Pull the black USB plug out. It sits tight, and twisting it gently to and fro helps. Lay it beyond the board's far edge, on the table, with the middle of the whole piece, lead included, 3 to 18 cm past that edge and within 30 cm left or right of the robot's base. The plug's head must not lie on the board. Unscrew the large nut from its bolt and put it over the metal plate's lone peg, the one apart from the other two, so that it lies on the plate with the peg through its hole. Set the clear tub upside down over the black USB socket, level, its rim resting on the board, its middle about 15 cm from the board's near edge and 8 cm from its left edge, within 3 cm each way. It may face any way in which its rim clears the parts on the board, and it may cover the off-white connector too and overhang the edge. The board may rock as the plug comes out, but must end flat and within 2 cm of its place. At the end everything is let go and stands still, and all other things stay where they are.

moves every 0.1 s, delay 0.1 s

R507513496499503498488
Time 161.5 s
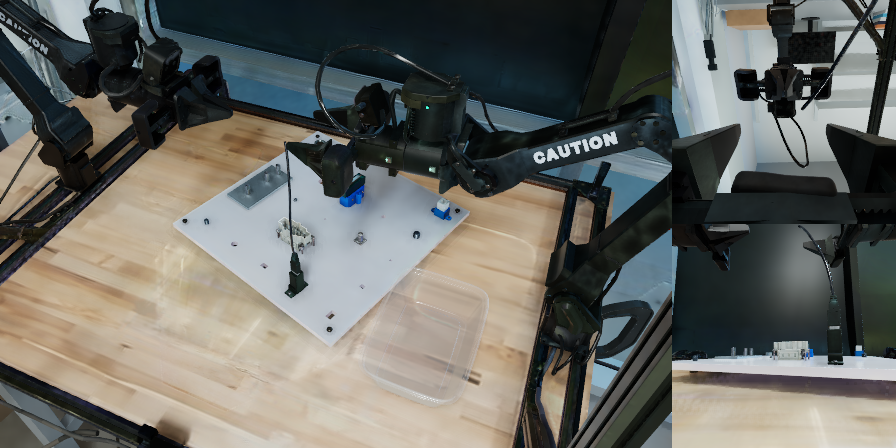C545 R486610410409505541459497409080

R513525493498505497488
R516534491498507495492
R511522495498505497500
R510522494498505497486
R512528492498506496487
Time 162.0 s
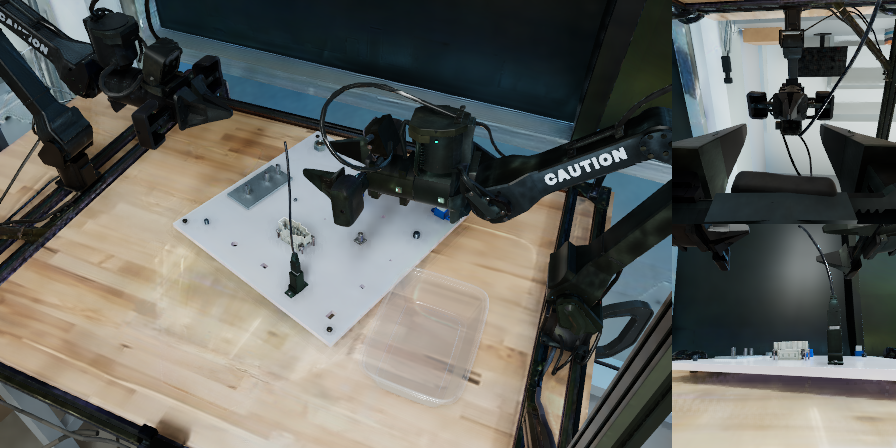C545 R492621407413512547452498412066

R514534489498507495492
R510521494499504497500
R504520491499504498491
R501528487498505497491
R501532485498506496494
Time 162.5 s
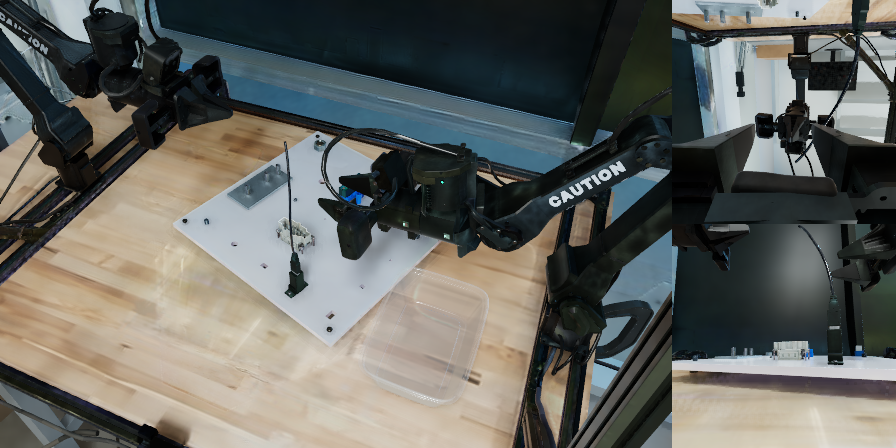C545 R496634402418518554445499417050

R496530484498506496495
R491530482498505496495
R489527482498505497500
R493517488499504499500
R493513490499503499500
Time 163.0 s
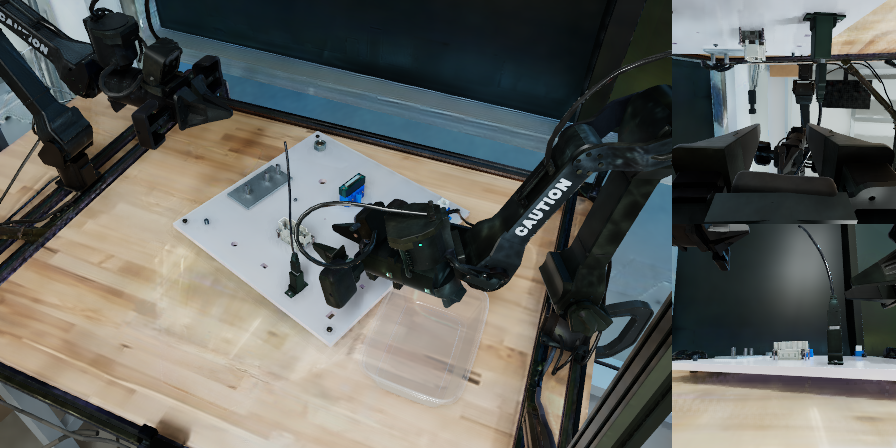C545 R493649393425524561437500422043

R492514491499502498500
R492512490499502499500
R494510492500502499500
R495508494
R496507495500501499500
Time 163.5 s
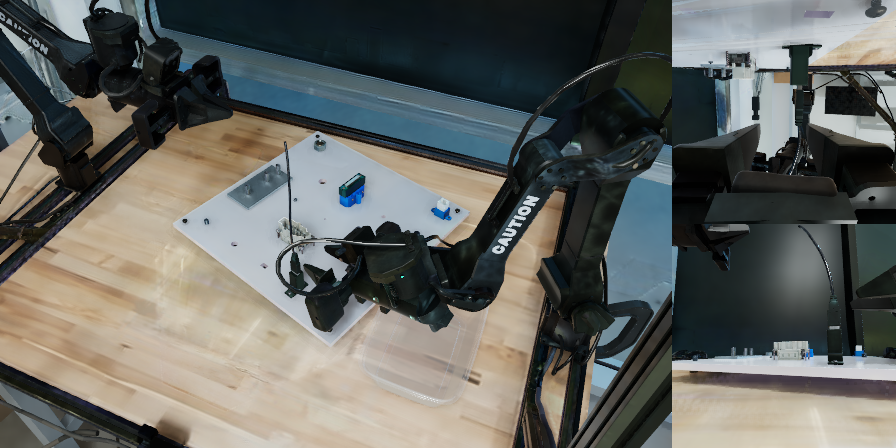C545 R490655389427527563435502424043

R497506495
R497505496499501499500
R497504497
R497504497
R497504497500501500500
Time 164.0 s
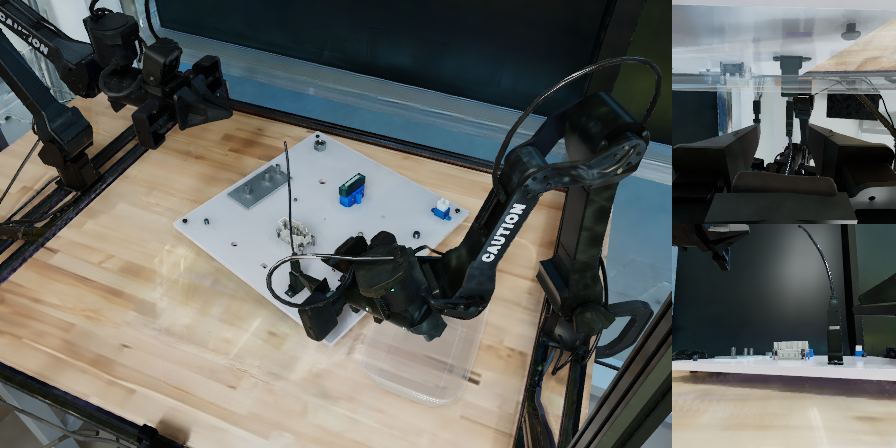C545 R489657387428528564434501425043

R498502498
hold
hold
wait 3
R494502504500500500491
R490503510500500500491
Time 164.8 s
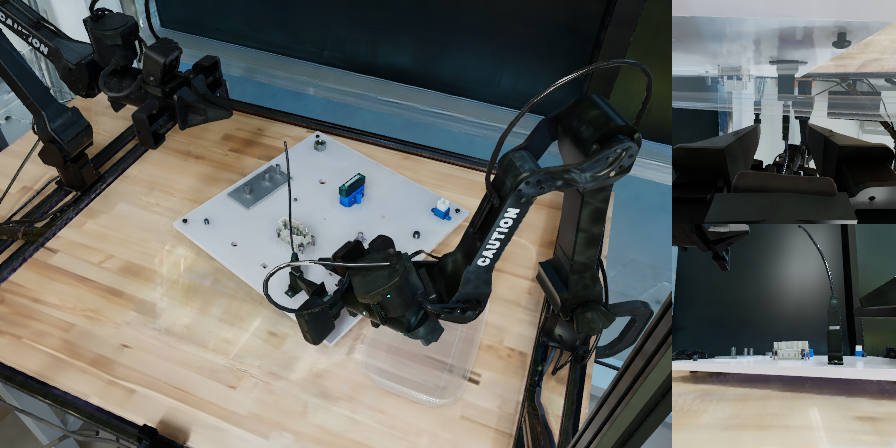C545 R488658387429528565433502426041

R488503510500500500494
R493501506
R495502504500500500494
R495502505500500500494
R494502506
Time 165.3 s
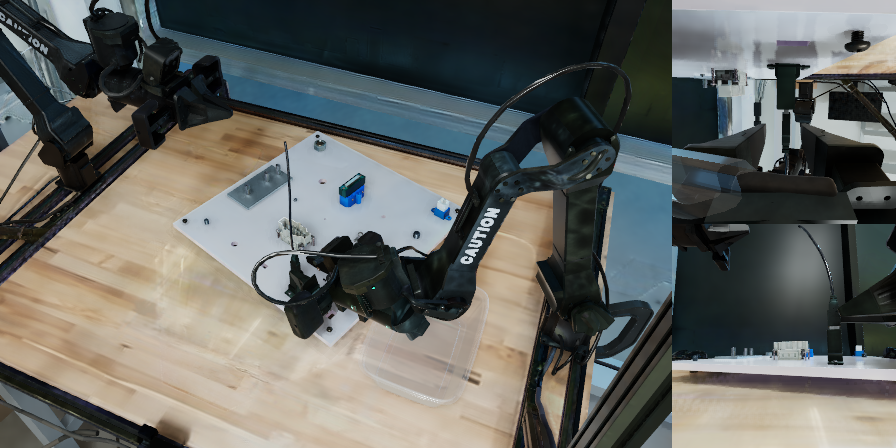C545 R484659390429528565433501426031

R495501505
R496502504
R496502504
R495501504
R496500503
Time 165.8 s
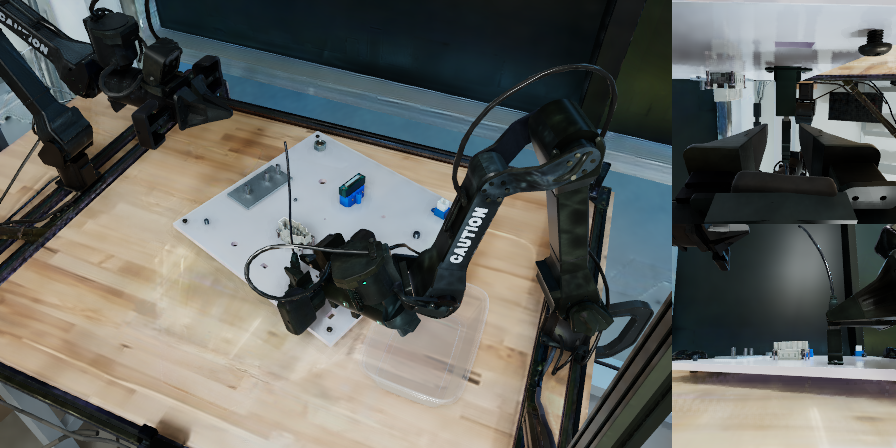C545 R481660393429528565433501426029

R498500502
hold
hold
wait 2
R500500500500500500472
R501500500500500500472
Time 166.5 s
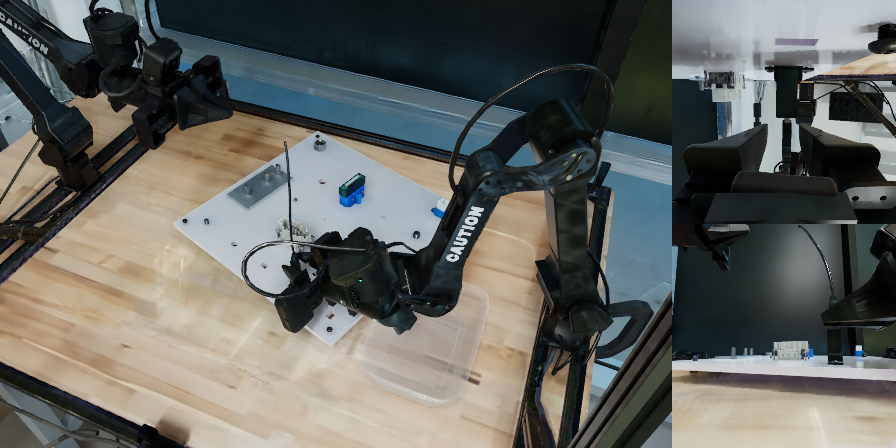C545 R481660393429528565433501426023

R500500500500500500484
R501500500500500500494
R501500500500500500494
R501500500500500500494
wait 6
R499499500500497500494
R499498500500494500494
R500498500500501500494
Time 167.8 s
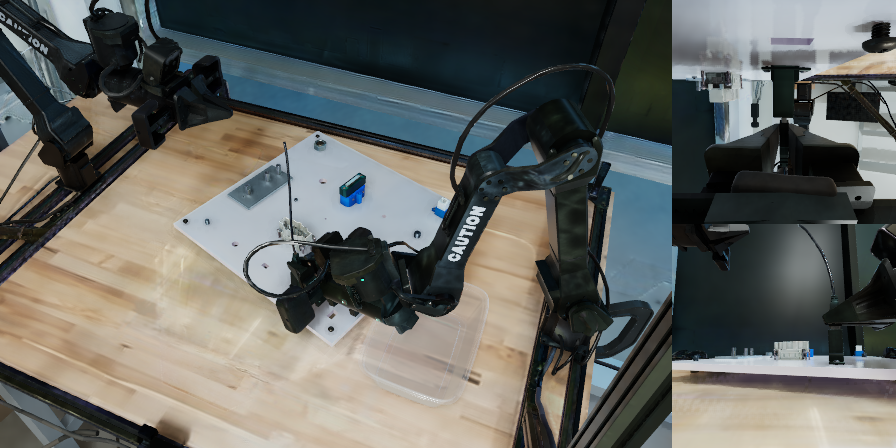C545 R481660393427529561436501423007

R500497501500511500494
R500496501500503500494
R499495500500491501494
R499495500500497501494
R499494501500509501494
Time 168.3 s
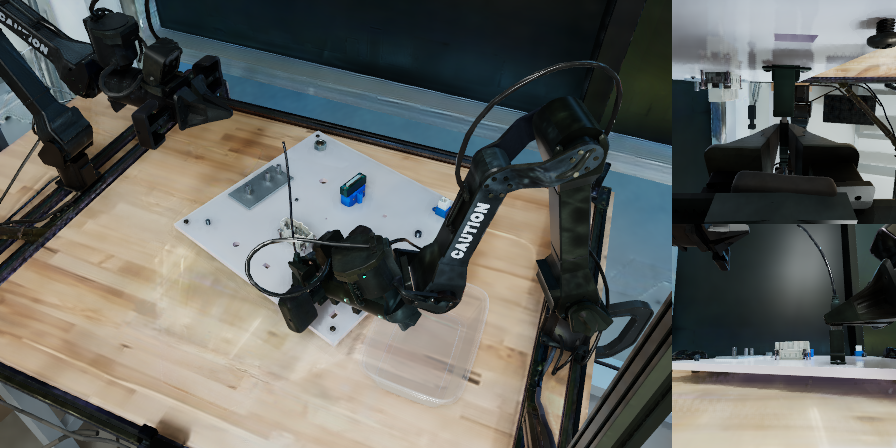C545 R481660393427530562436503423007

R498492500500503501494
R497493499500491502494
R497492500500496502494
R499491501500507502494
R498487500500506502494
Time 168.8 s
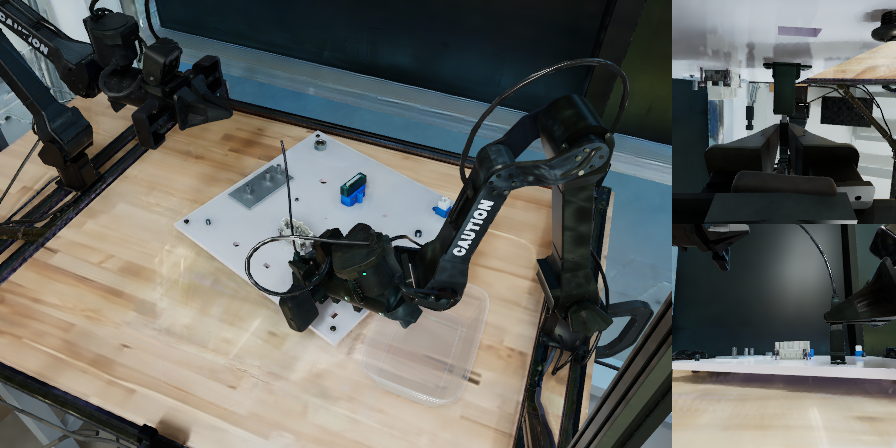C545 R481659393429531563435503425007

R498486500500499502494
R498485499500497501494
R499482499
R499487500
R499495500
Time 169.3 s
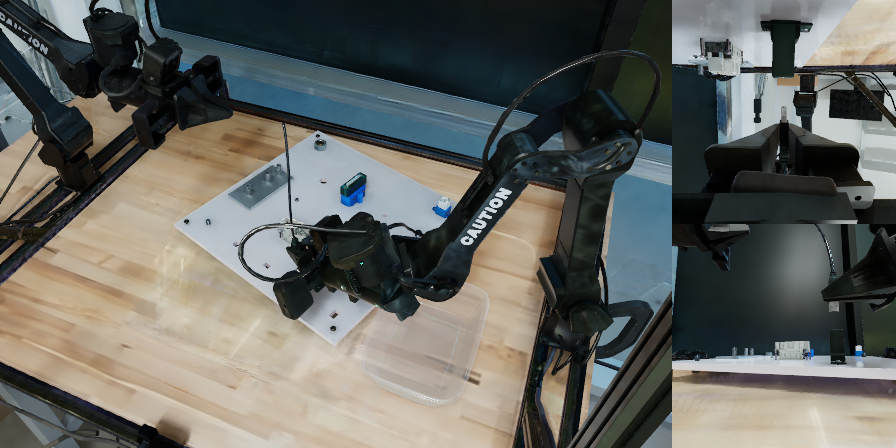C545 R481651393430528565433502426007

R499499499
R499500500
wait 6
R502498504503497493494
R504496508505494486494
R504494510507492483494
R503494509507492484494
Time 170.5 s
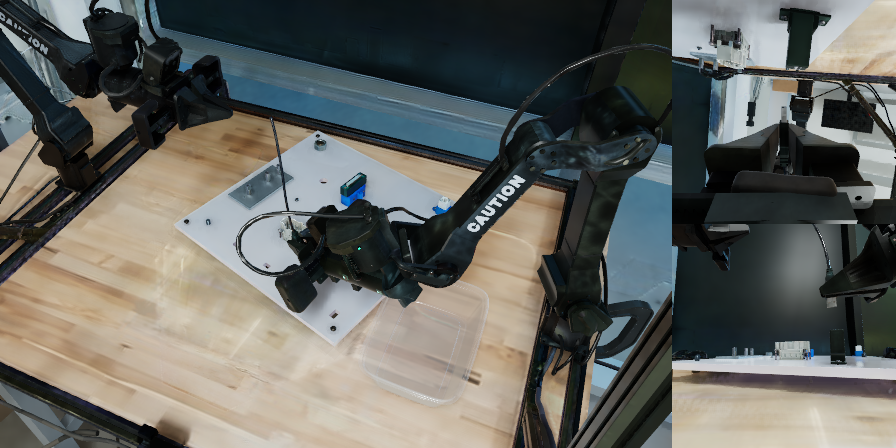C545 R482650395430534563437512423007

R503493509507492484494
R504493510507492483494
R504494509507492483494
R504494509507493484494
R504494510507493484494
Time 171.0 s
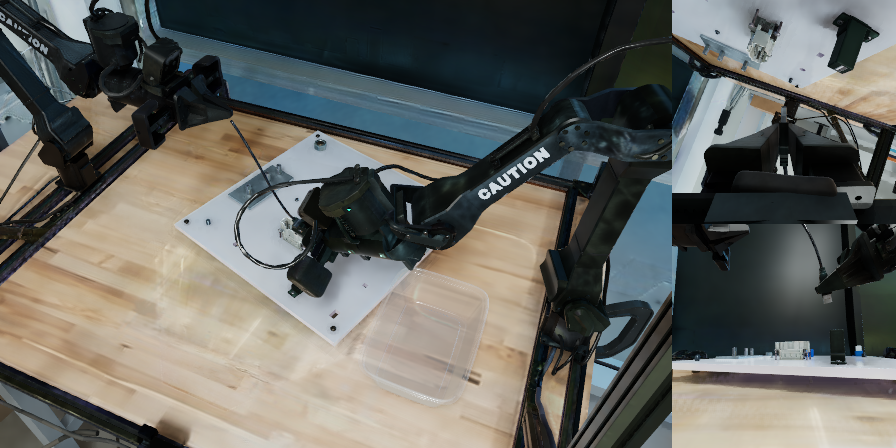C545 R484647400433547557456537418007

R504493510507492484494
R504493510507492484494
R504493509507492484494
R504494512507493484494
R503495514506493484494
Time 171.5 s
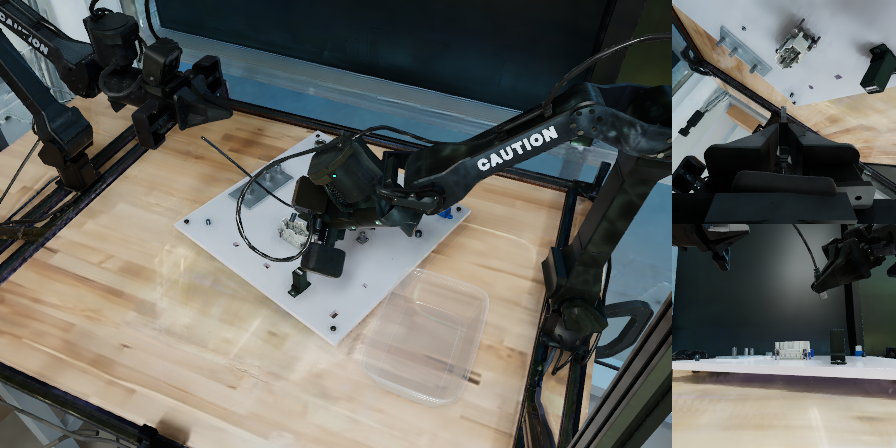C545 R486644405441560554483556419008

R501497516506492484494
R501498519506493485494
R500500523506493486494
R499501526506493486494
R497503529506493486494
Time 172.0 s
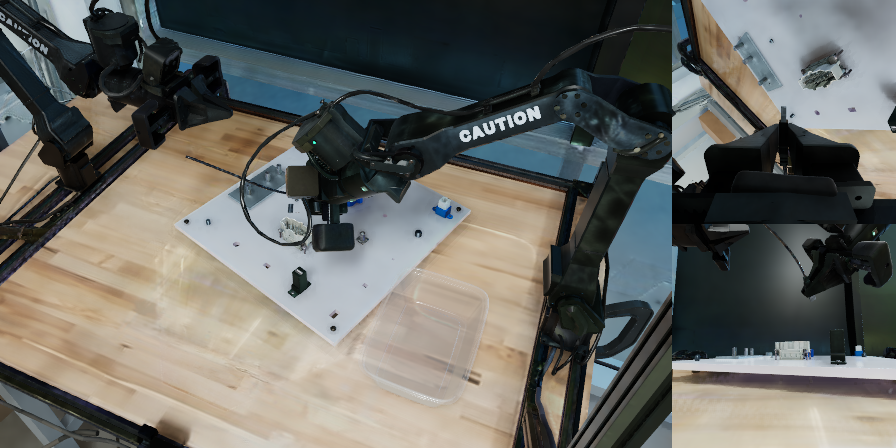C545 R486643416451569554508565424007

R496504532506494487494
R495504535505495489494
R495506536504495489494
R496505524503496492494
R496505525503497493494
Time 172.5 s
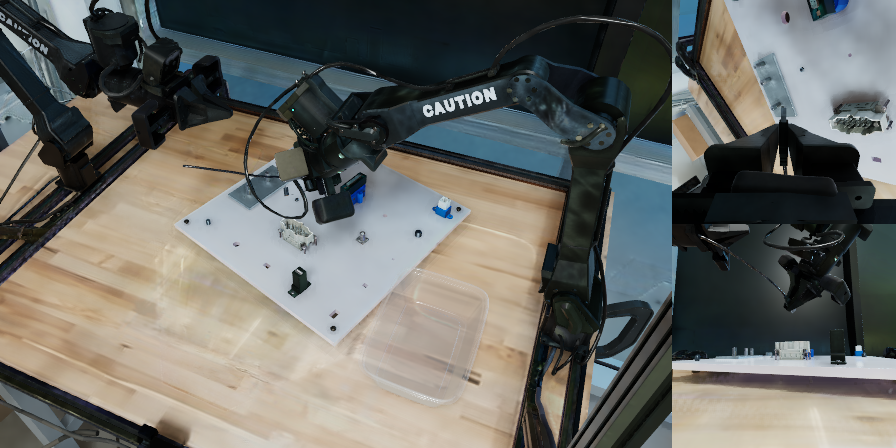C545 R485646432460574555528567431008

R495506530503497493494
R495506531503496494494
R495507530503496494494
R494507533503497494494
R493507535503497494494
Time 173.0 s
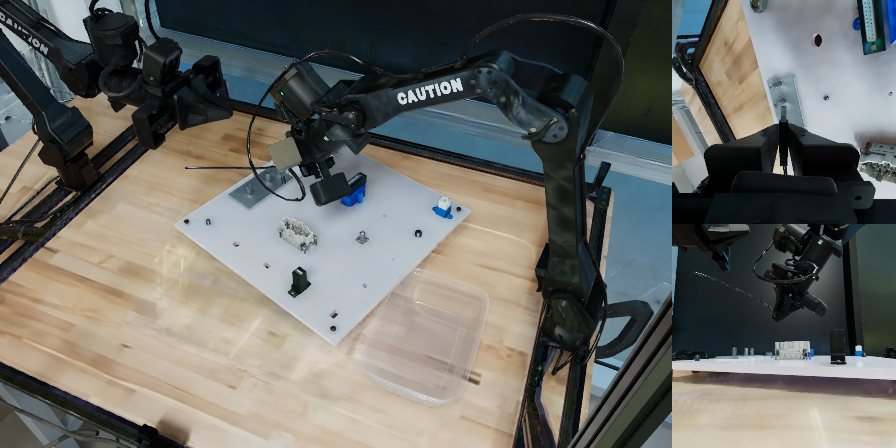C545 R482650445464575555538566435008

R494508535503497493494
R492508535503497494494
R493509535503497494494
R495505521501498496494
R496505522501498496494
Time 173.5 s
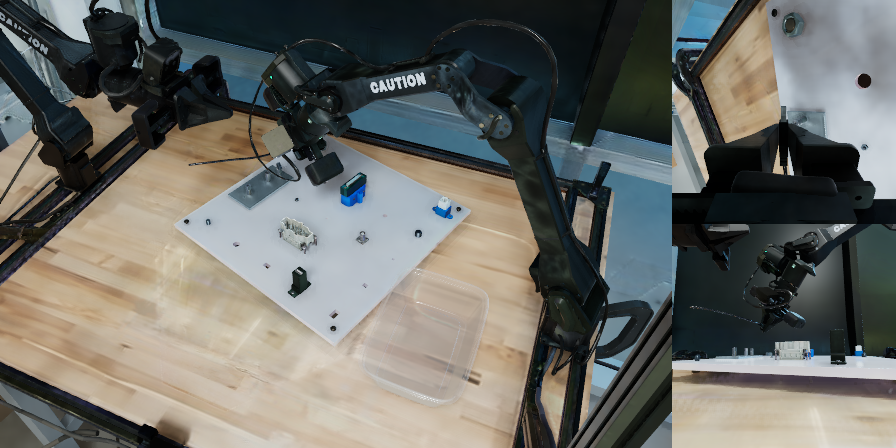C545 R479654462469576557548564440008

R494508528502498495494
R494509536503497494494
R496506522502498496494
R495506521502498496494
R494510527502498495494
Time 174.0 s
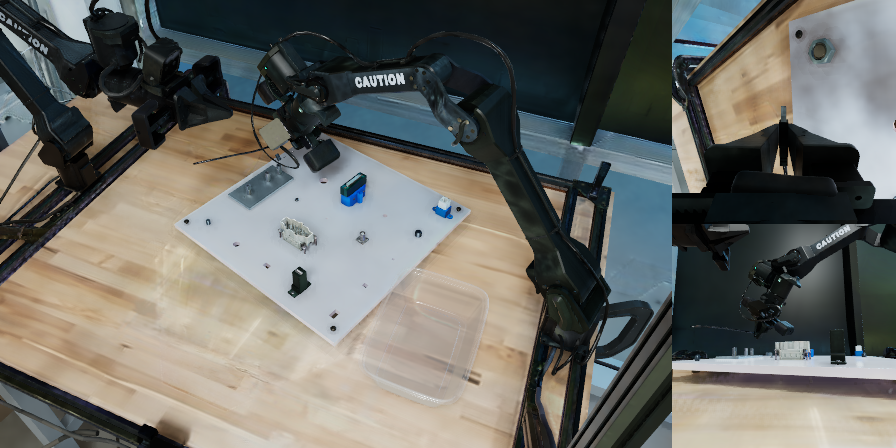C545 R476658475473577558555562444008

R493510530502498495494
R494514524501498496494
R493517517501498498494
R495517513501499498494
R497511507
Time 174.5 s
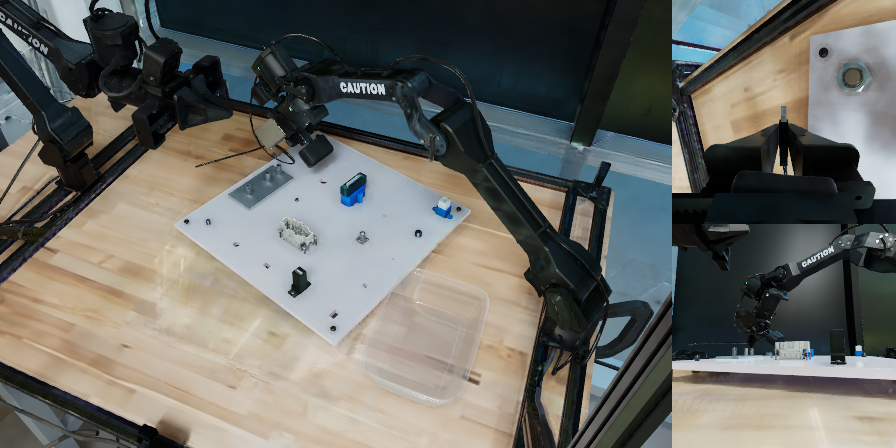C545 R474667486476577559561559447007

R498508505
R498509504
R498510504
R497509502
R498506502
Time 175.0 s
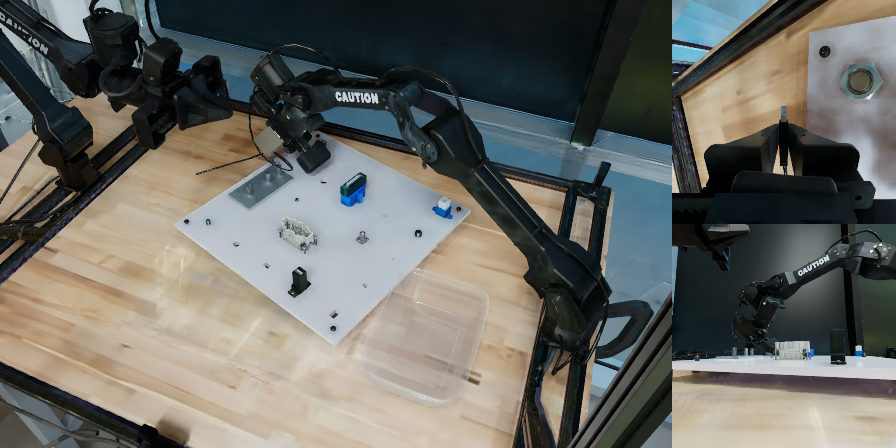C545 R473671488476577559561559447007

R498506501
R499504502
R499506502
R499505502
R500502501
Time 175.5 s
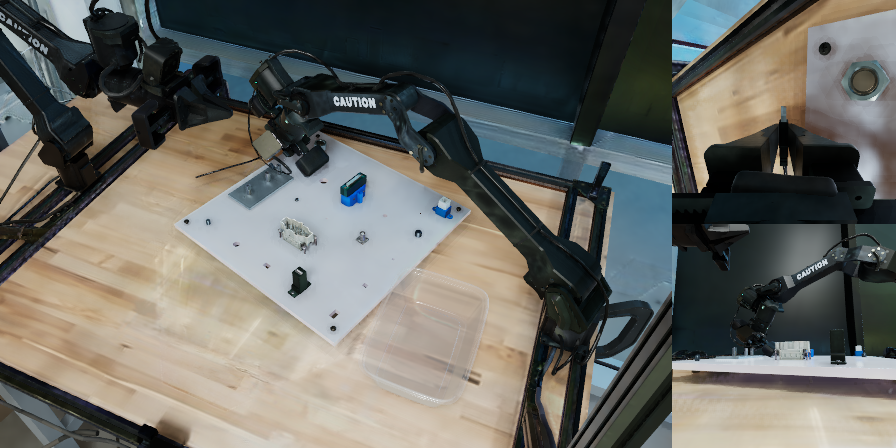C545 R472673488476577559561559447007

hold
R501504500
R500503499
R500502500
R501502500
R501502500
R500503499
hold
R501503500
hold
R500502500
R501502500
R500502499
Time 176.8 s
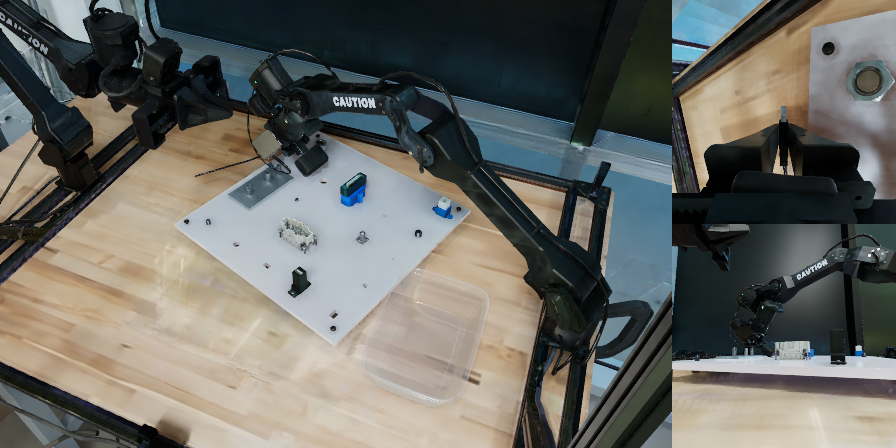C545 R472673489476577559560560447007

R501503500
R501502500
R500503499
R501502499
R501502500
R501504500
hold
R500502499500500500517
R500502499500500500517
R501503500499500499514
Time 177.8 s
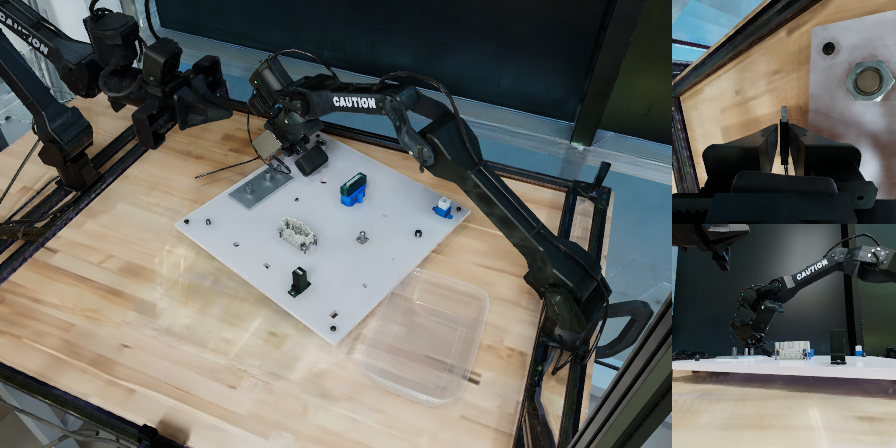C545 R472673489475577559560560448022

R501503500
R501502500
hold
hold
R505484489500500500500
R510466480500501501500
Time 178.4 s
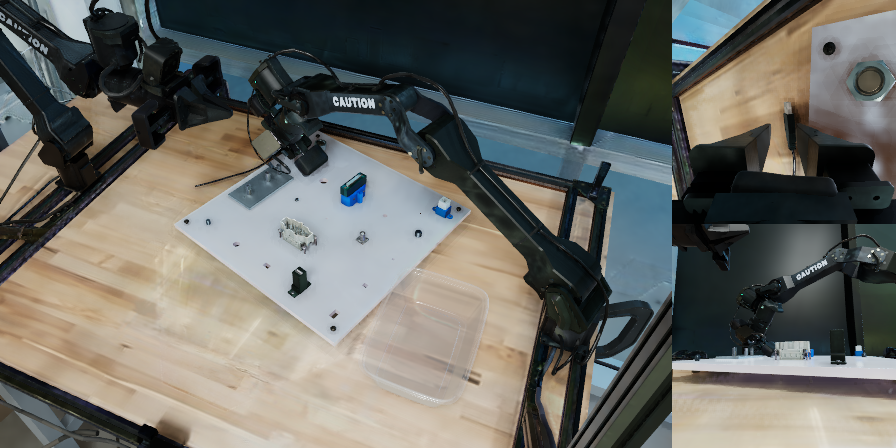C545 R473672488476577559561559447023

R510471482499506505500
R506480491500511509500
R507492498500514511500
R506496499499515513500
R505496500499516514505
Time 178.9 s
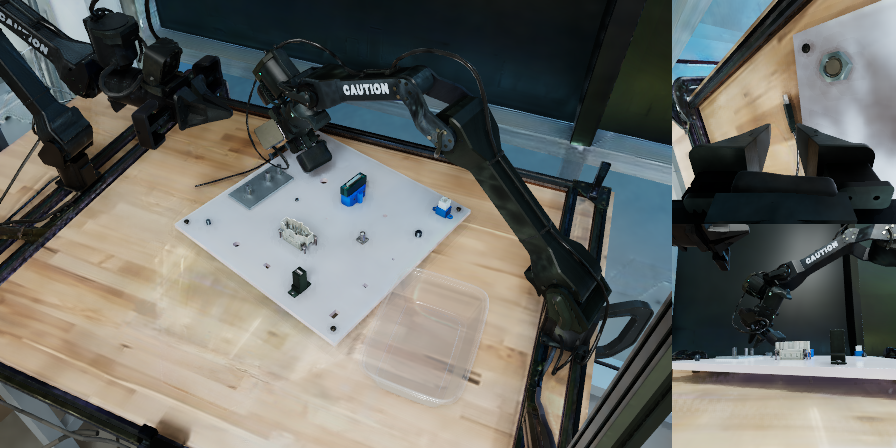C545 R476664482477575562542565437023

R505496500500516513505
R505496500500515512500
R505497501500516513500
R505497500499516513500
R505496501499516513500
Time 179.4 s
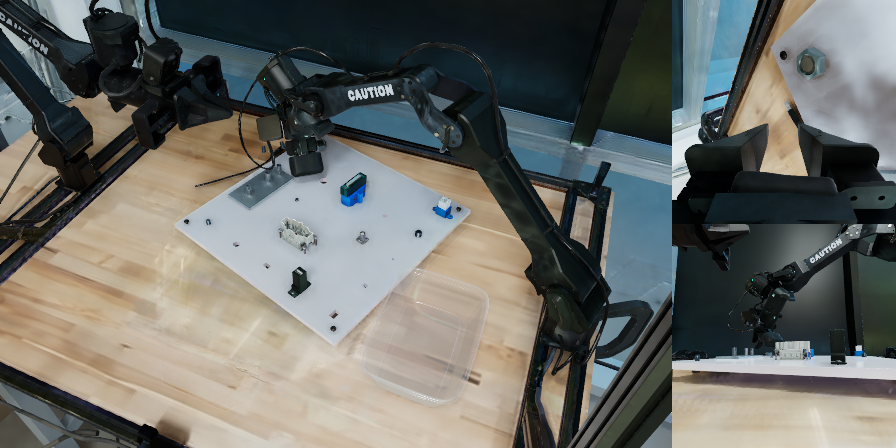C545 R479664482480571568509570430027

R505496500500516513505
R505497500500515513505
R505497500500515513500
R505497501499516513500
R505497501500516513500
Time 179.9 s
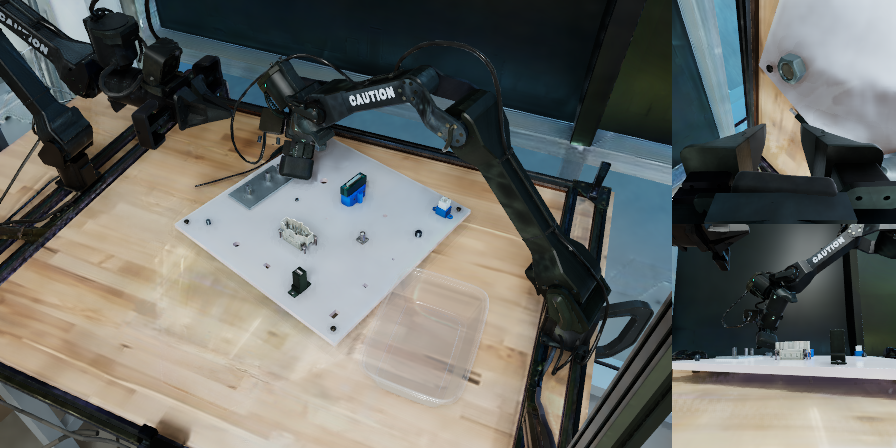C545 R481664482485568572478569431032

R505496500500516513500
R506497500500516513505
R506497501499516513505
R505497502500515513500
R505498502500515513500
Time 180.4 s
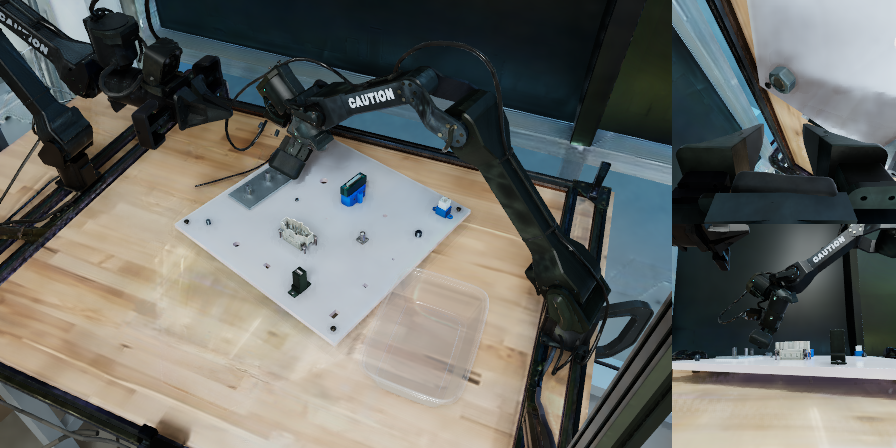C545 R484664482492565575446561441036

R505499502500516513500
R505500502499516513500
R505500502499516513500
R505500503499515513500
R504500503500515513500
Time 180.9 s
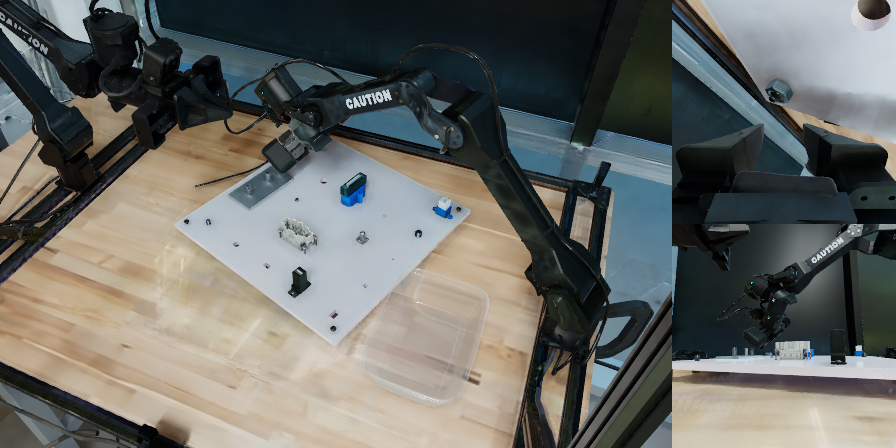C545 R487665482499565576421546460036

R504501503500516513500
R505501504500516512500
R504501504499516513500
R504501504499516513500
R505501505500516513500
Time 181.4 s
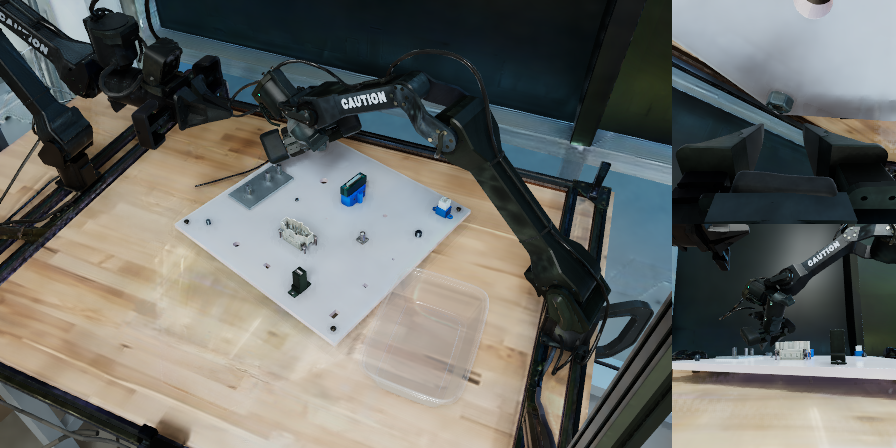C545 R489667483507566574404526487036

R505500504500515512500
R504501504500514512500
R502500503500510508500
R502499503500510509500
R503500503500512510500
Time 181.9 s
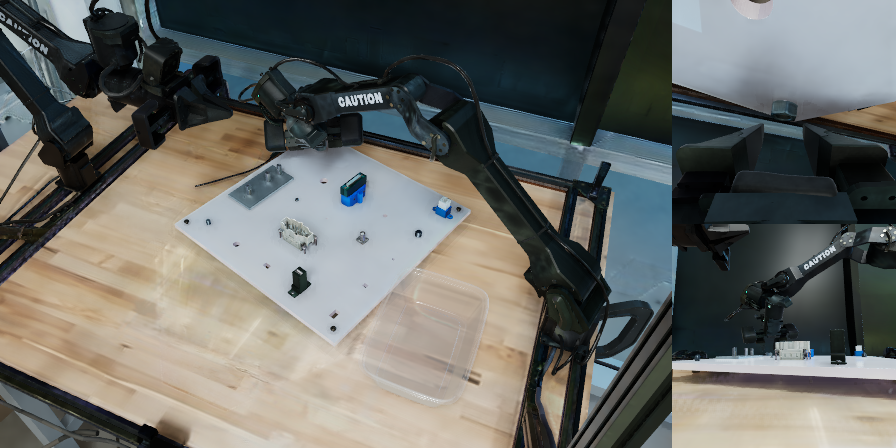C545 R492668485513568572401510508036

R503500503500510508500
R501498502500504504500
R500498501
R500497501
R499497501
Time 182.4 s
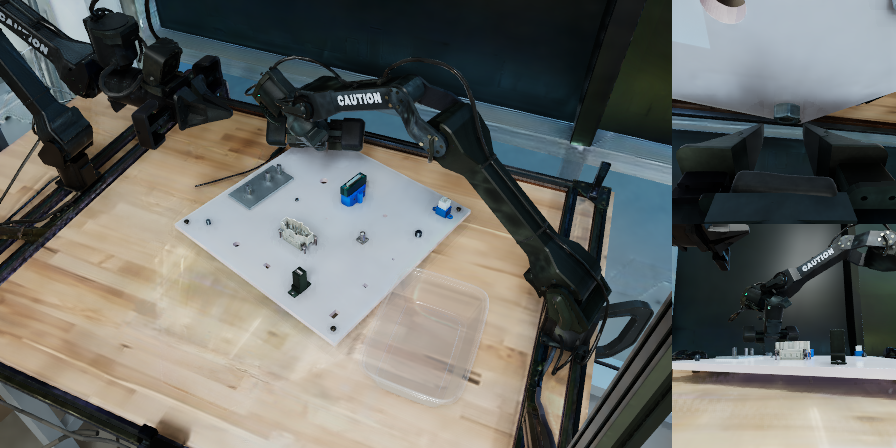C545 R492669485514569571402503517036

R499497501
R500497501
hold
hold
hold
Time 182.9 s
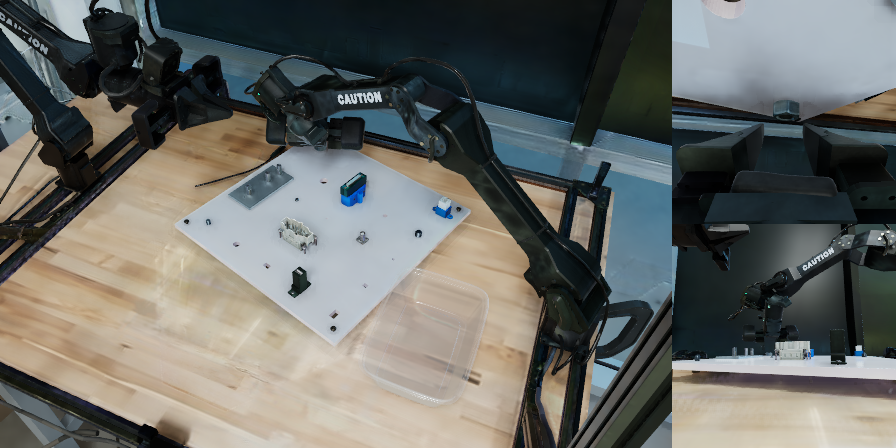C545 R492668485514569571402502517036

hold
R500505500
R499509500
R500510500
R501507500
R501505500
R500506500
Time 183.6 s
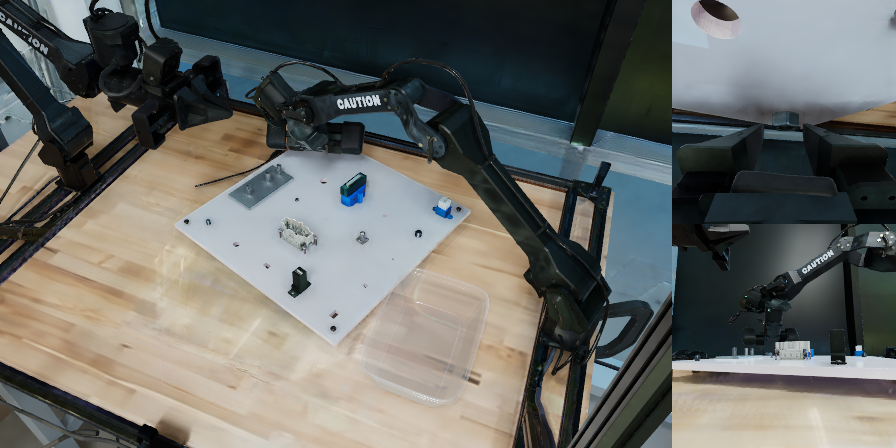C545 R492671485514569571402502517036

R500507499
R501508500
R500507500
R500505499
R500503499
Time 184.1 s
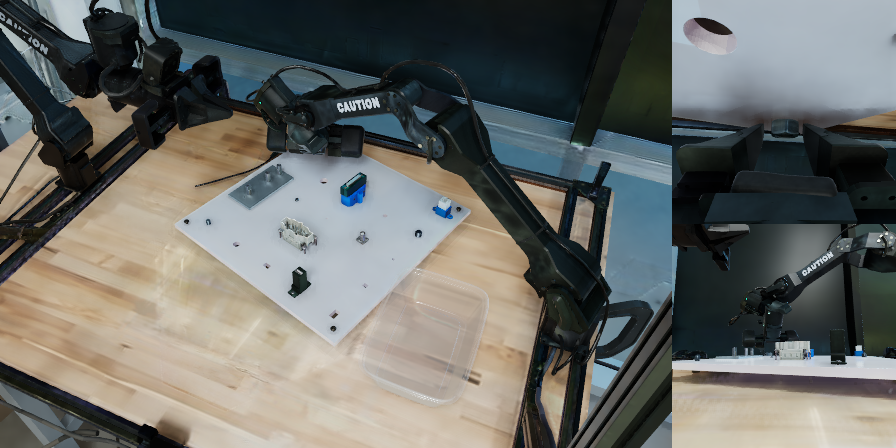C545 R492673486514569571402501517036

R500504499
R500503500
R500503499
R501503499499500499464
R501503499499500499464
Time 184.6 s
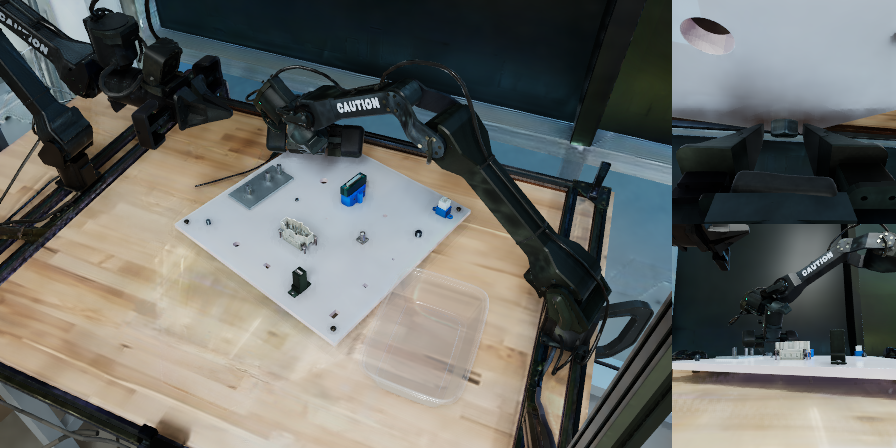C545 R492673486514569572402501517024

R501501499500500499477
R501501500500500500478
R500502499500500500478
hold
R501503499
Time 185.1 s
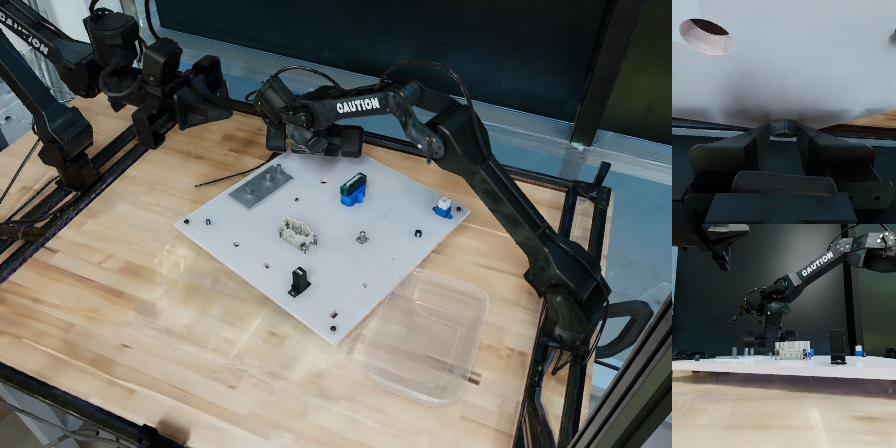C545 R492673486514568572402501518024

R501502500
R500503499
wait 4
R500500500499492500490
R500500499499483499490
R500500500500479499490
R500500500500479499490
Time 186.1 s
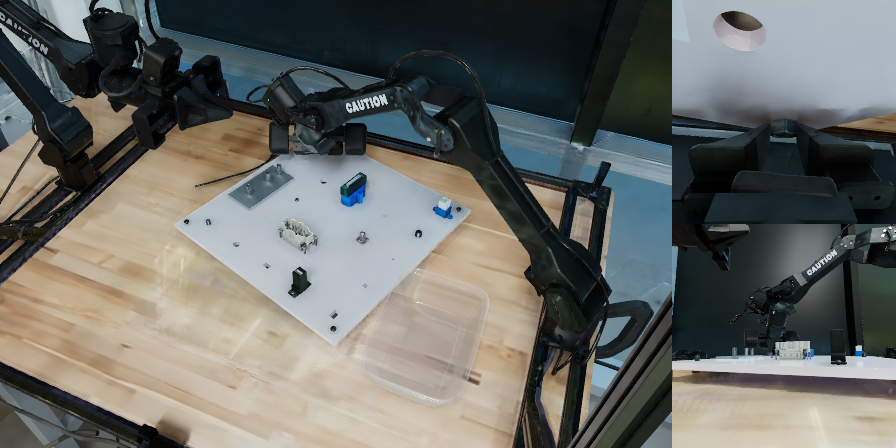C545 R492673486503569572400501503024

R499500500500479500490
R499500499500478500490
R500499499500479500490
R500500499500479499490
R500500500500479499490
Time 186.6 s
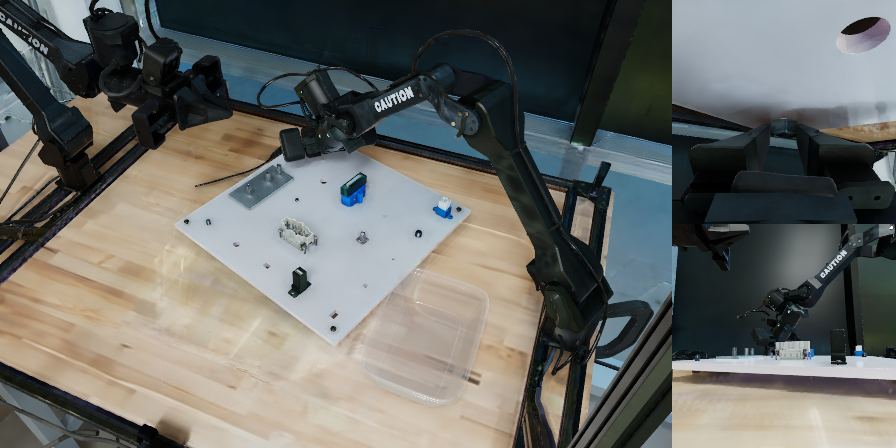C545 R491673486476569568406500467024

R500499500500479500490
R500498500500479500490
R500499500500479500490
R500498500500479500490
R500499500500480500490
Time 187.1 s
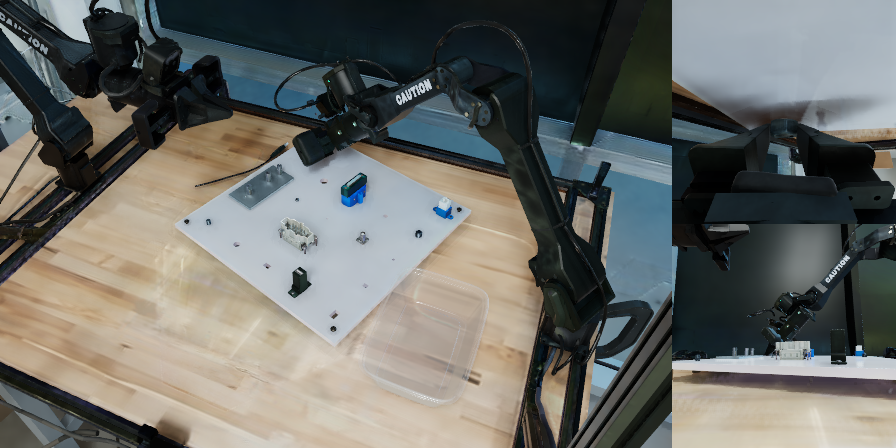C545 R491673485452570554424498435024

R500498500501480500490
R500497500501479500490
R500497500500479500490
R500496500500479500490
R501496501500479500490
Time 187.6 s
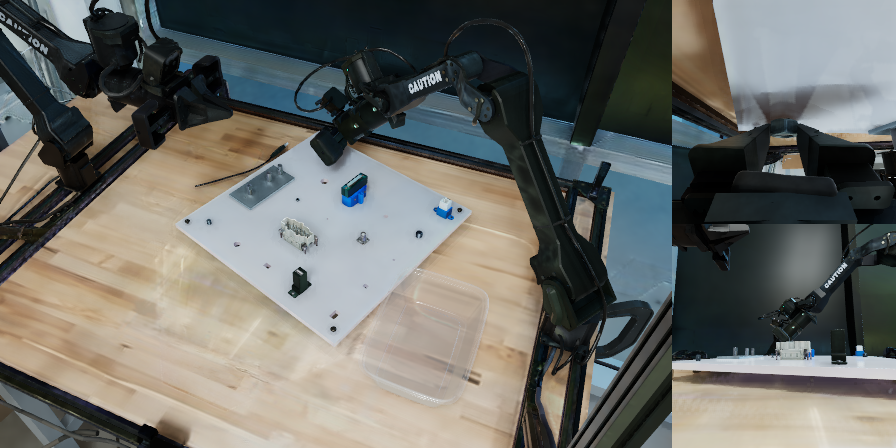C545 R491672485436569533452497412024

R500496501501479501490
R501493501501488501490
R500488501500497500490
R500483501
R500477501
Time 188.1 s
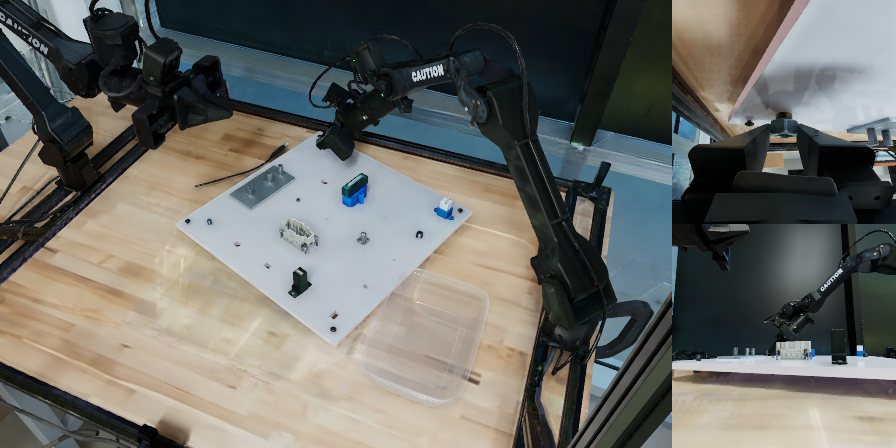C545 R491670484430570517472496404024

R500484501
R499492501
R499497501
R499497501
R500497501
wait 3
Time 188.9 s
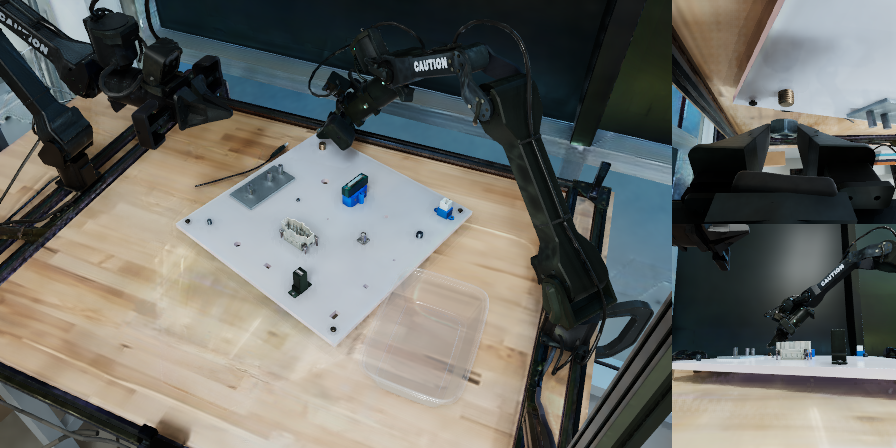C545 R492665485430569518472496404024

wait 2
R492497488500503500490
R484495475500506500490
R480494468500508500490
R487497480500505501490
R488499482500505500490
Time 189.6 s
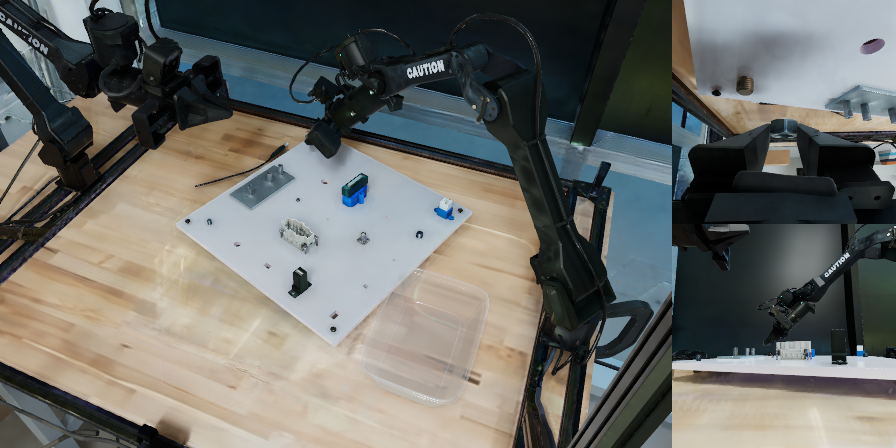C545 R485663476432569523465497406024

R483498477500505500490
R476498469500506500490
R486499481500504500490
R486500483500504499490
R481500480500504500490
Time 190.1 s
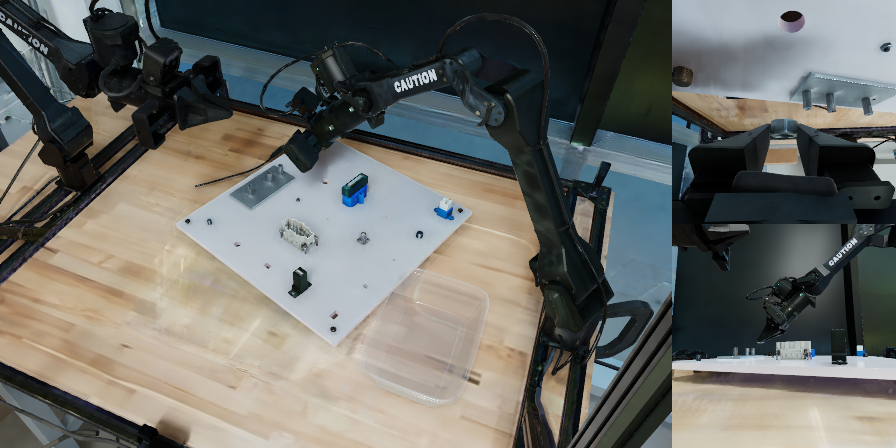C545 R478662466434569529457498410024

R474500472500504500490
R484500483
R485502486500502500490
R483502485
R480502481500502500490
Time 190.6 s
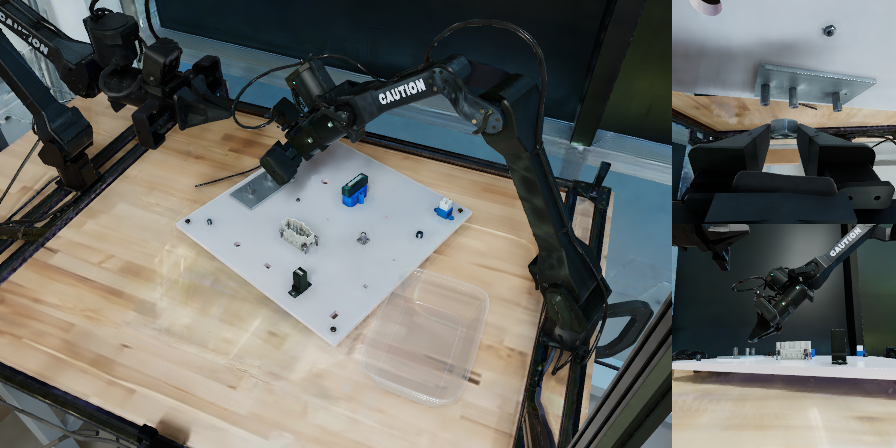C545 R468662457436569533453499412024

R486502487
R489503492
R490504494
R491503493
R492502494
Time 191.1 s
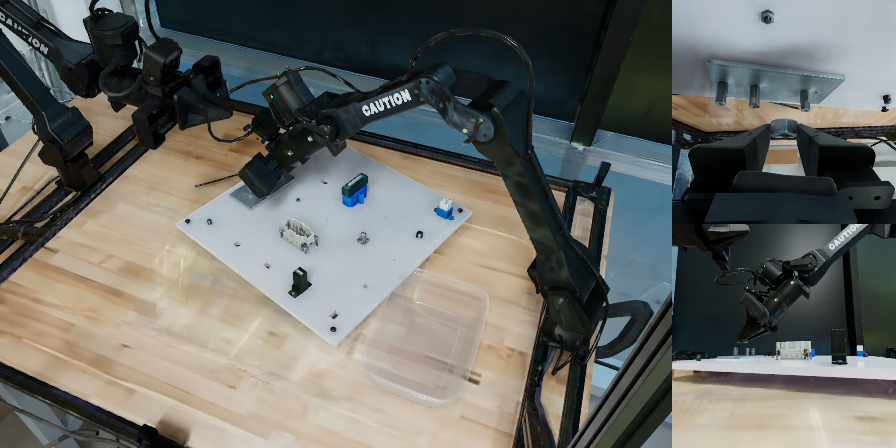C545 R462663451437570534451499413024

R494503496
R495503496
R495501496
R495501497
R495502497
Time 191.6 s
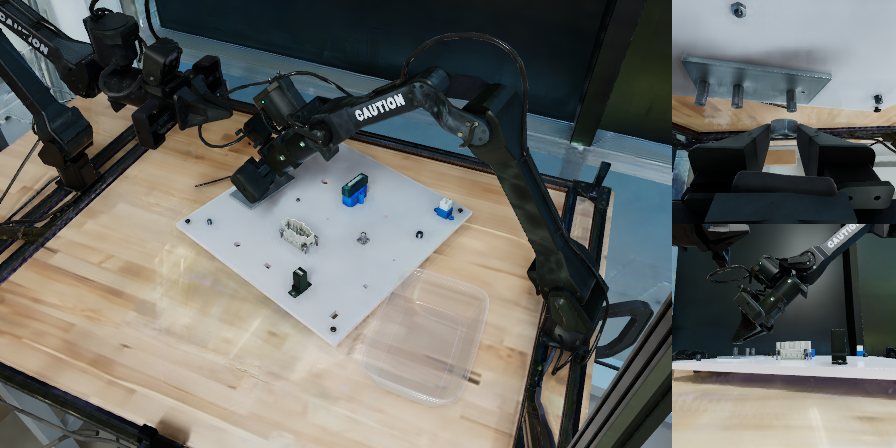C545 R459664449437570534451499413024

R498502499
R500502499
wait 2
R499503500
R499506499
R499506499
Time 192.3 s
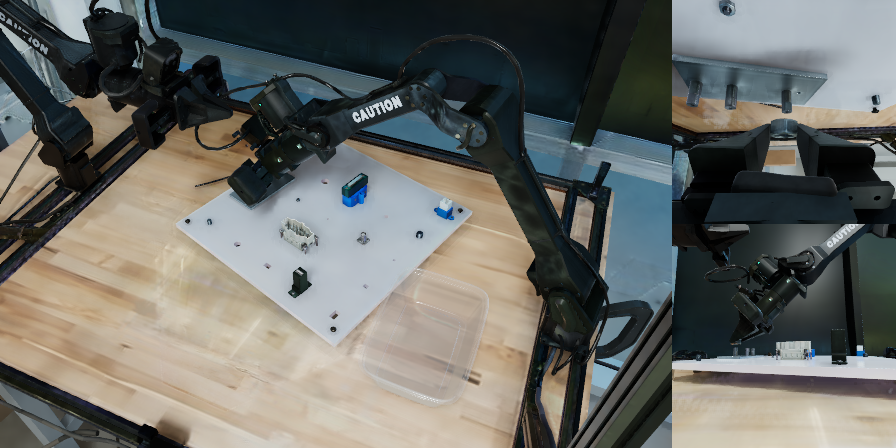C545 R458664449437570534451499413024

R499506499
R501507500
R500507499
R500506500
R500506500
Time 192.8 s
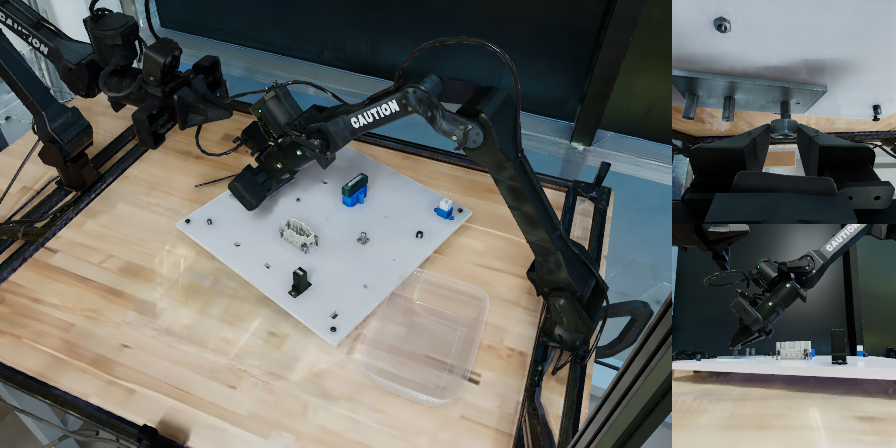C545 R457667449437570534451499413024

R500507499
R500507499
R500507500
R500506500
R500506499
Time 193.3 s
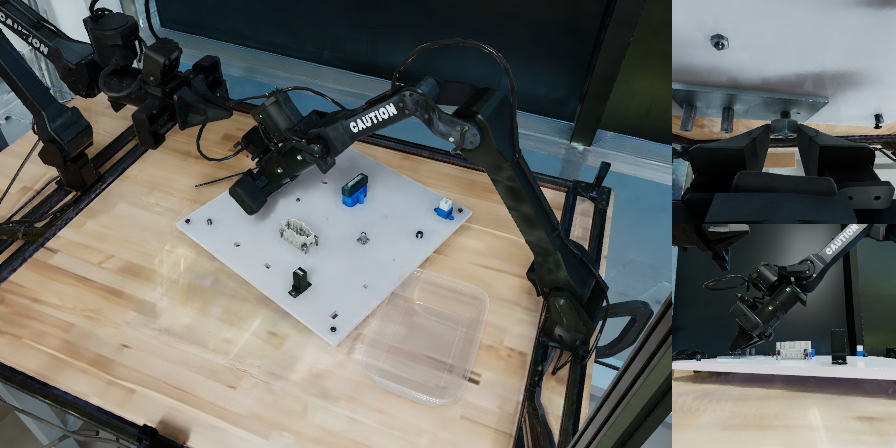C545 R458670449437570534451499413024

R501507500
R501507500
R500504500
hold
hold
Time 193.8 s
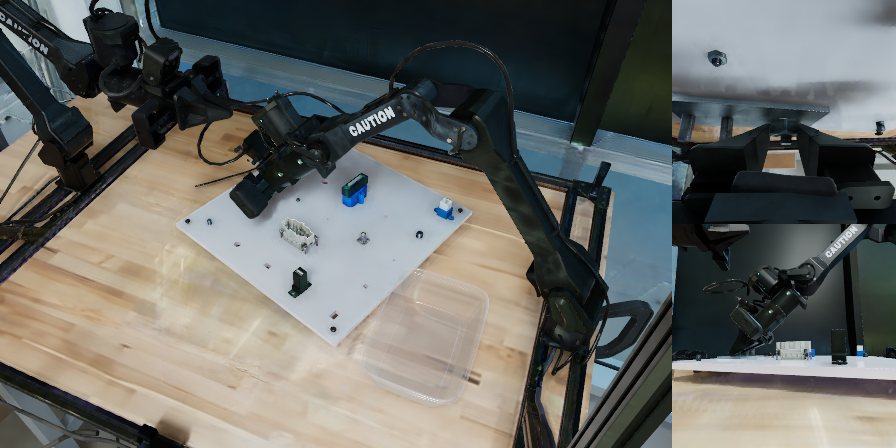C545 R457671449437569534451499413024

R500502500
hold
R501503500
R500500500
R500500500
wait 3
R499499500500500501514
R500499501501500501513
R500500499500500500511
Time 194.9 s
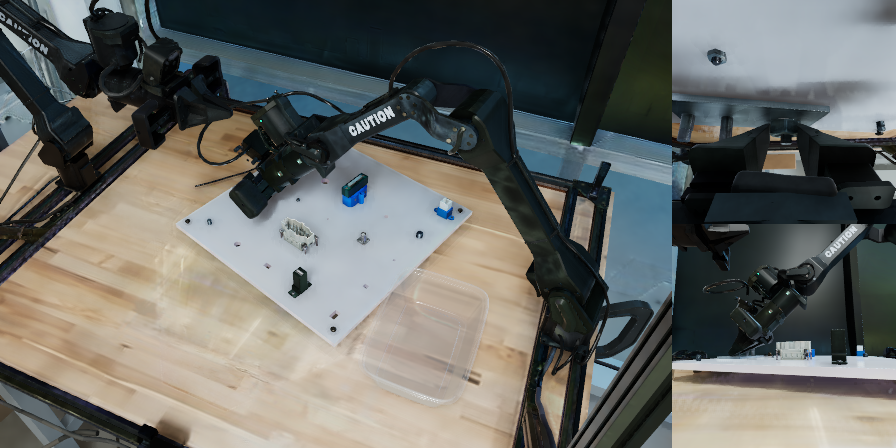C545 R457671449437569534451499413029

hold
hold
hold
R501499499
R502497499
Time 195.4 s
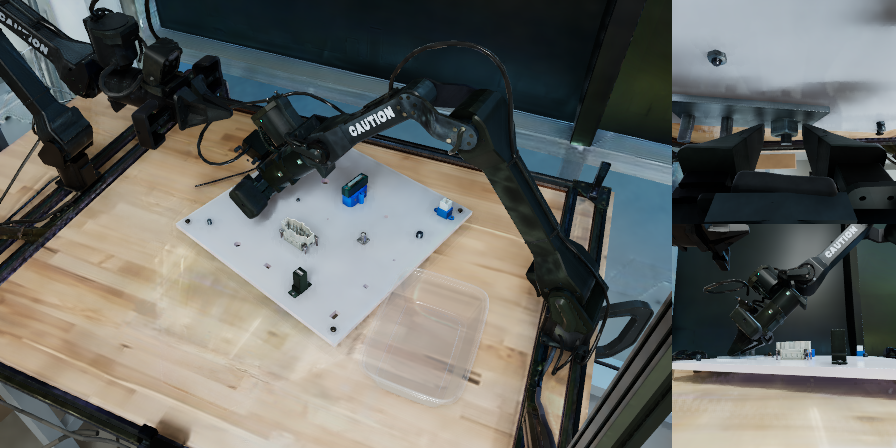C545 R457671449437569534451499413035

R518483491
R532468482499499500500
R535470479495498499500
R531480481492497499500
R529485481490497499500
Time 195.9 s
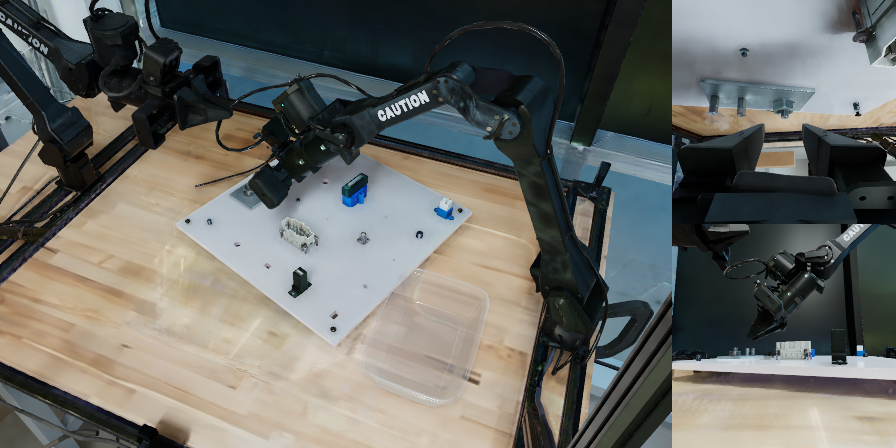C545 R470661441437572529453494412035

R518491487494498499500
R518491487493497499500
R524490482490496498500
R530487479488496498500
R520493486492497499500
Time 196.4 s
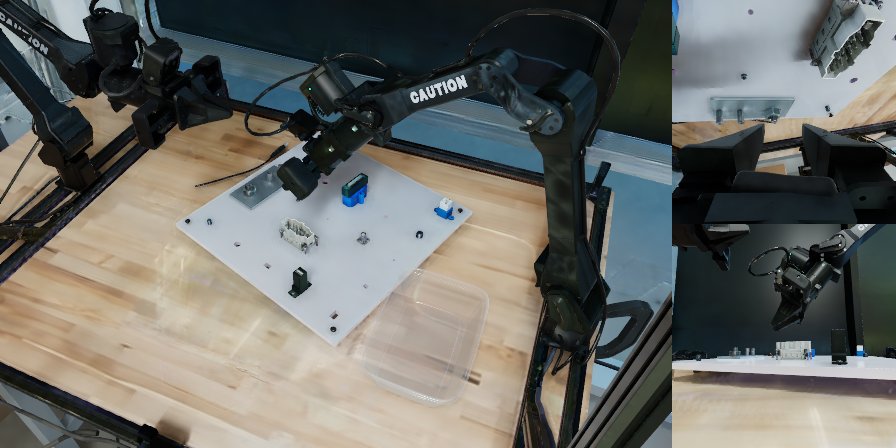C545 R480655434437576516456482412035

R519492486492497499500
R524490482490496498500
R530488478488496498500
R519493487493497499500
R520494487493497499500
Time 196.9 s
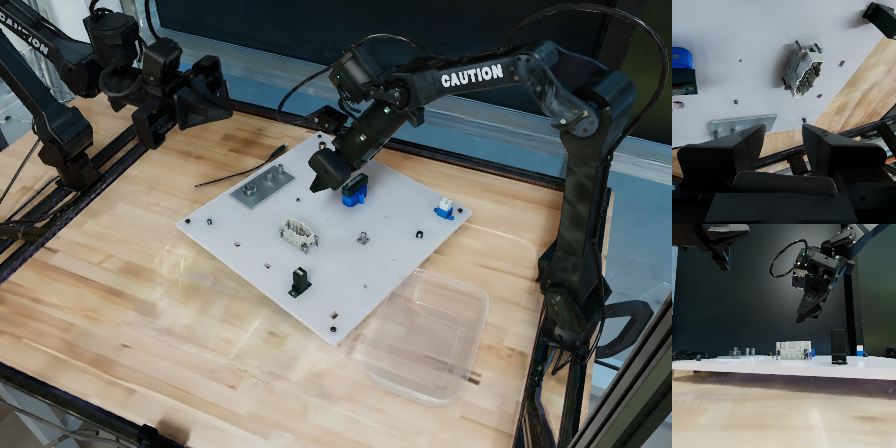C545 R493650425439579498460467414035

R525494482490497498500
R531491479488496498500
R519495486493497499500
R519496486493497500500
R525497482490497499500
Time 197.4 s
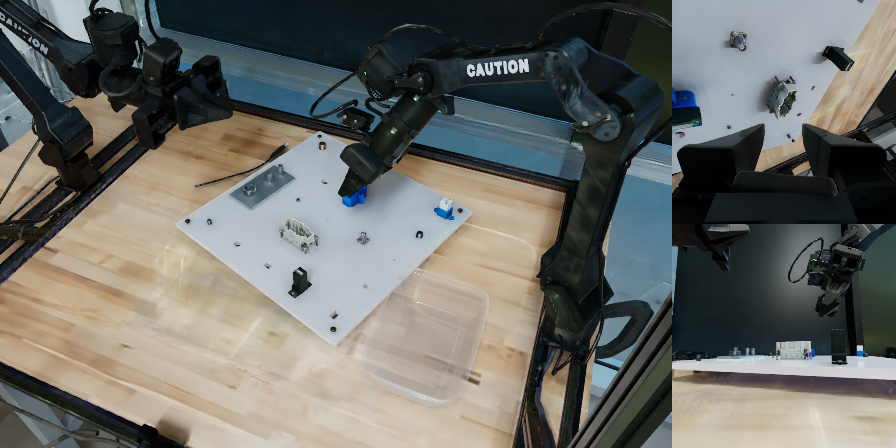C545 R503647418441579485464457417035

R531496479488496498500
R520498485493497498500
R519499486494497499500
R526501482491497499500
R532502479489497499500
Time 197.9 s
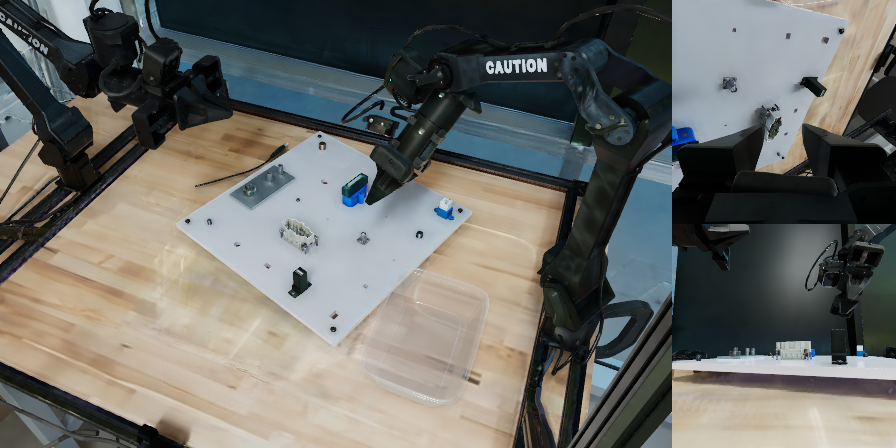C545 R515646410443577470466446423035

R521501485492498499500
R520501487493497499500
R525502483491497498500
R531504479489496498500
R520503485493497499500
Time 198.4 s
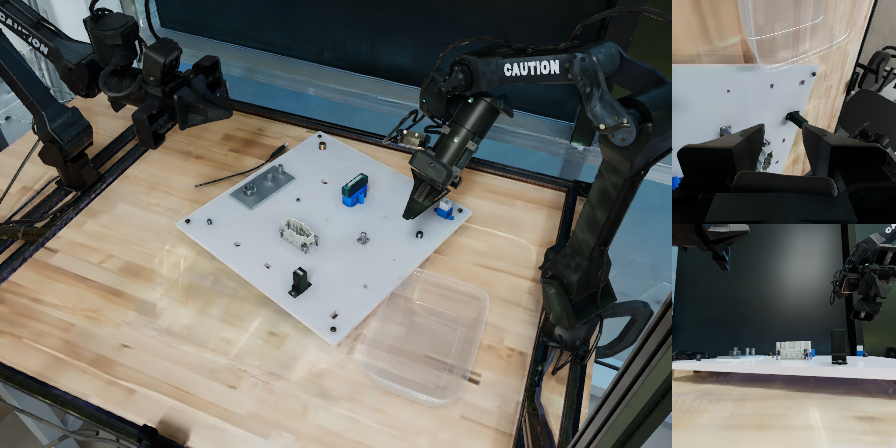C545 R529647400448571454469433433035

R520504486493498499500
R525507483492497499500
R528507482491497499500
R518504487494498499500
R510510493
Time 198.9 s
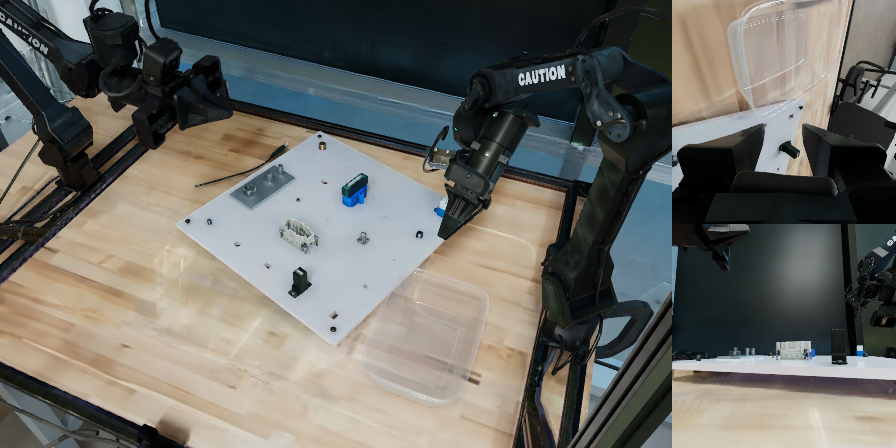C545 R539649394450566444471426439035

R507515495
R507515497500499500500
R505512498
R504510497
R503508498
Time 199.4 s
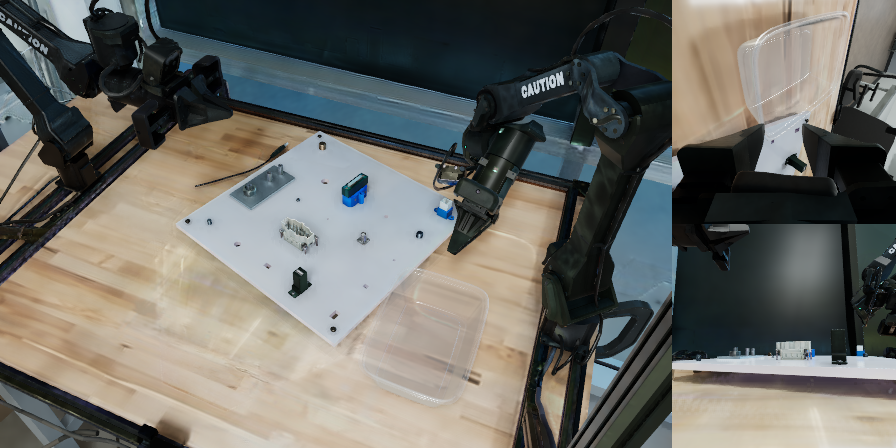C545 R543655391451565443471425440035

R502506499
R502506499
R502506498499500500500
R502506498
R502504499
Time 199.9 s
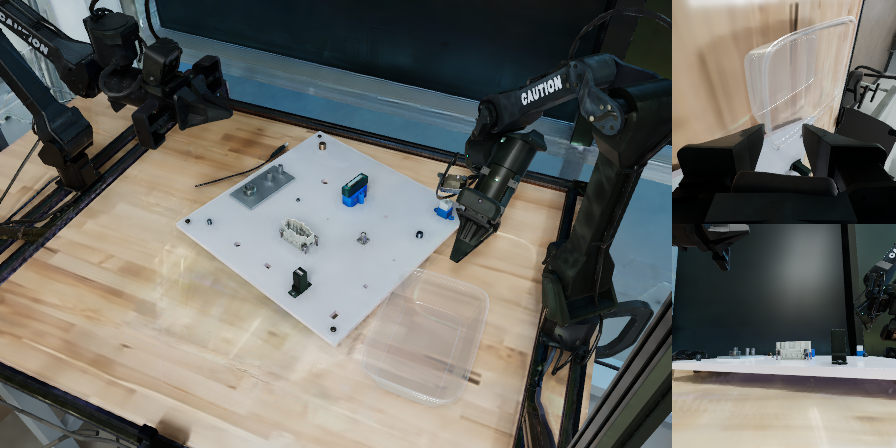C545 R544659390451565442471425441035

R501502500
hold
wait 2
R497506497
R495511495
R495511495
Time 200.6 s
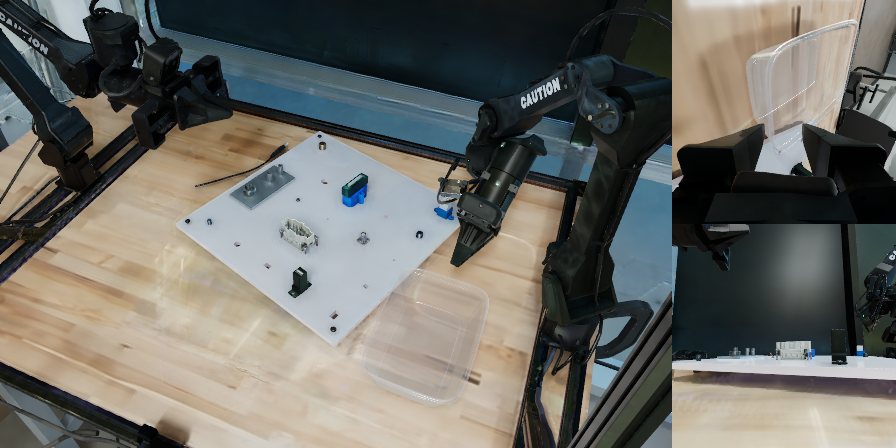C545 R543662389451565442472425440035

R497507498
R498505497499500500495
R497506497500500500495
R497506497
R497505498
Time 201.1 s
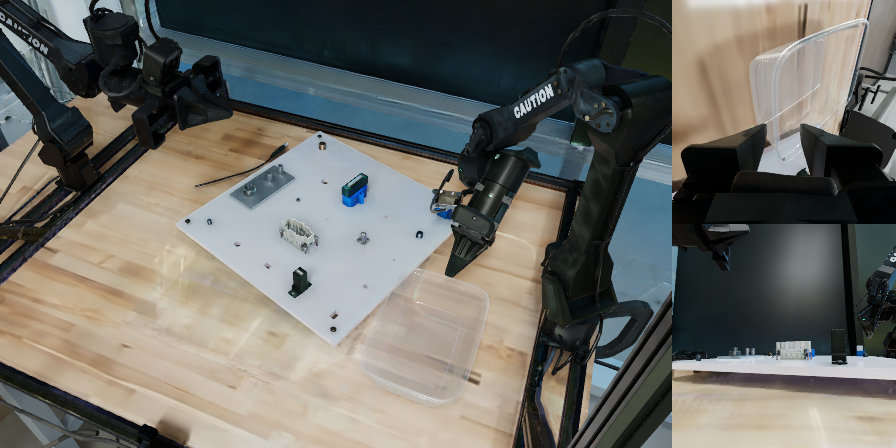C545 R542665388451565442471425440031

R498505498
R498505497
R498504498
R498502499
hold
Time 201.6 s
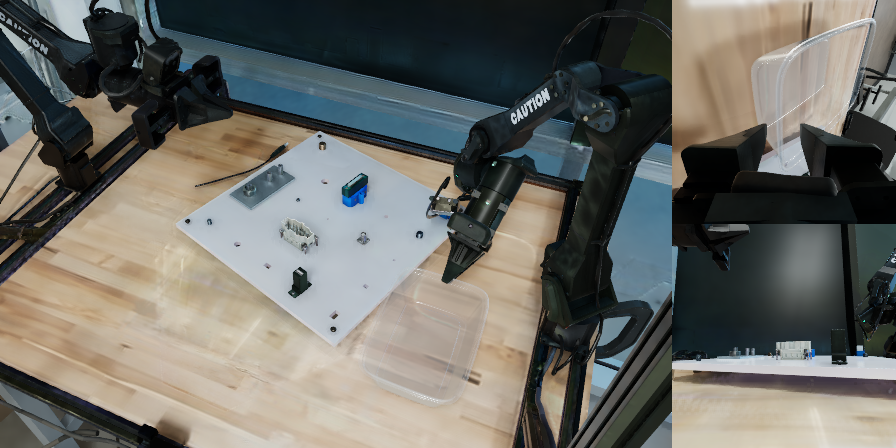C545 R541667387451565442471425440031

hold
hold
hold
R500500500499500499470
R500500500500500500470
R500500500500500500482
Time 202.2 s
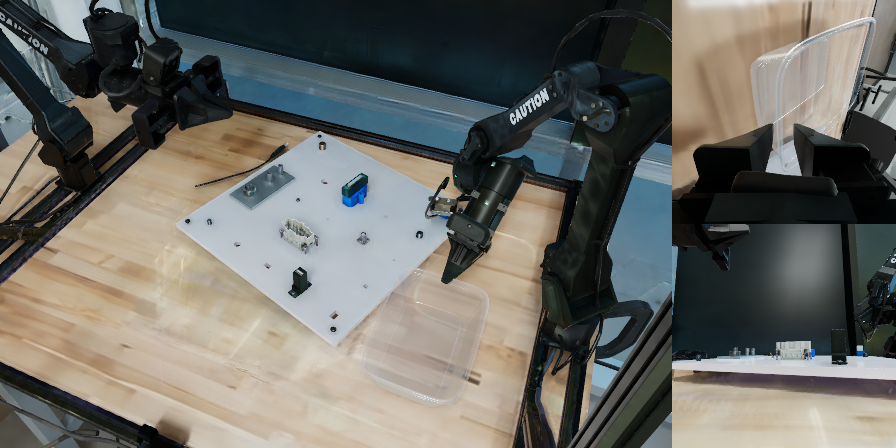C545 R541667387451565442471425441006

R501500500500500500495
R500500501500500500495
R500500500500500500495
hold
hold
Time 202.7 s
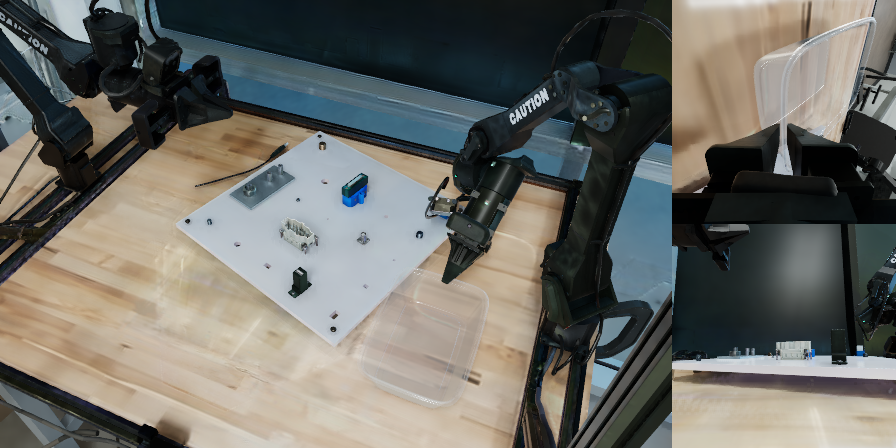C545 R541667387451565442471425441006

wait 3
R489481505504499500495
R477462511509498501495
R472453513512498502495
R473454511512498502495
R475458510513497502495
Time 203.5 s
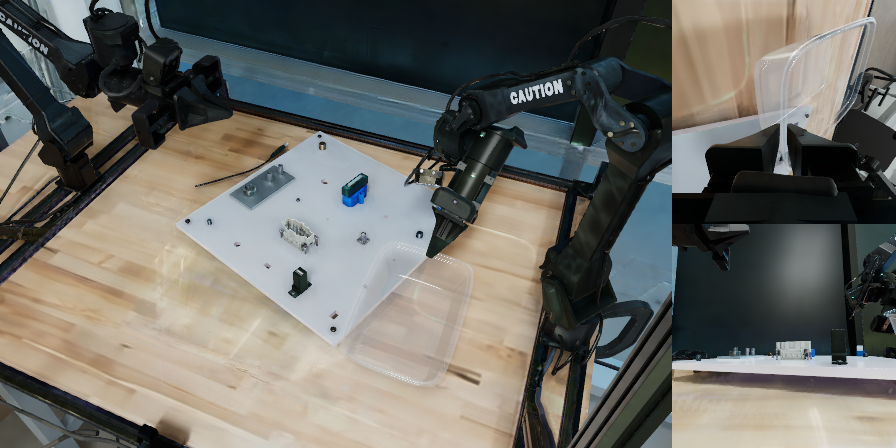C545 R531651392452572450474434430006

R477462508515497502495
R480468506517497502495
R482472504518496502495
R484474503519496502495
R484474502519496503495
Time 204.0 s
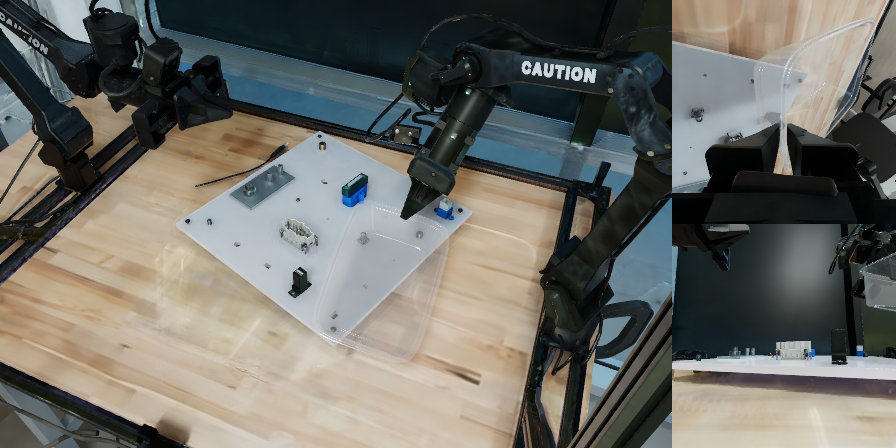C545 R522637394453582467480453414006

R484475502520496503495
R484475502519496503495
R484475502520496503495
R484475502519497503495
R484475502519497503495
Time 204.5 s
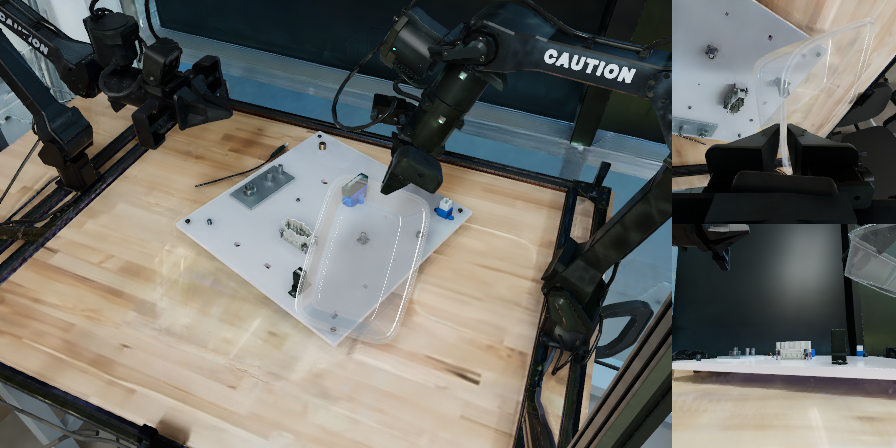C545 R514625395451587491488484402006

R484475502519497503495
R484477502520496502495
R484478503520496502495
R485481503519496503495
R485483503519496503495
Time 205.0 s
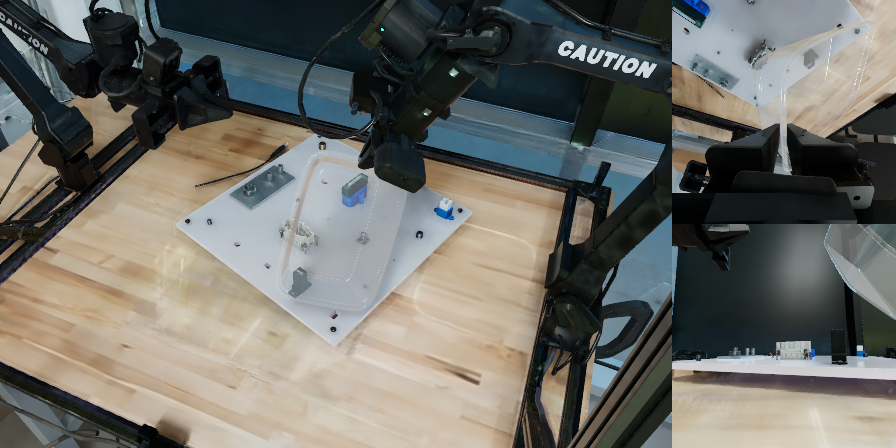C545 R506613396447583519496520402006

R485485503519496503495
R485486502519496503495
R486489503520497502495
R486491503520497502495
R487494503519496502495
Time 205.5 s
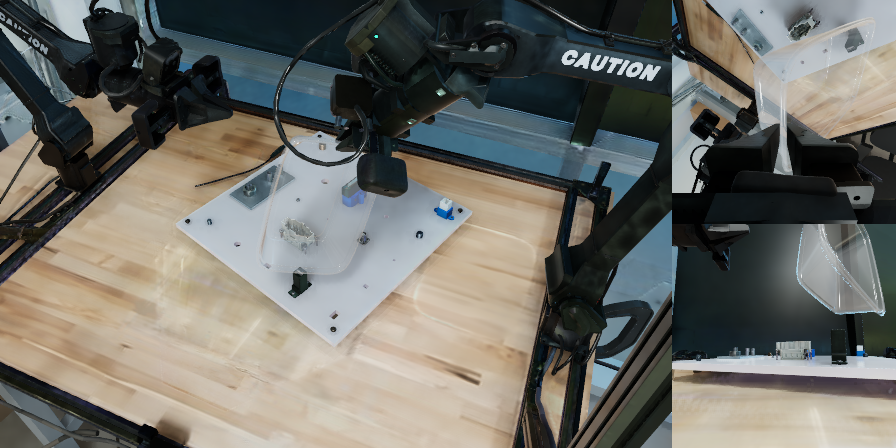C545 R499608397442572539501548413006

R487495504519496502495
R487496503519496502495
R487495503519496503495
R488498503519496503495
R490500503520497503495
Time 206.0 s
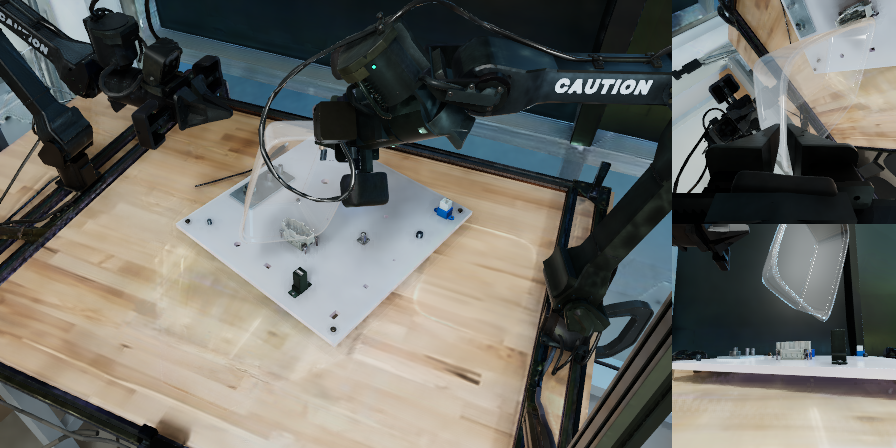C545 R492606399436554555506574433006

R491504502520497503495
R492506502519496502495
R493511501519496502495
R494513502519496502495
R495514501518496502495
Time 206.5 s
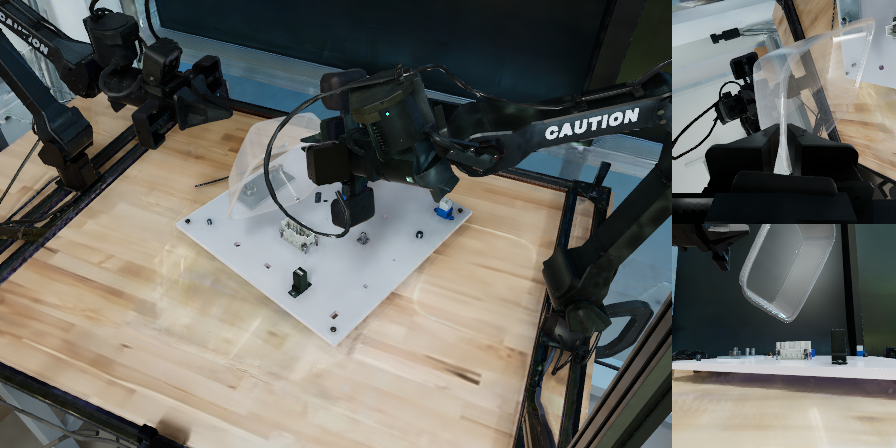C545 R487610400429528564506594465006

R497512501515497502495
R498512501512498502495
R499507500507499501495
R499505500506499500495
R498506499506499500495
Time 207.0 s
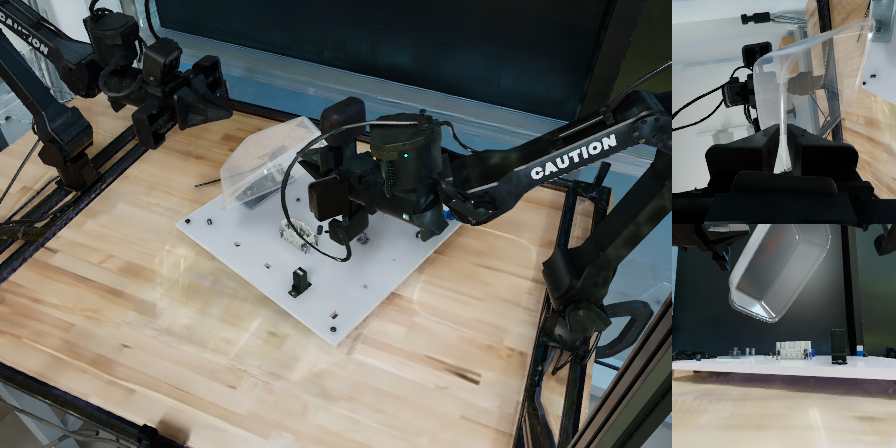C545 R486614400425515565504598483006

R498507500507499501495
R499506500506499501495
R499505501506498501495
R498506501506498500495
R499505500504499500495
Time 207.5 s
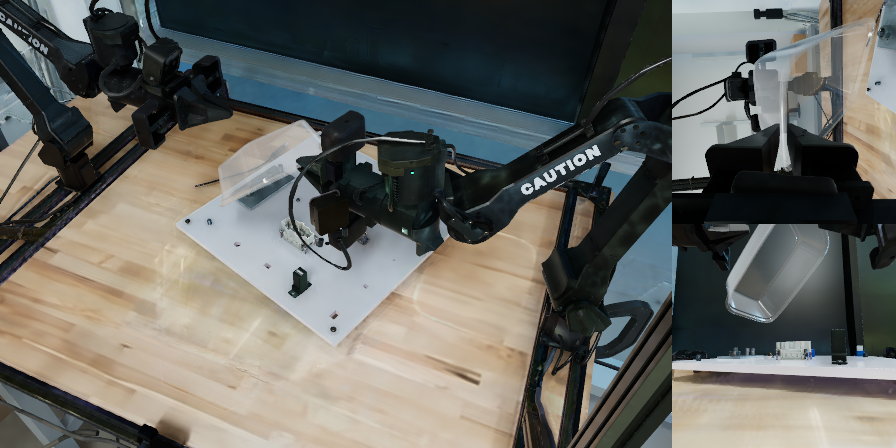C545 R486617401424507564503600493006

hold
hold
hold
hold
R502515499498501500495
R504528497496502500495
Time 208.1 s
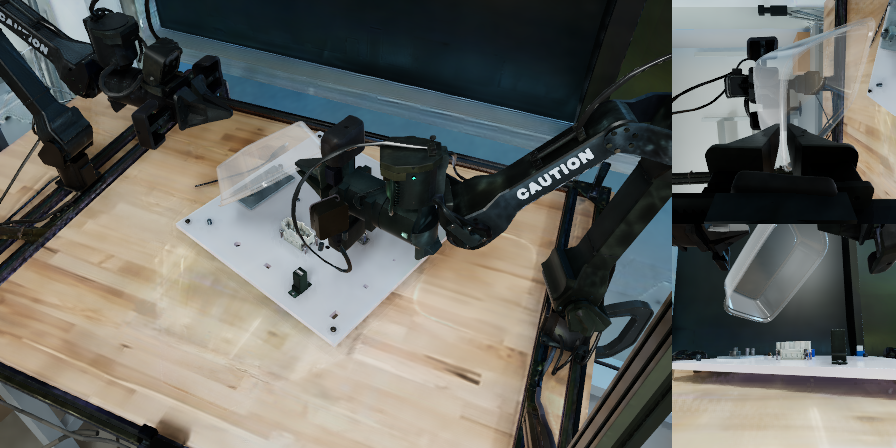C545 R486618400423505564504600496006

R504527497496502500495
R503522499497502500495
R502519499
R503517499498501500495
R502514499
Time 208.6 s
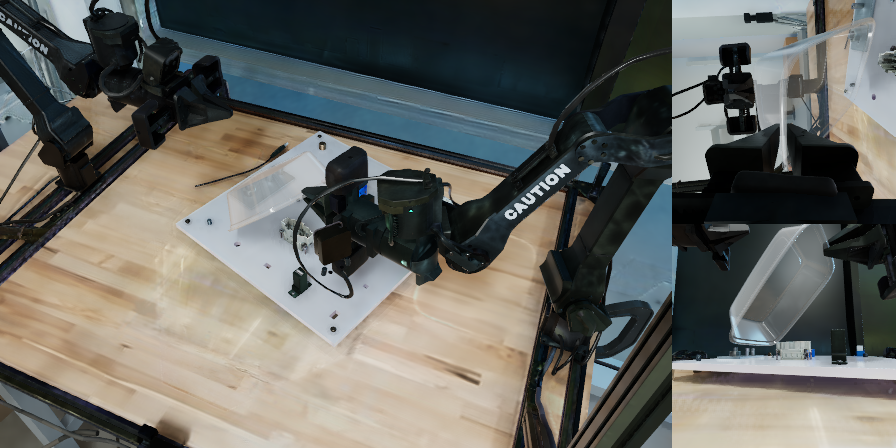C545 R488631399425509566503599490006

R501508500
R500506500
R500507500
R501508500
R500506500
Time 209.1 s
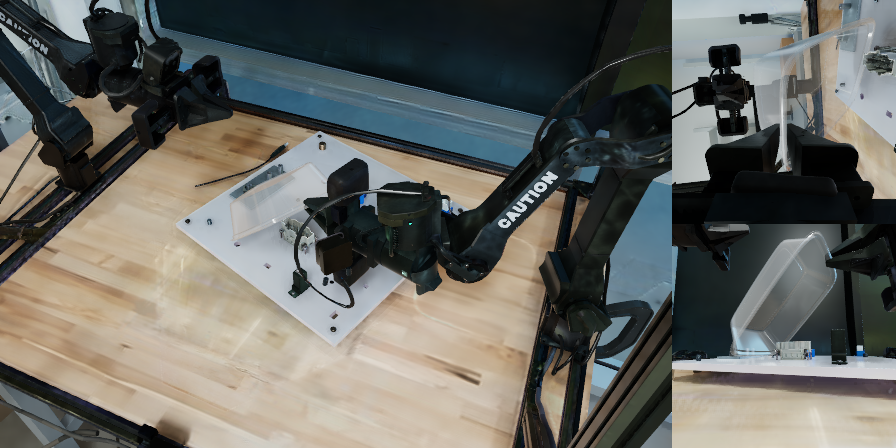C545 R488635399426510566503599490006

R500506500
R500507501
R501506500
R501504500
R500502500
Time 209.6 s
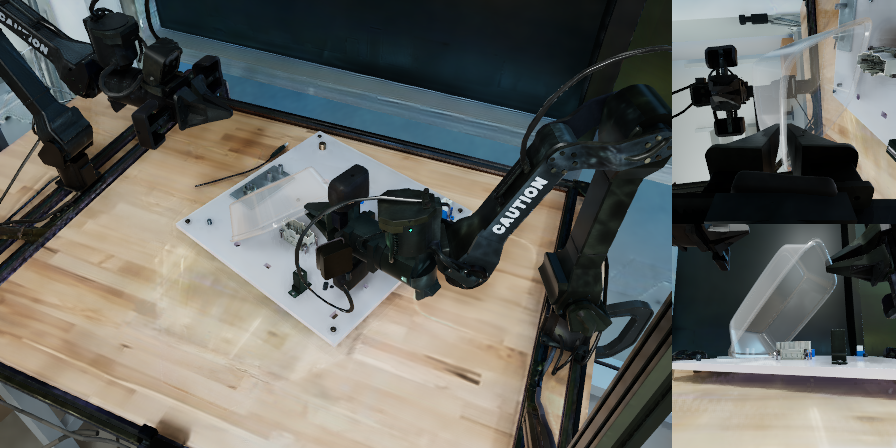C545 R488636399425509566502599490006

hold
hold
hold
R501499497502498497517
R501498494504496495517
R503502491503497496530
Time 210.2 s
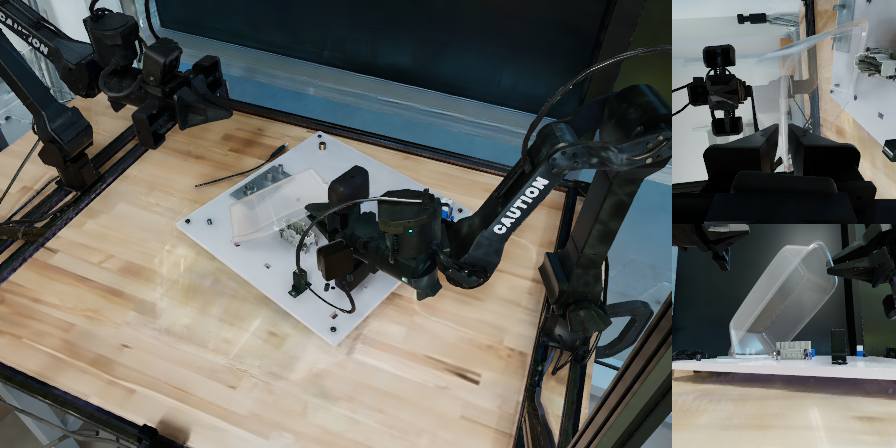C545 R488637399425510565506599491014

R504504491500499498518
R505506493498500498526
R504506493497500497517
R503507494496500497526
R503508494496500497517
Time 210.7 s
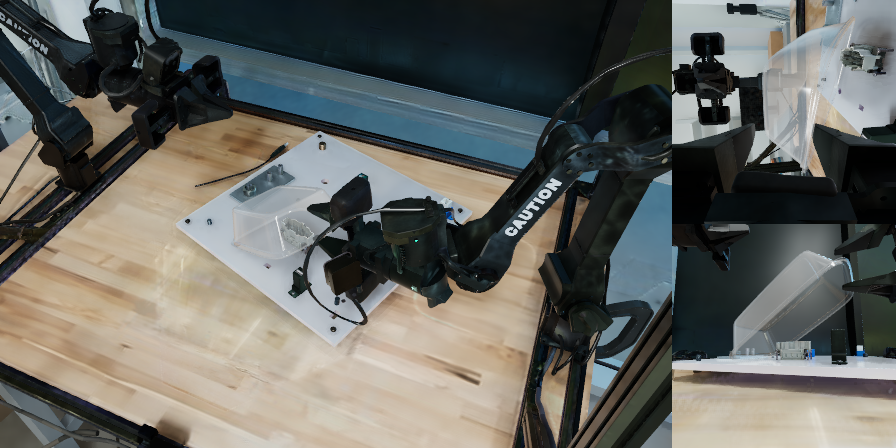C545 R490640395424516563513599490056

R503510494496500496520
R502511495496500496512
R502515496496500496507
R502518495496500495500
R502521496496500495500
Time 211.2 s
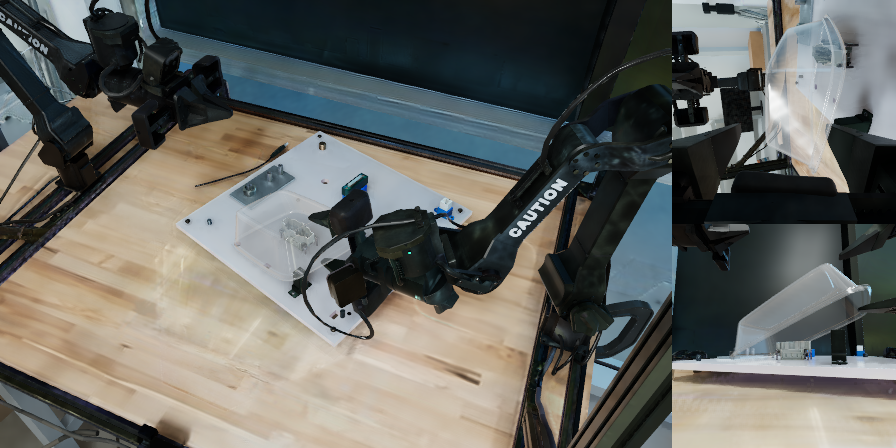C545 R492647392426526562520597484079

R501521497495500495500
R500521497494500494500
R500521498494500493500
R500518499495500494500
R499514499495499495500
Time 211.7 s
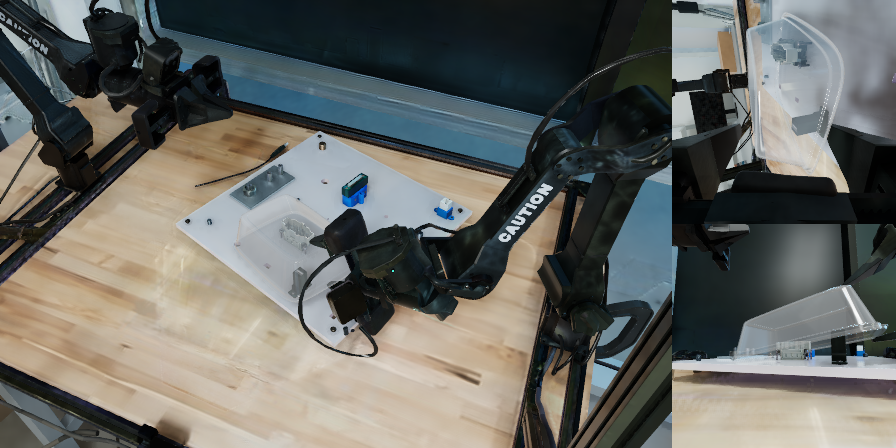C545 R493659391430541559532591474079

R498510499495499496500
R498508499496500496500
R501505498
R502501495
R504499493
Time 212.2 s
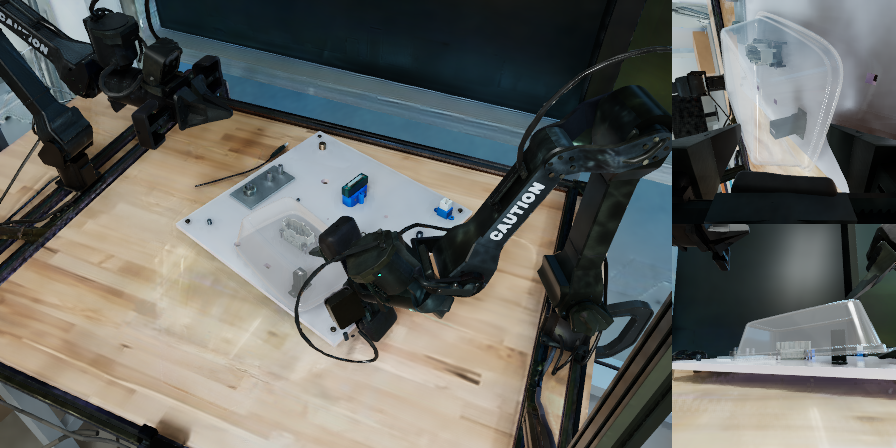C545 R493663390433548557537588470079

R506499493
R506499491
R507499491
R507499491
R507499492
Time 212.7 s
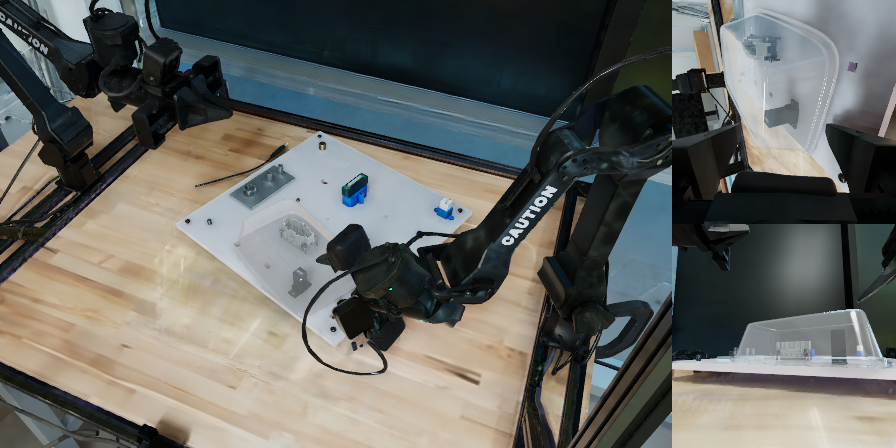C545 R496663386433548557537588470079

R508485490
R510471488
R507460491
R502455495
R501454498
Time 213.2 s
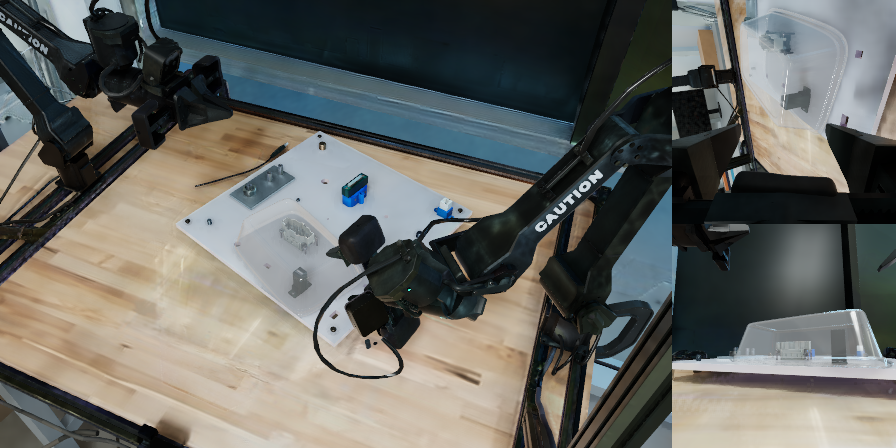C545 R500649381433548557537588470079

R501454498
R500471498
R500489500
hold
hold
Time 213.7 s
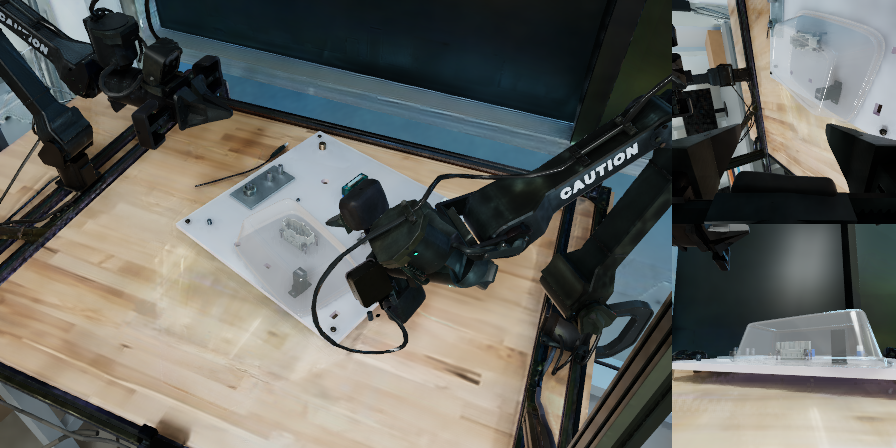C545 R500638380433547557537588470079

hold
hold
hold
hold
hold
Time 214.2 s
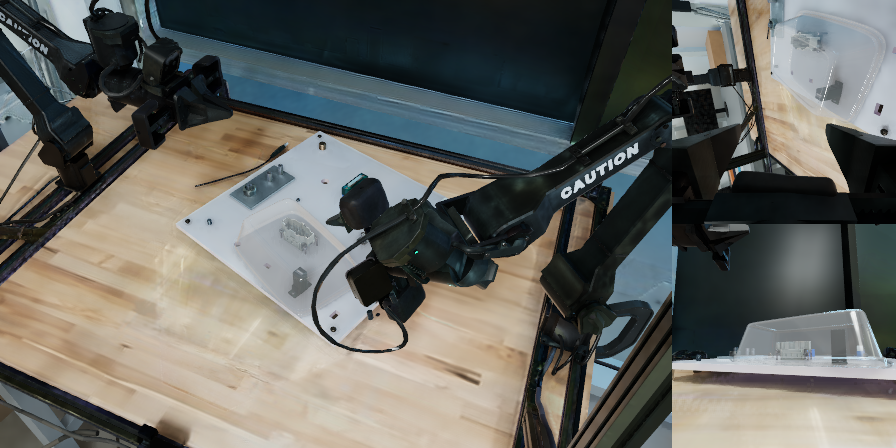C545 R500637381433547557536588470079

hold
hold
hold
hold
hold
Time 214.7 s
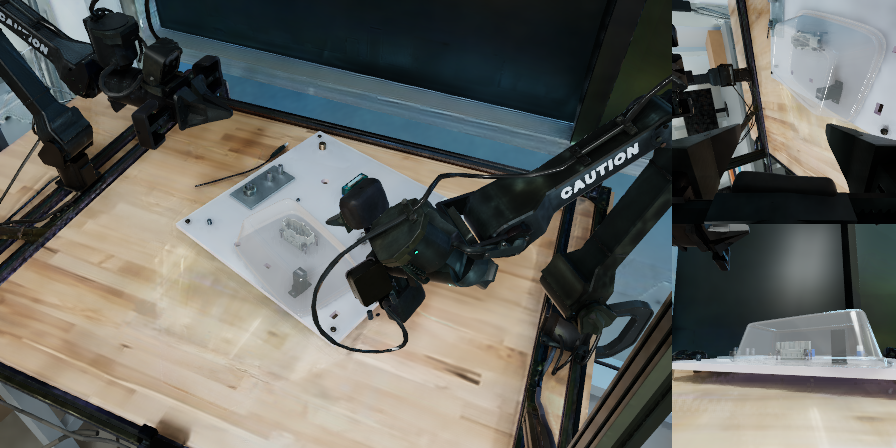C545 R500637381433547557536588470079

hold
hold
hold
hold
hold
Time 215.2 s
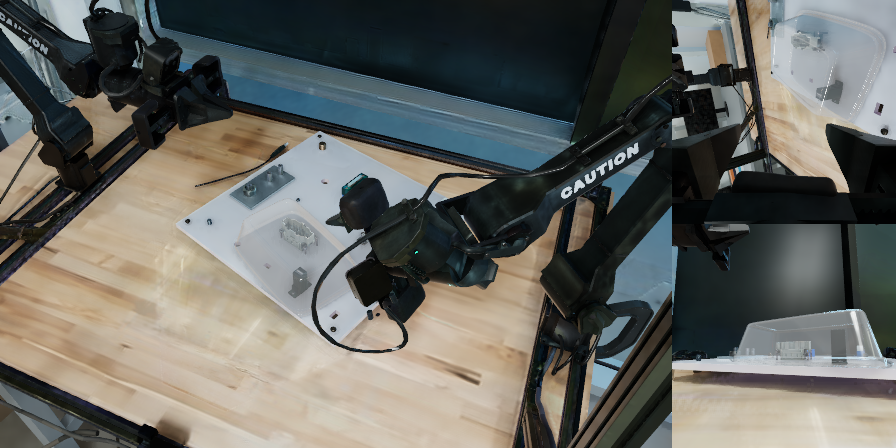C545 R500637381433547557536588470079

done
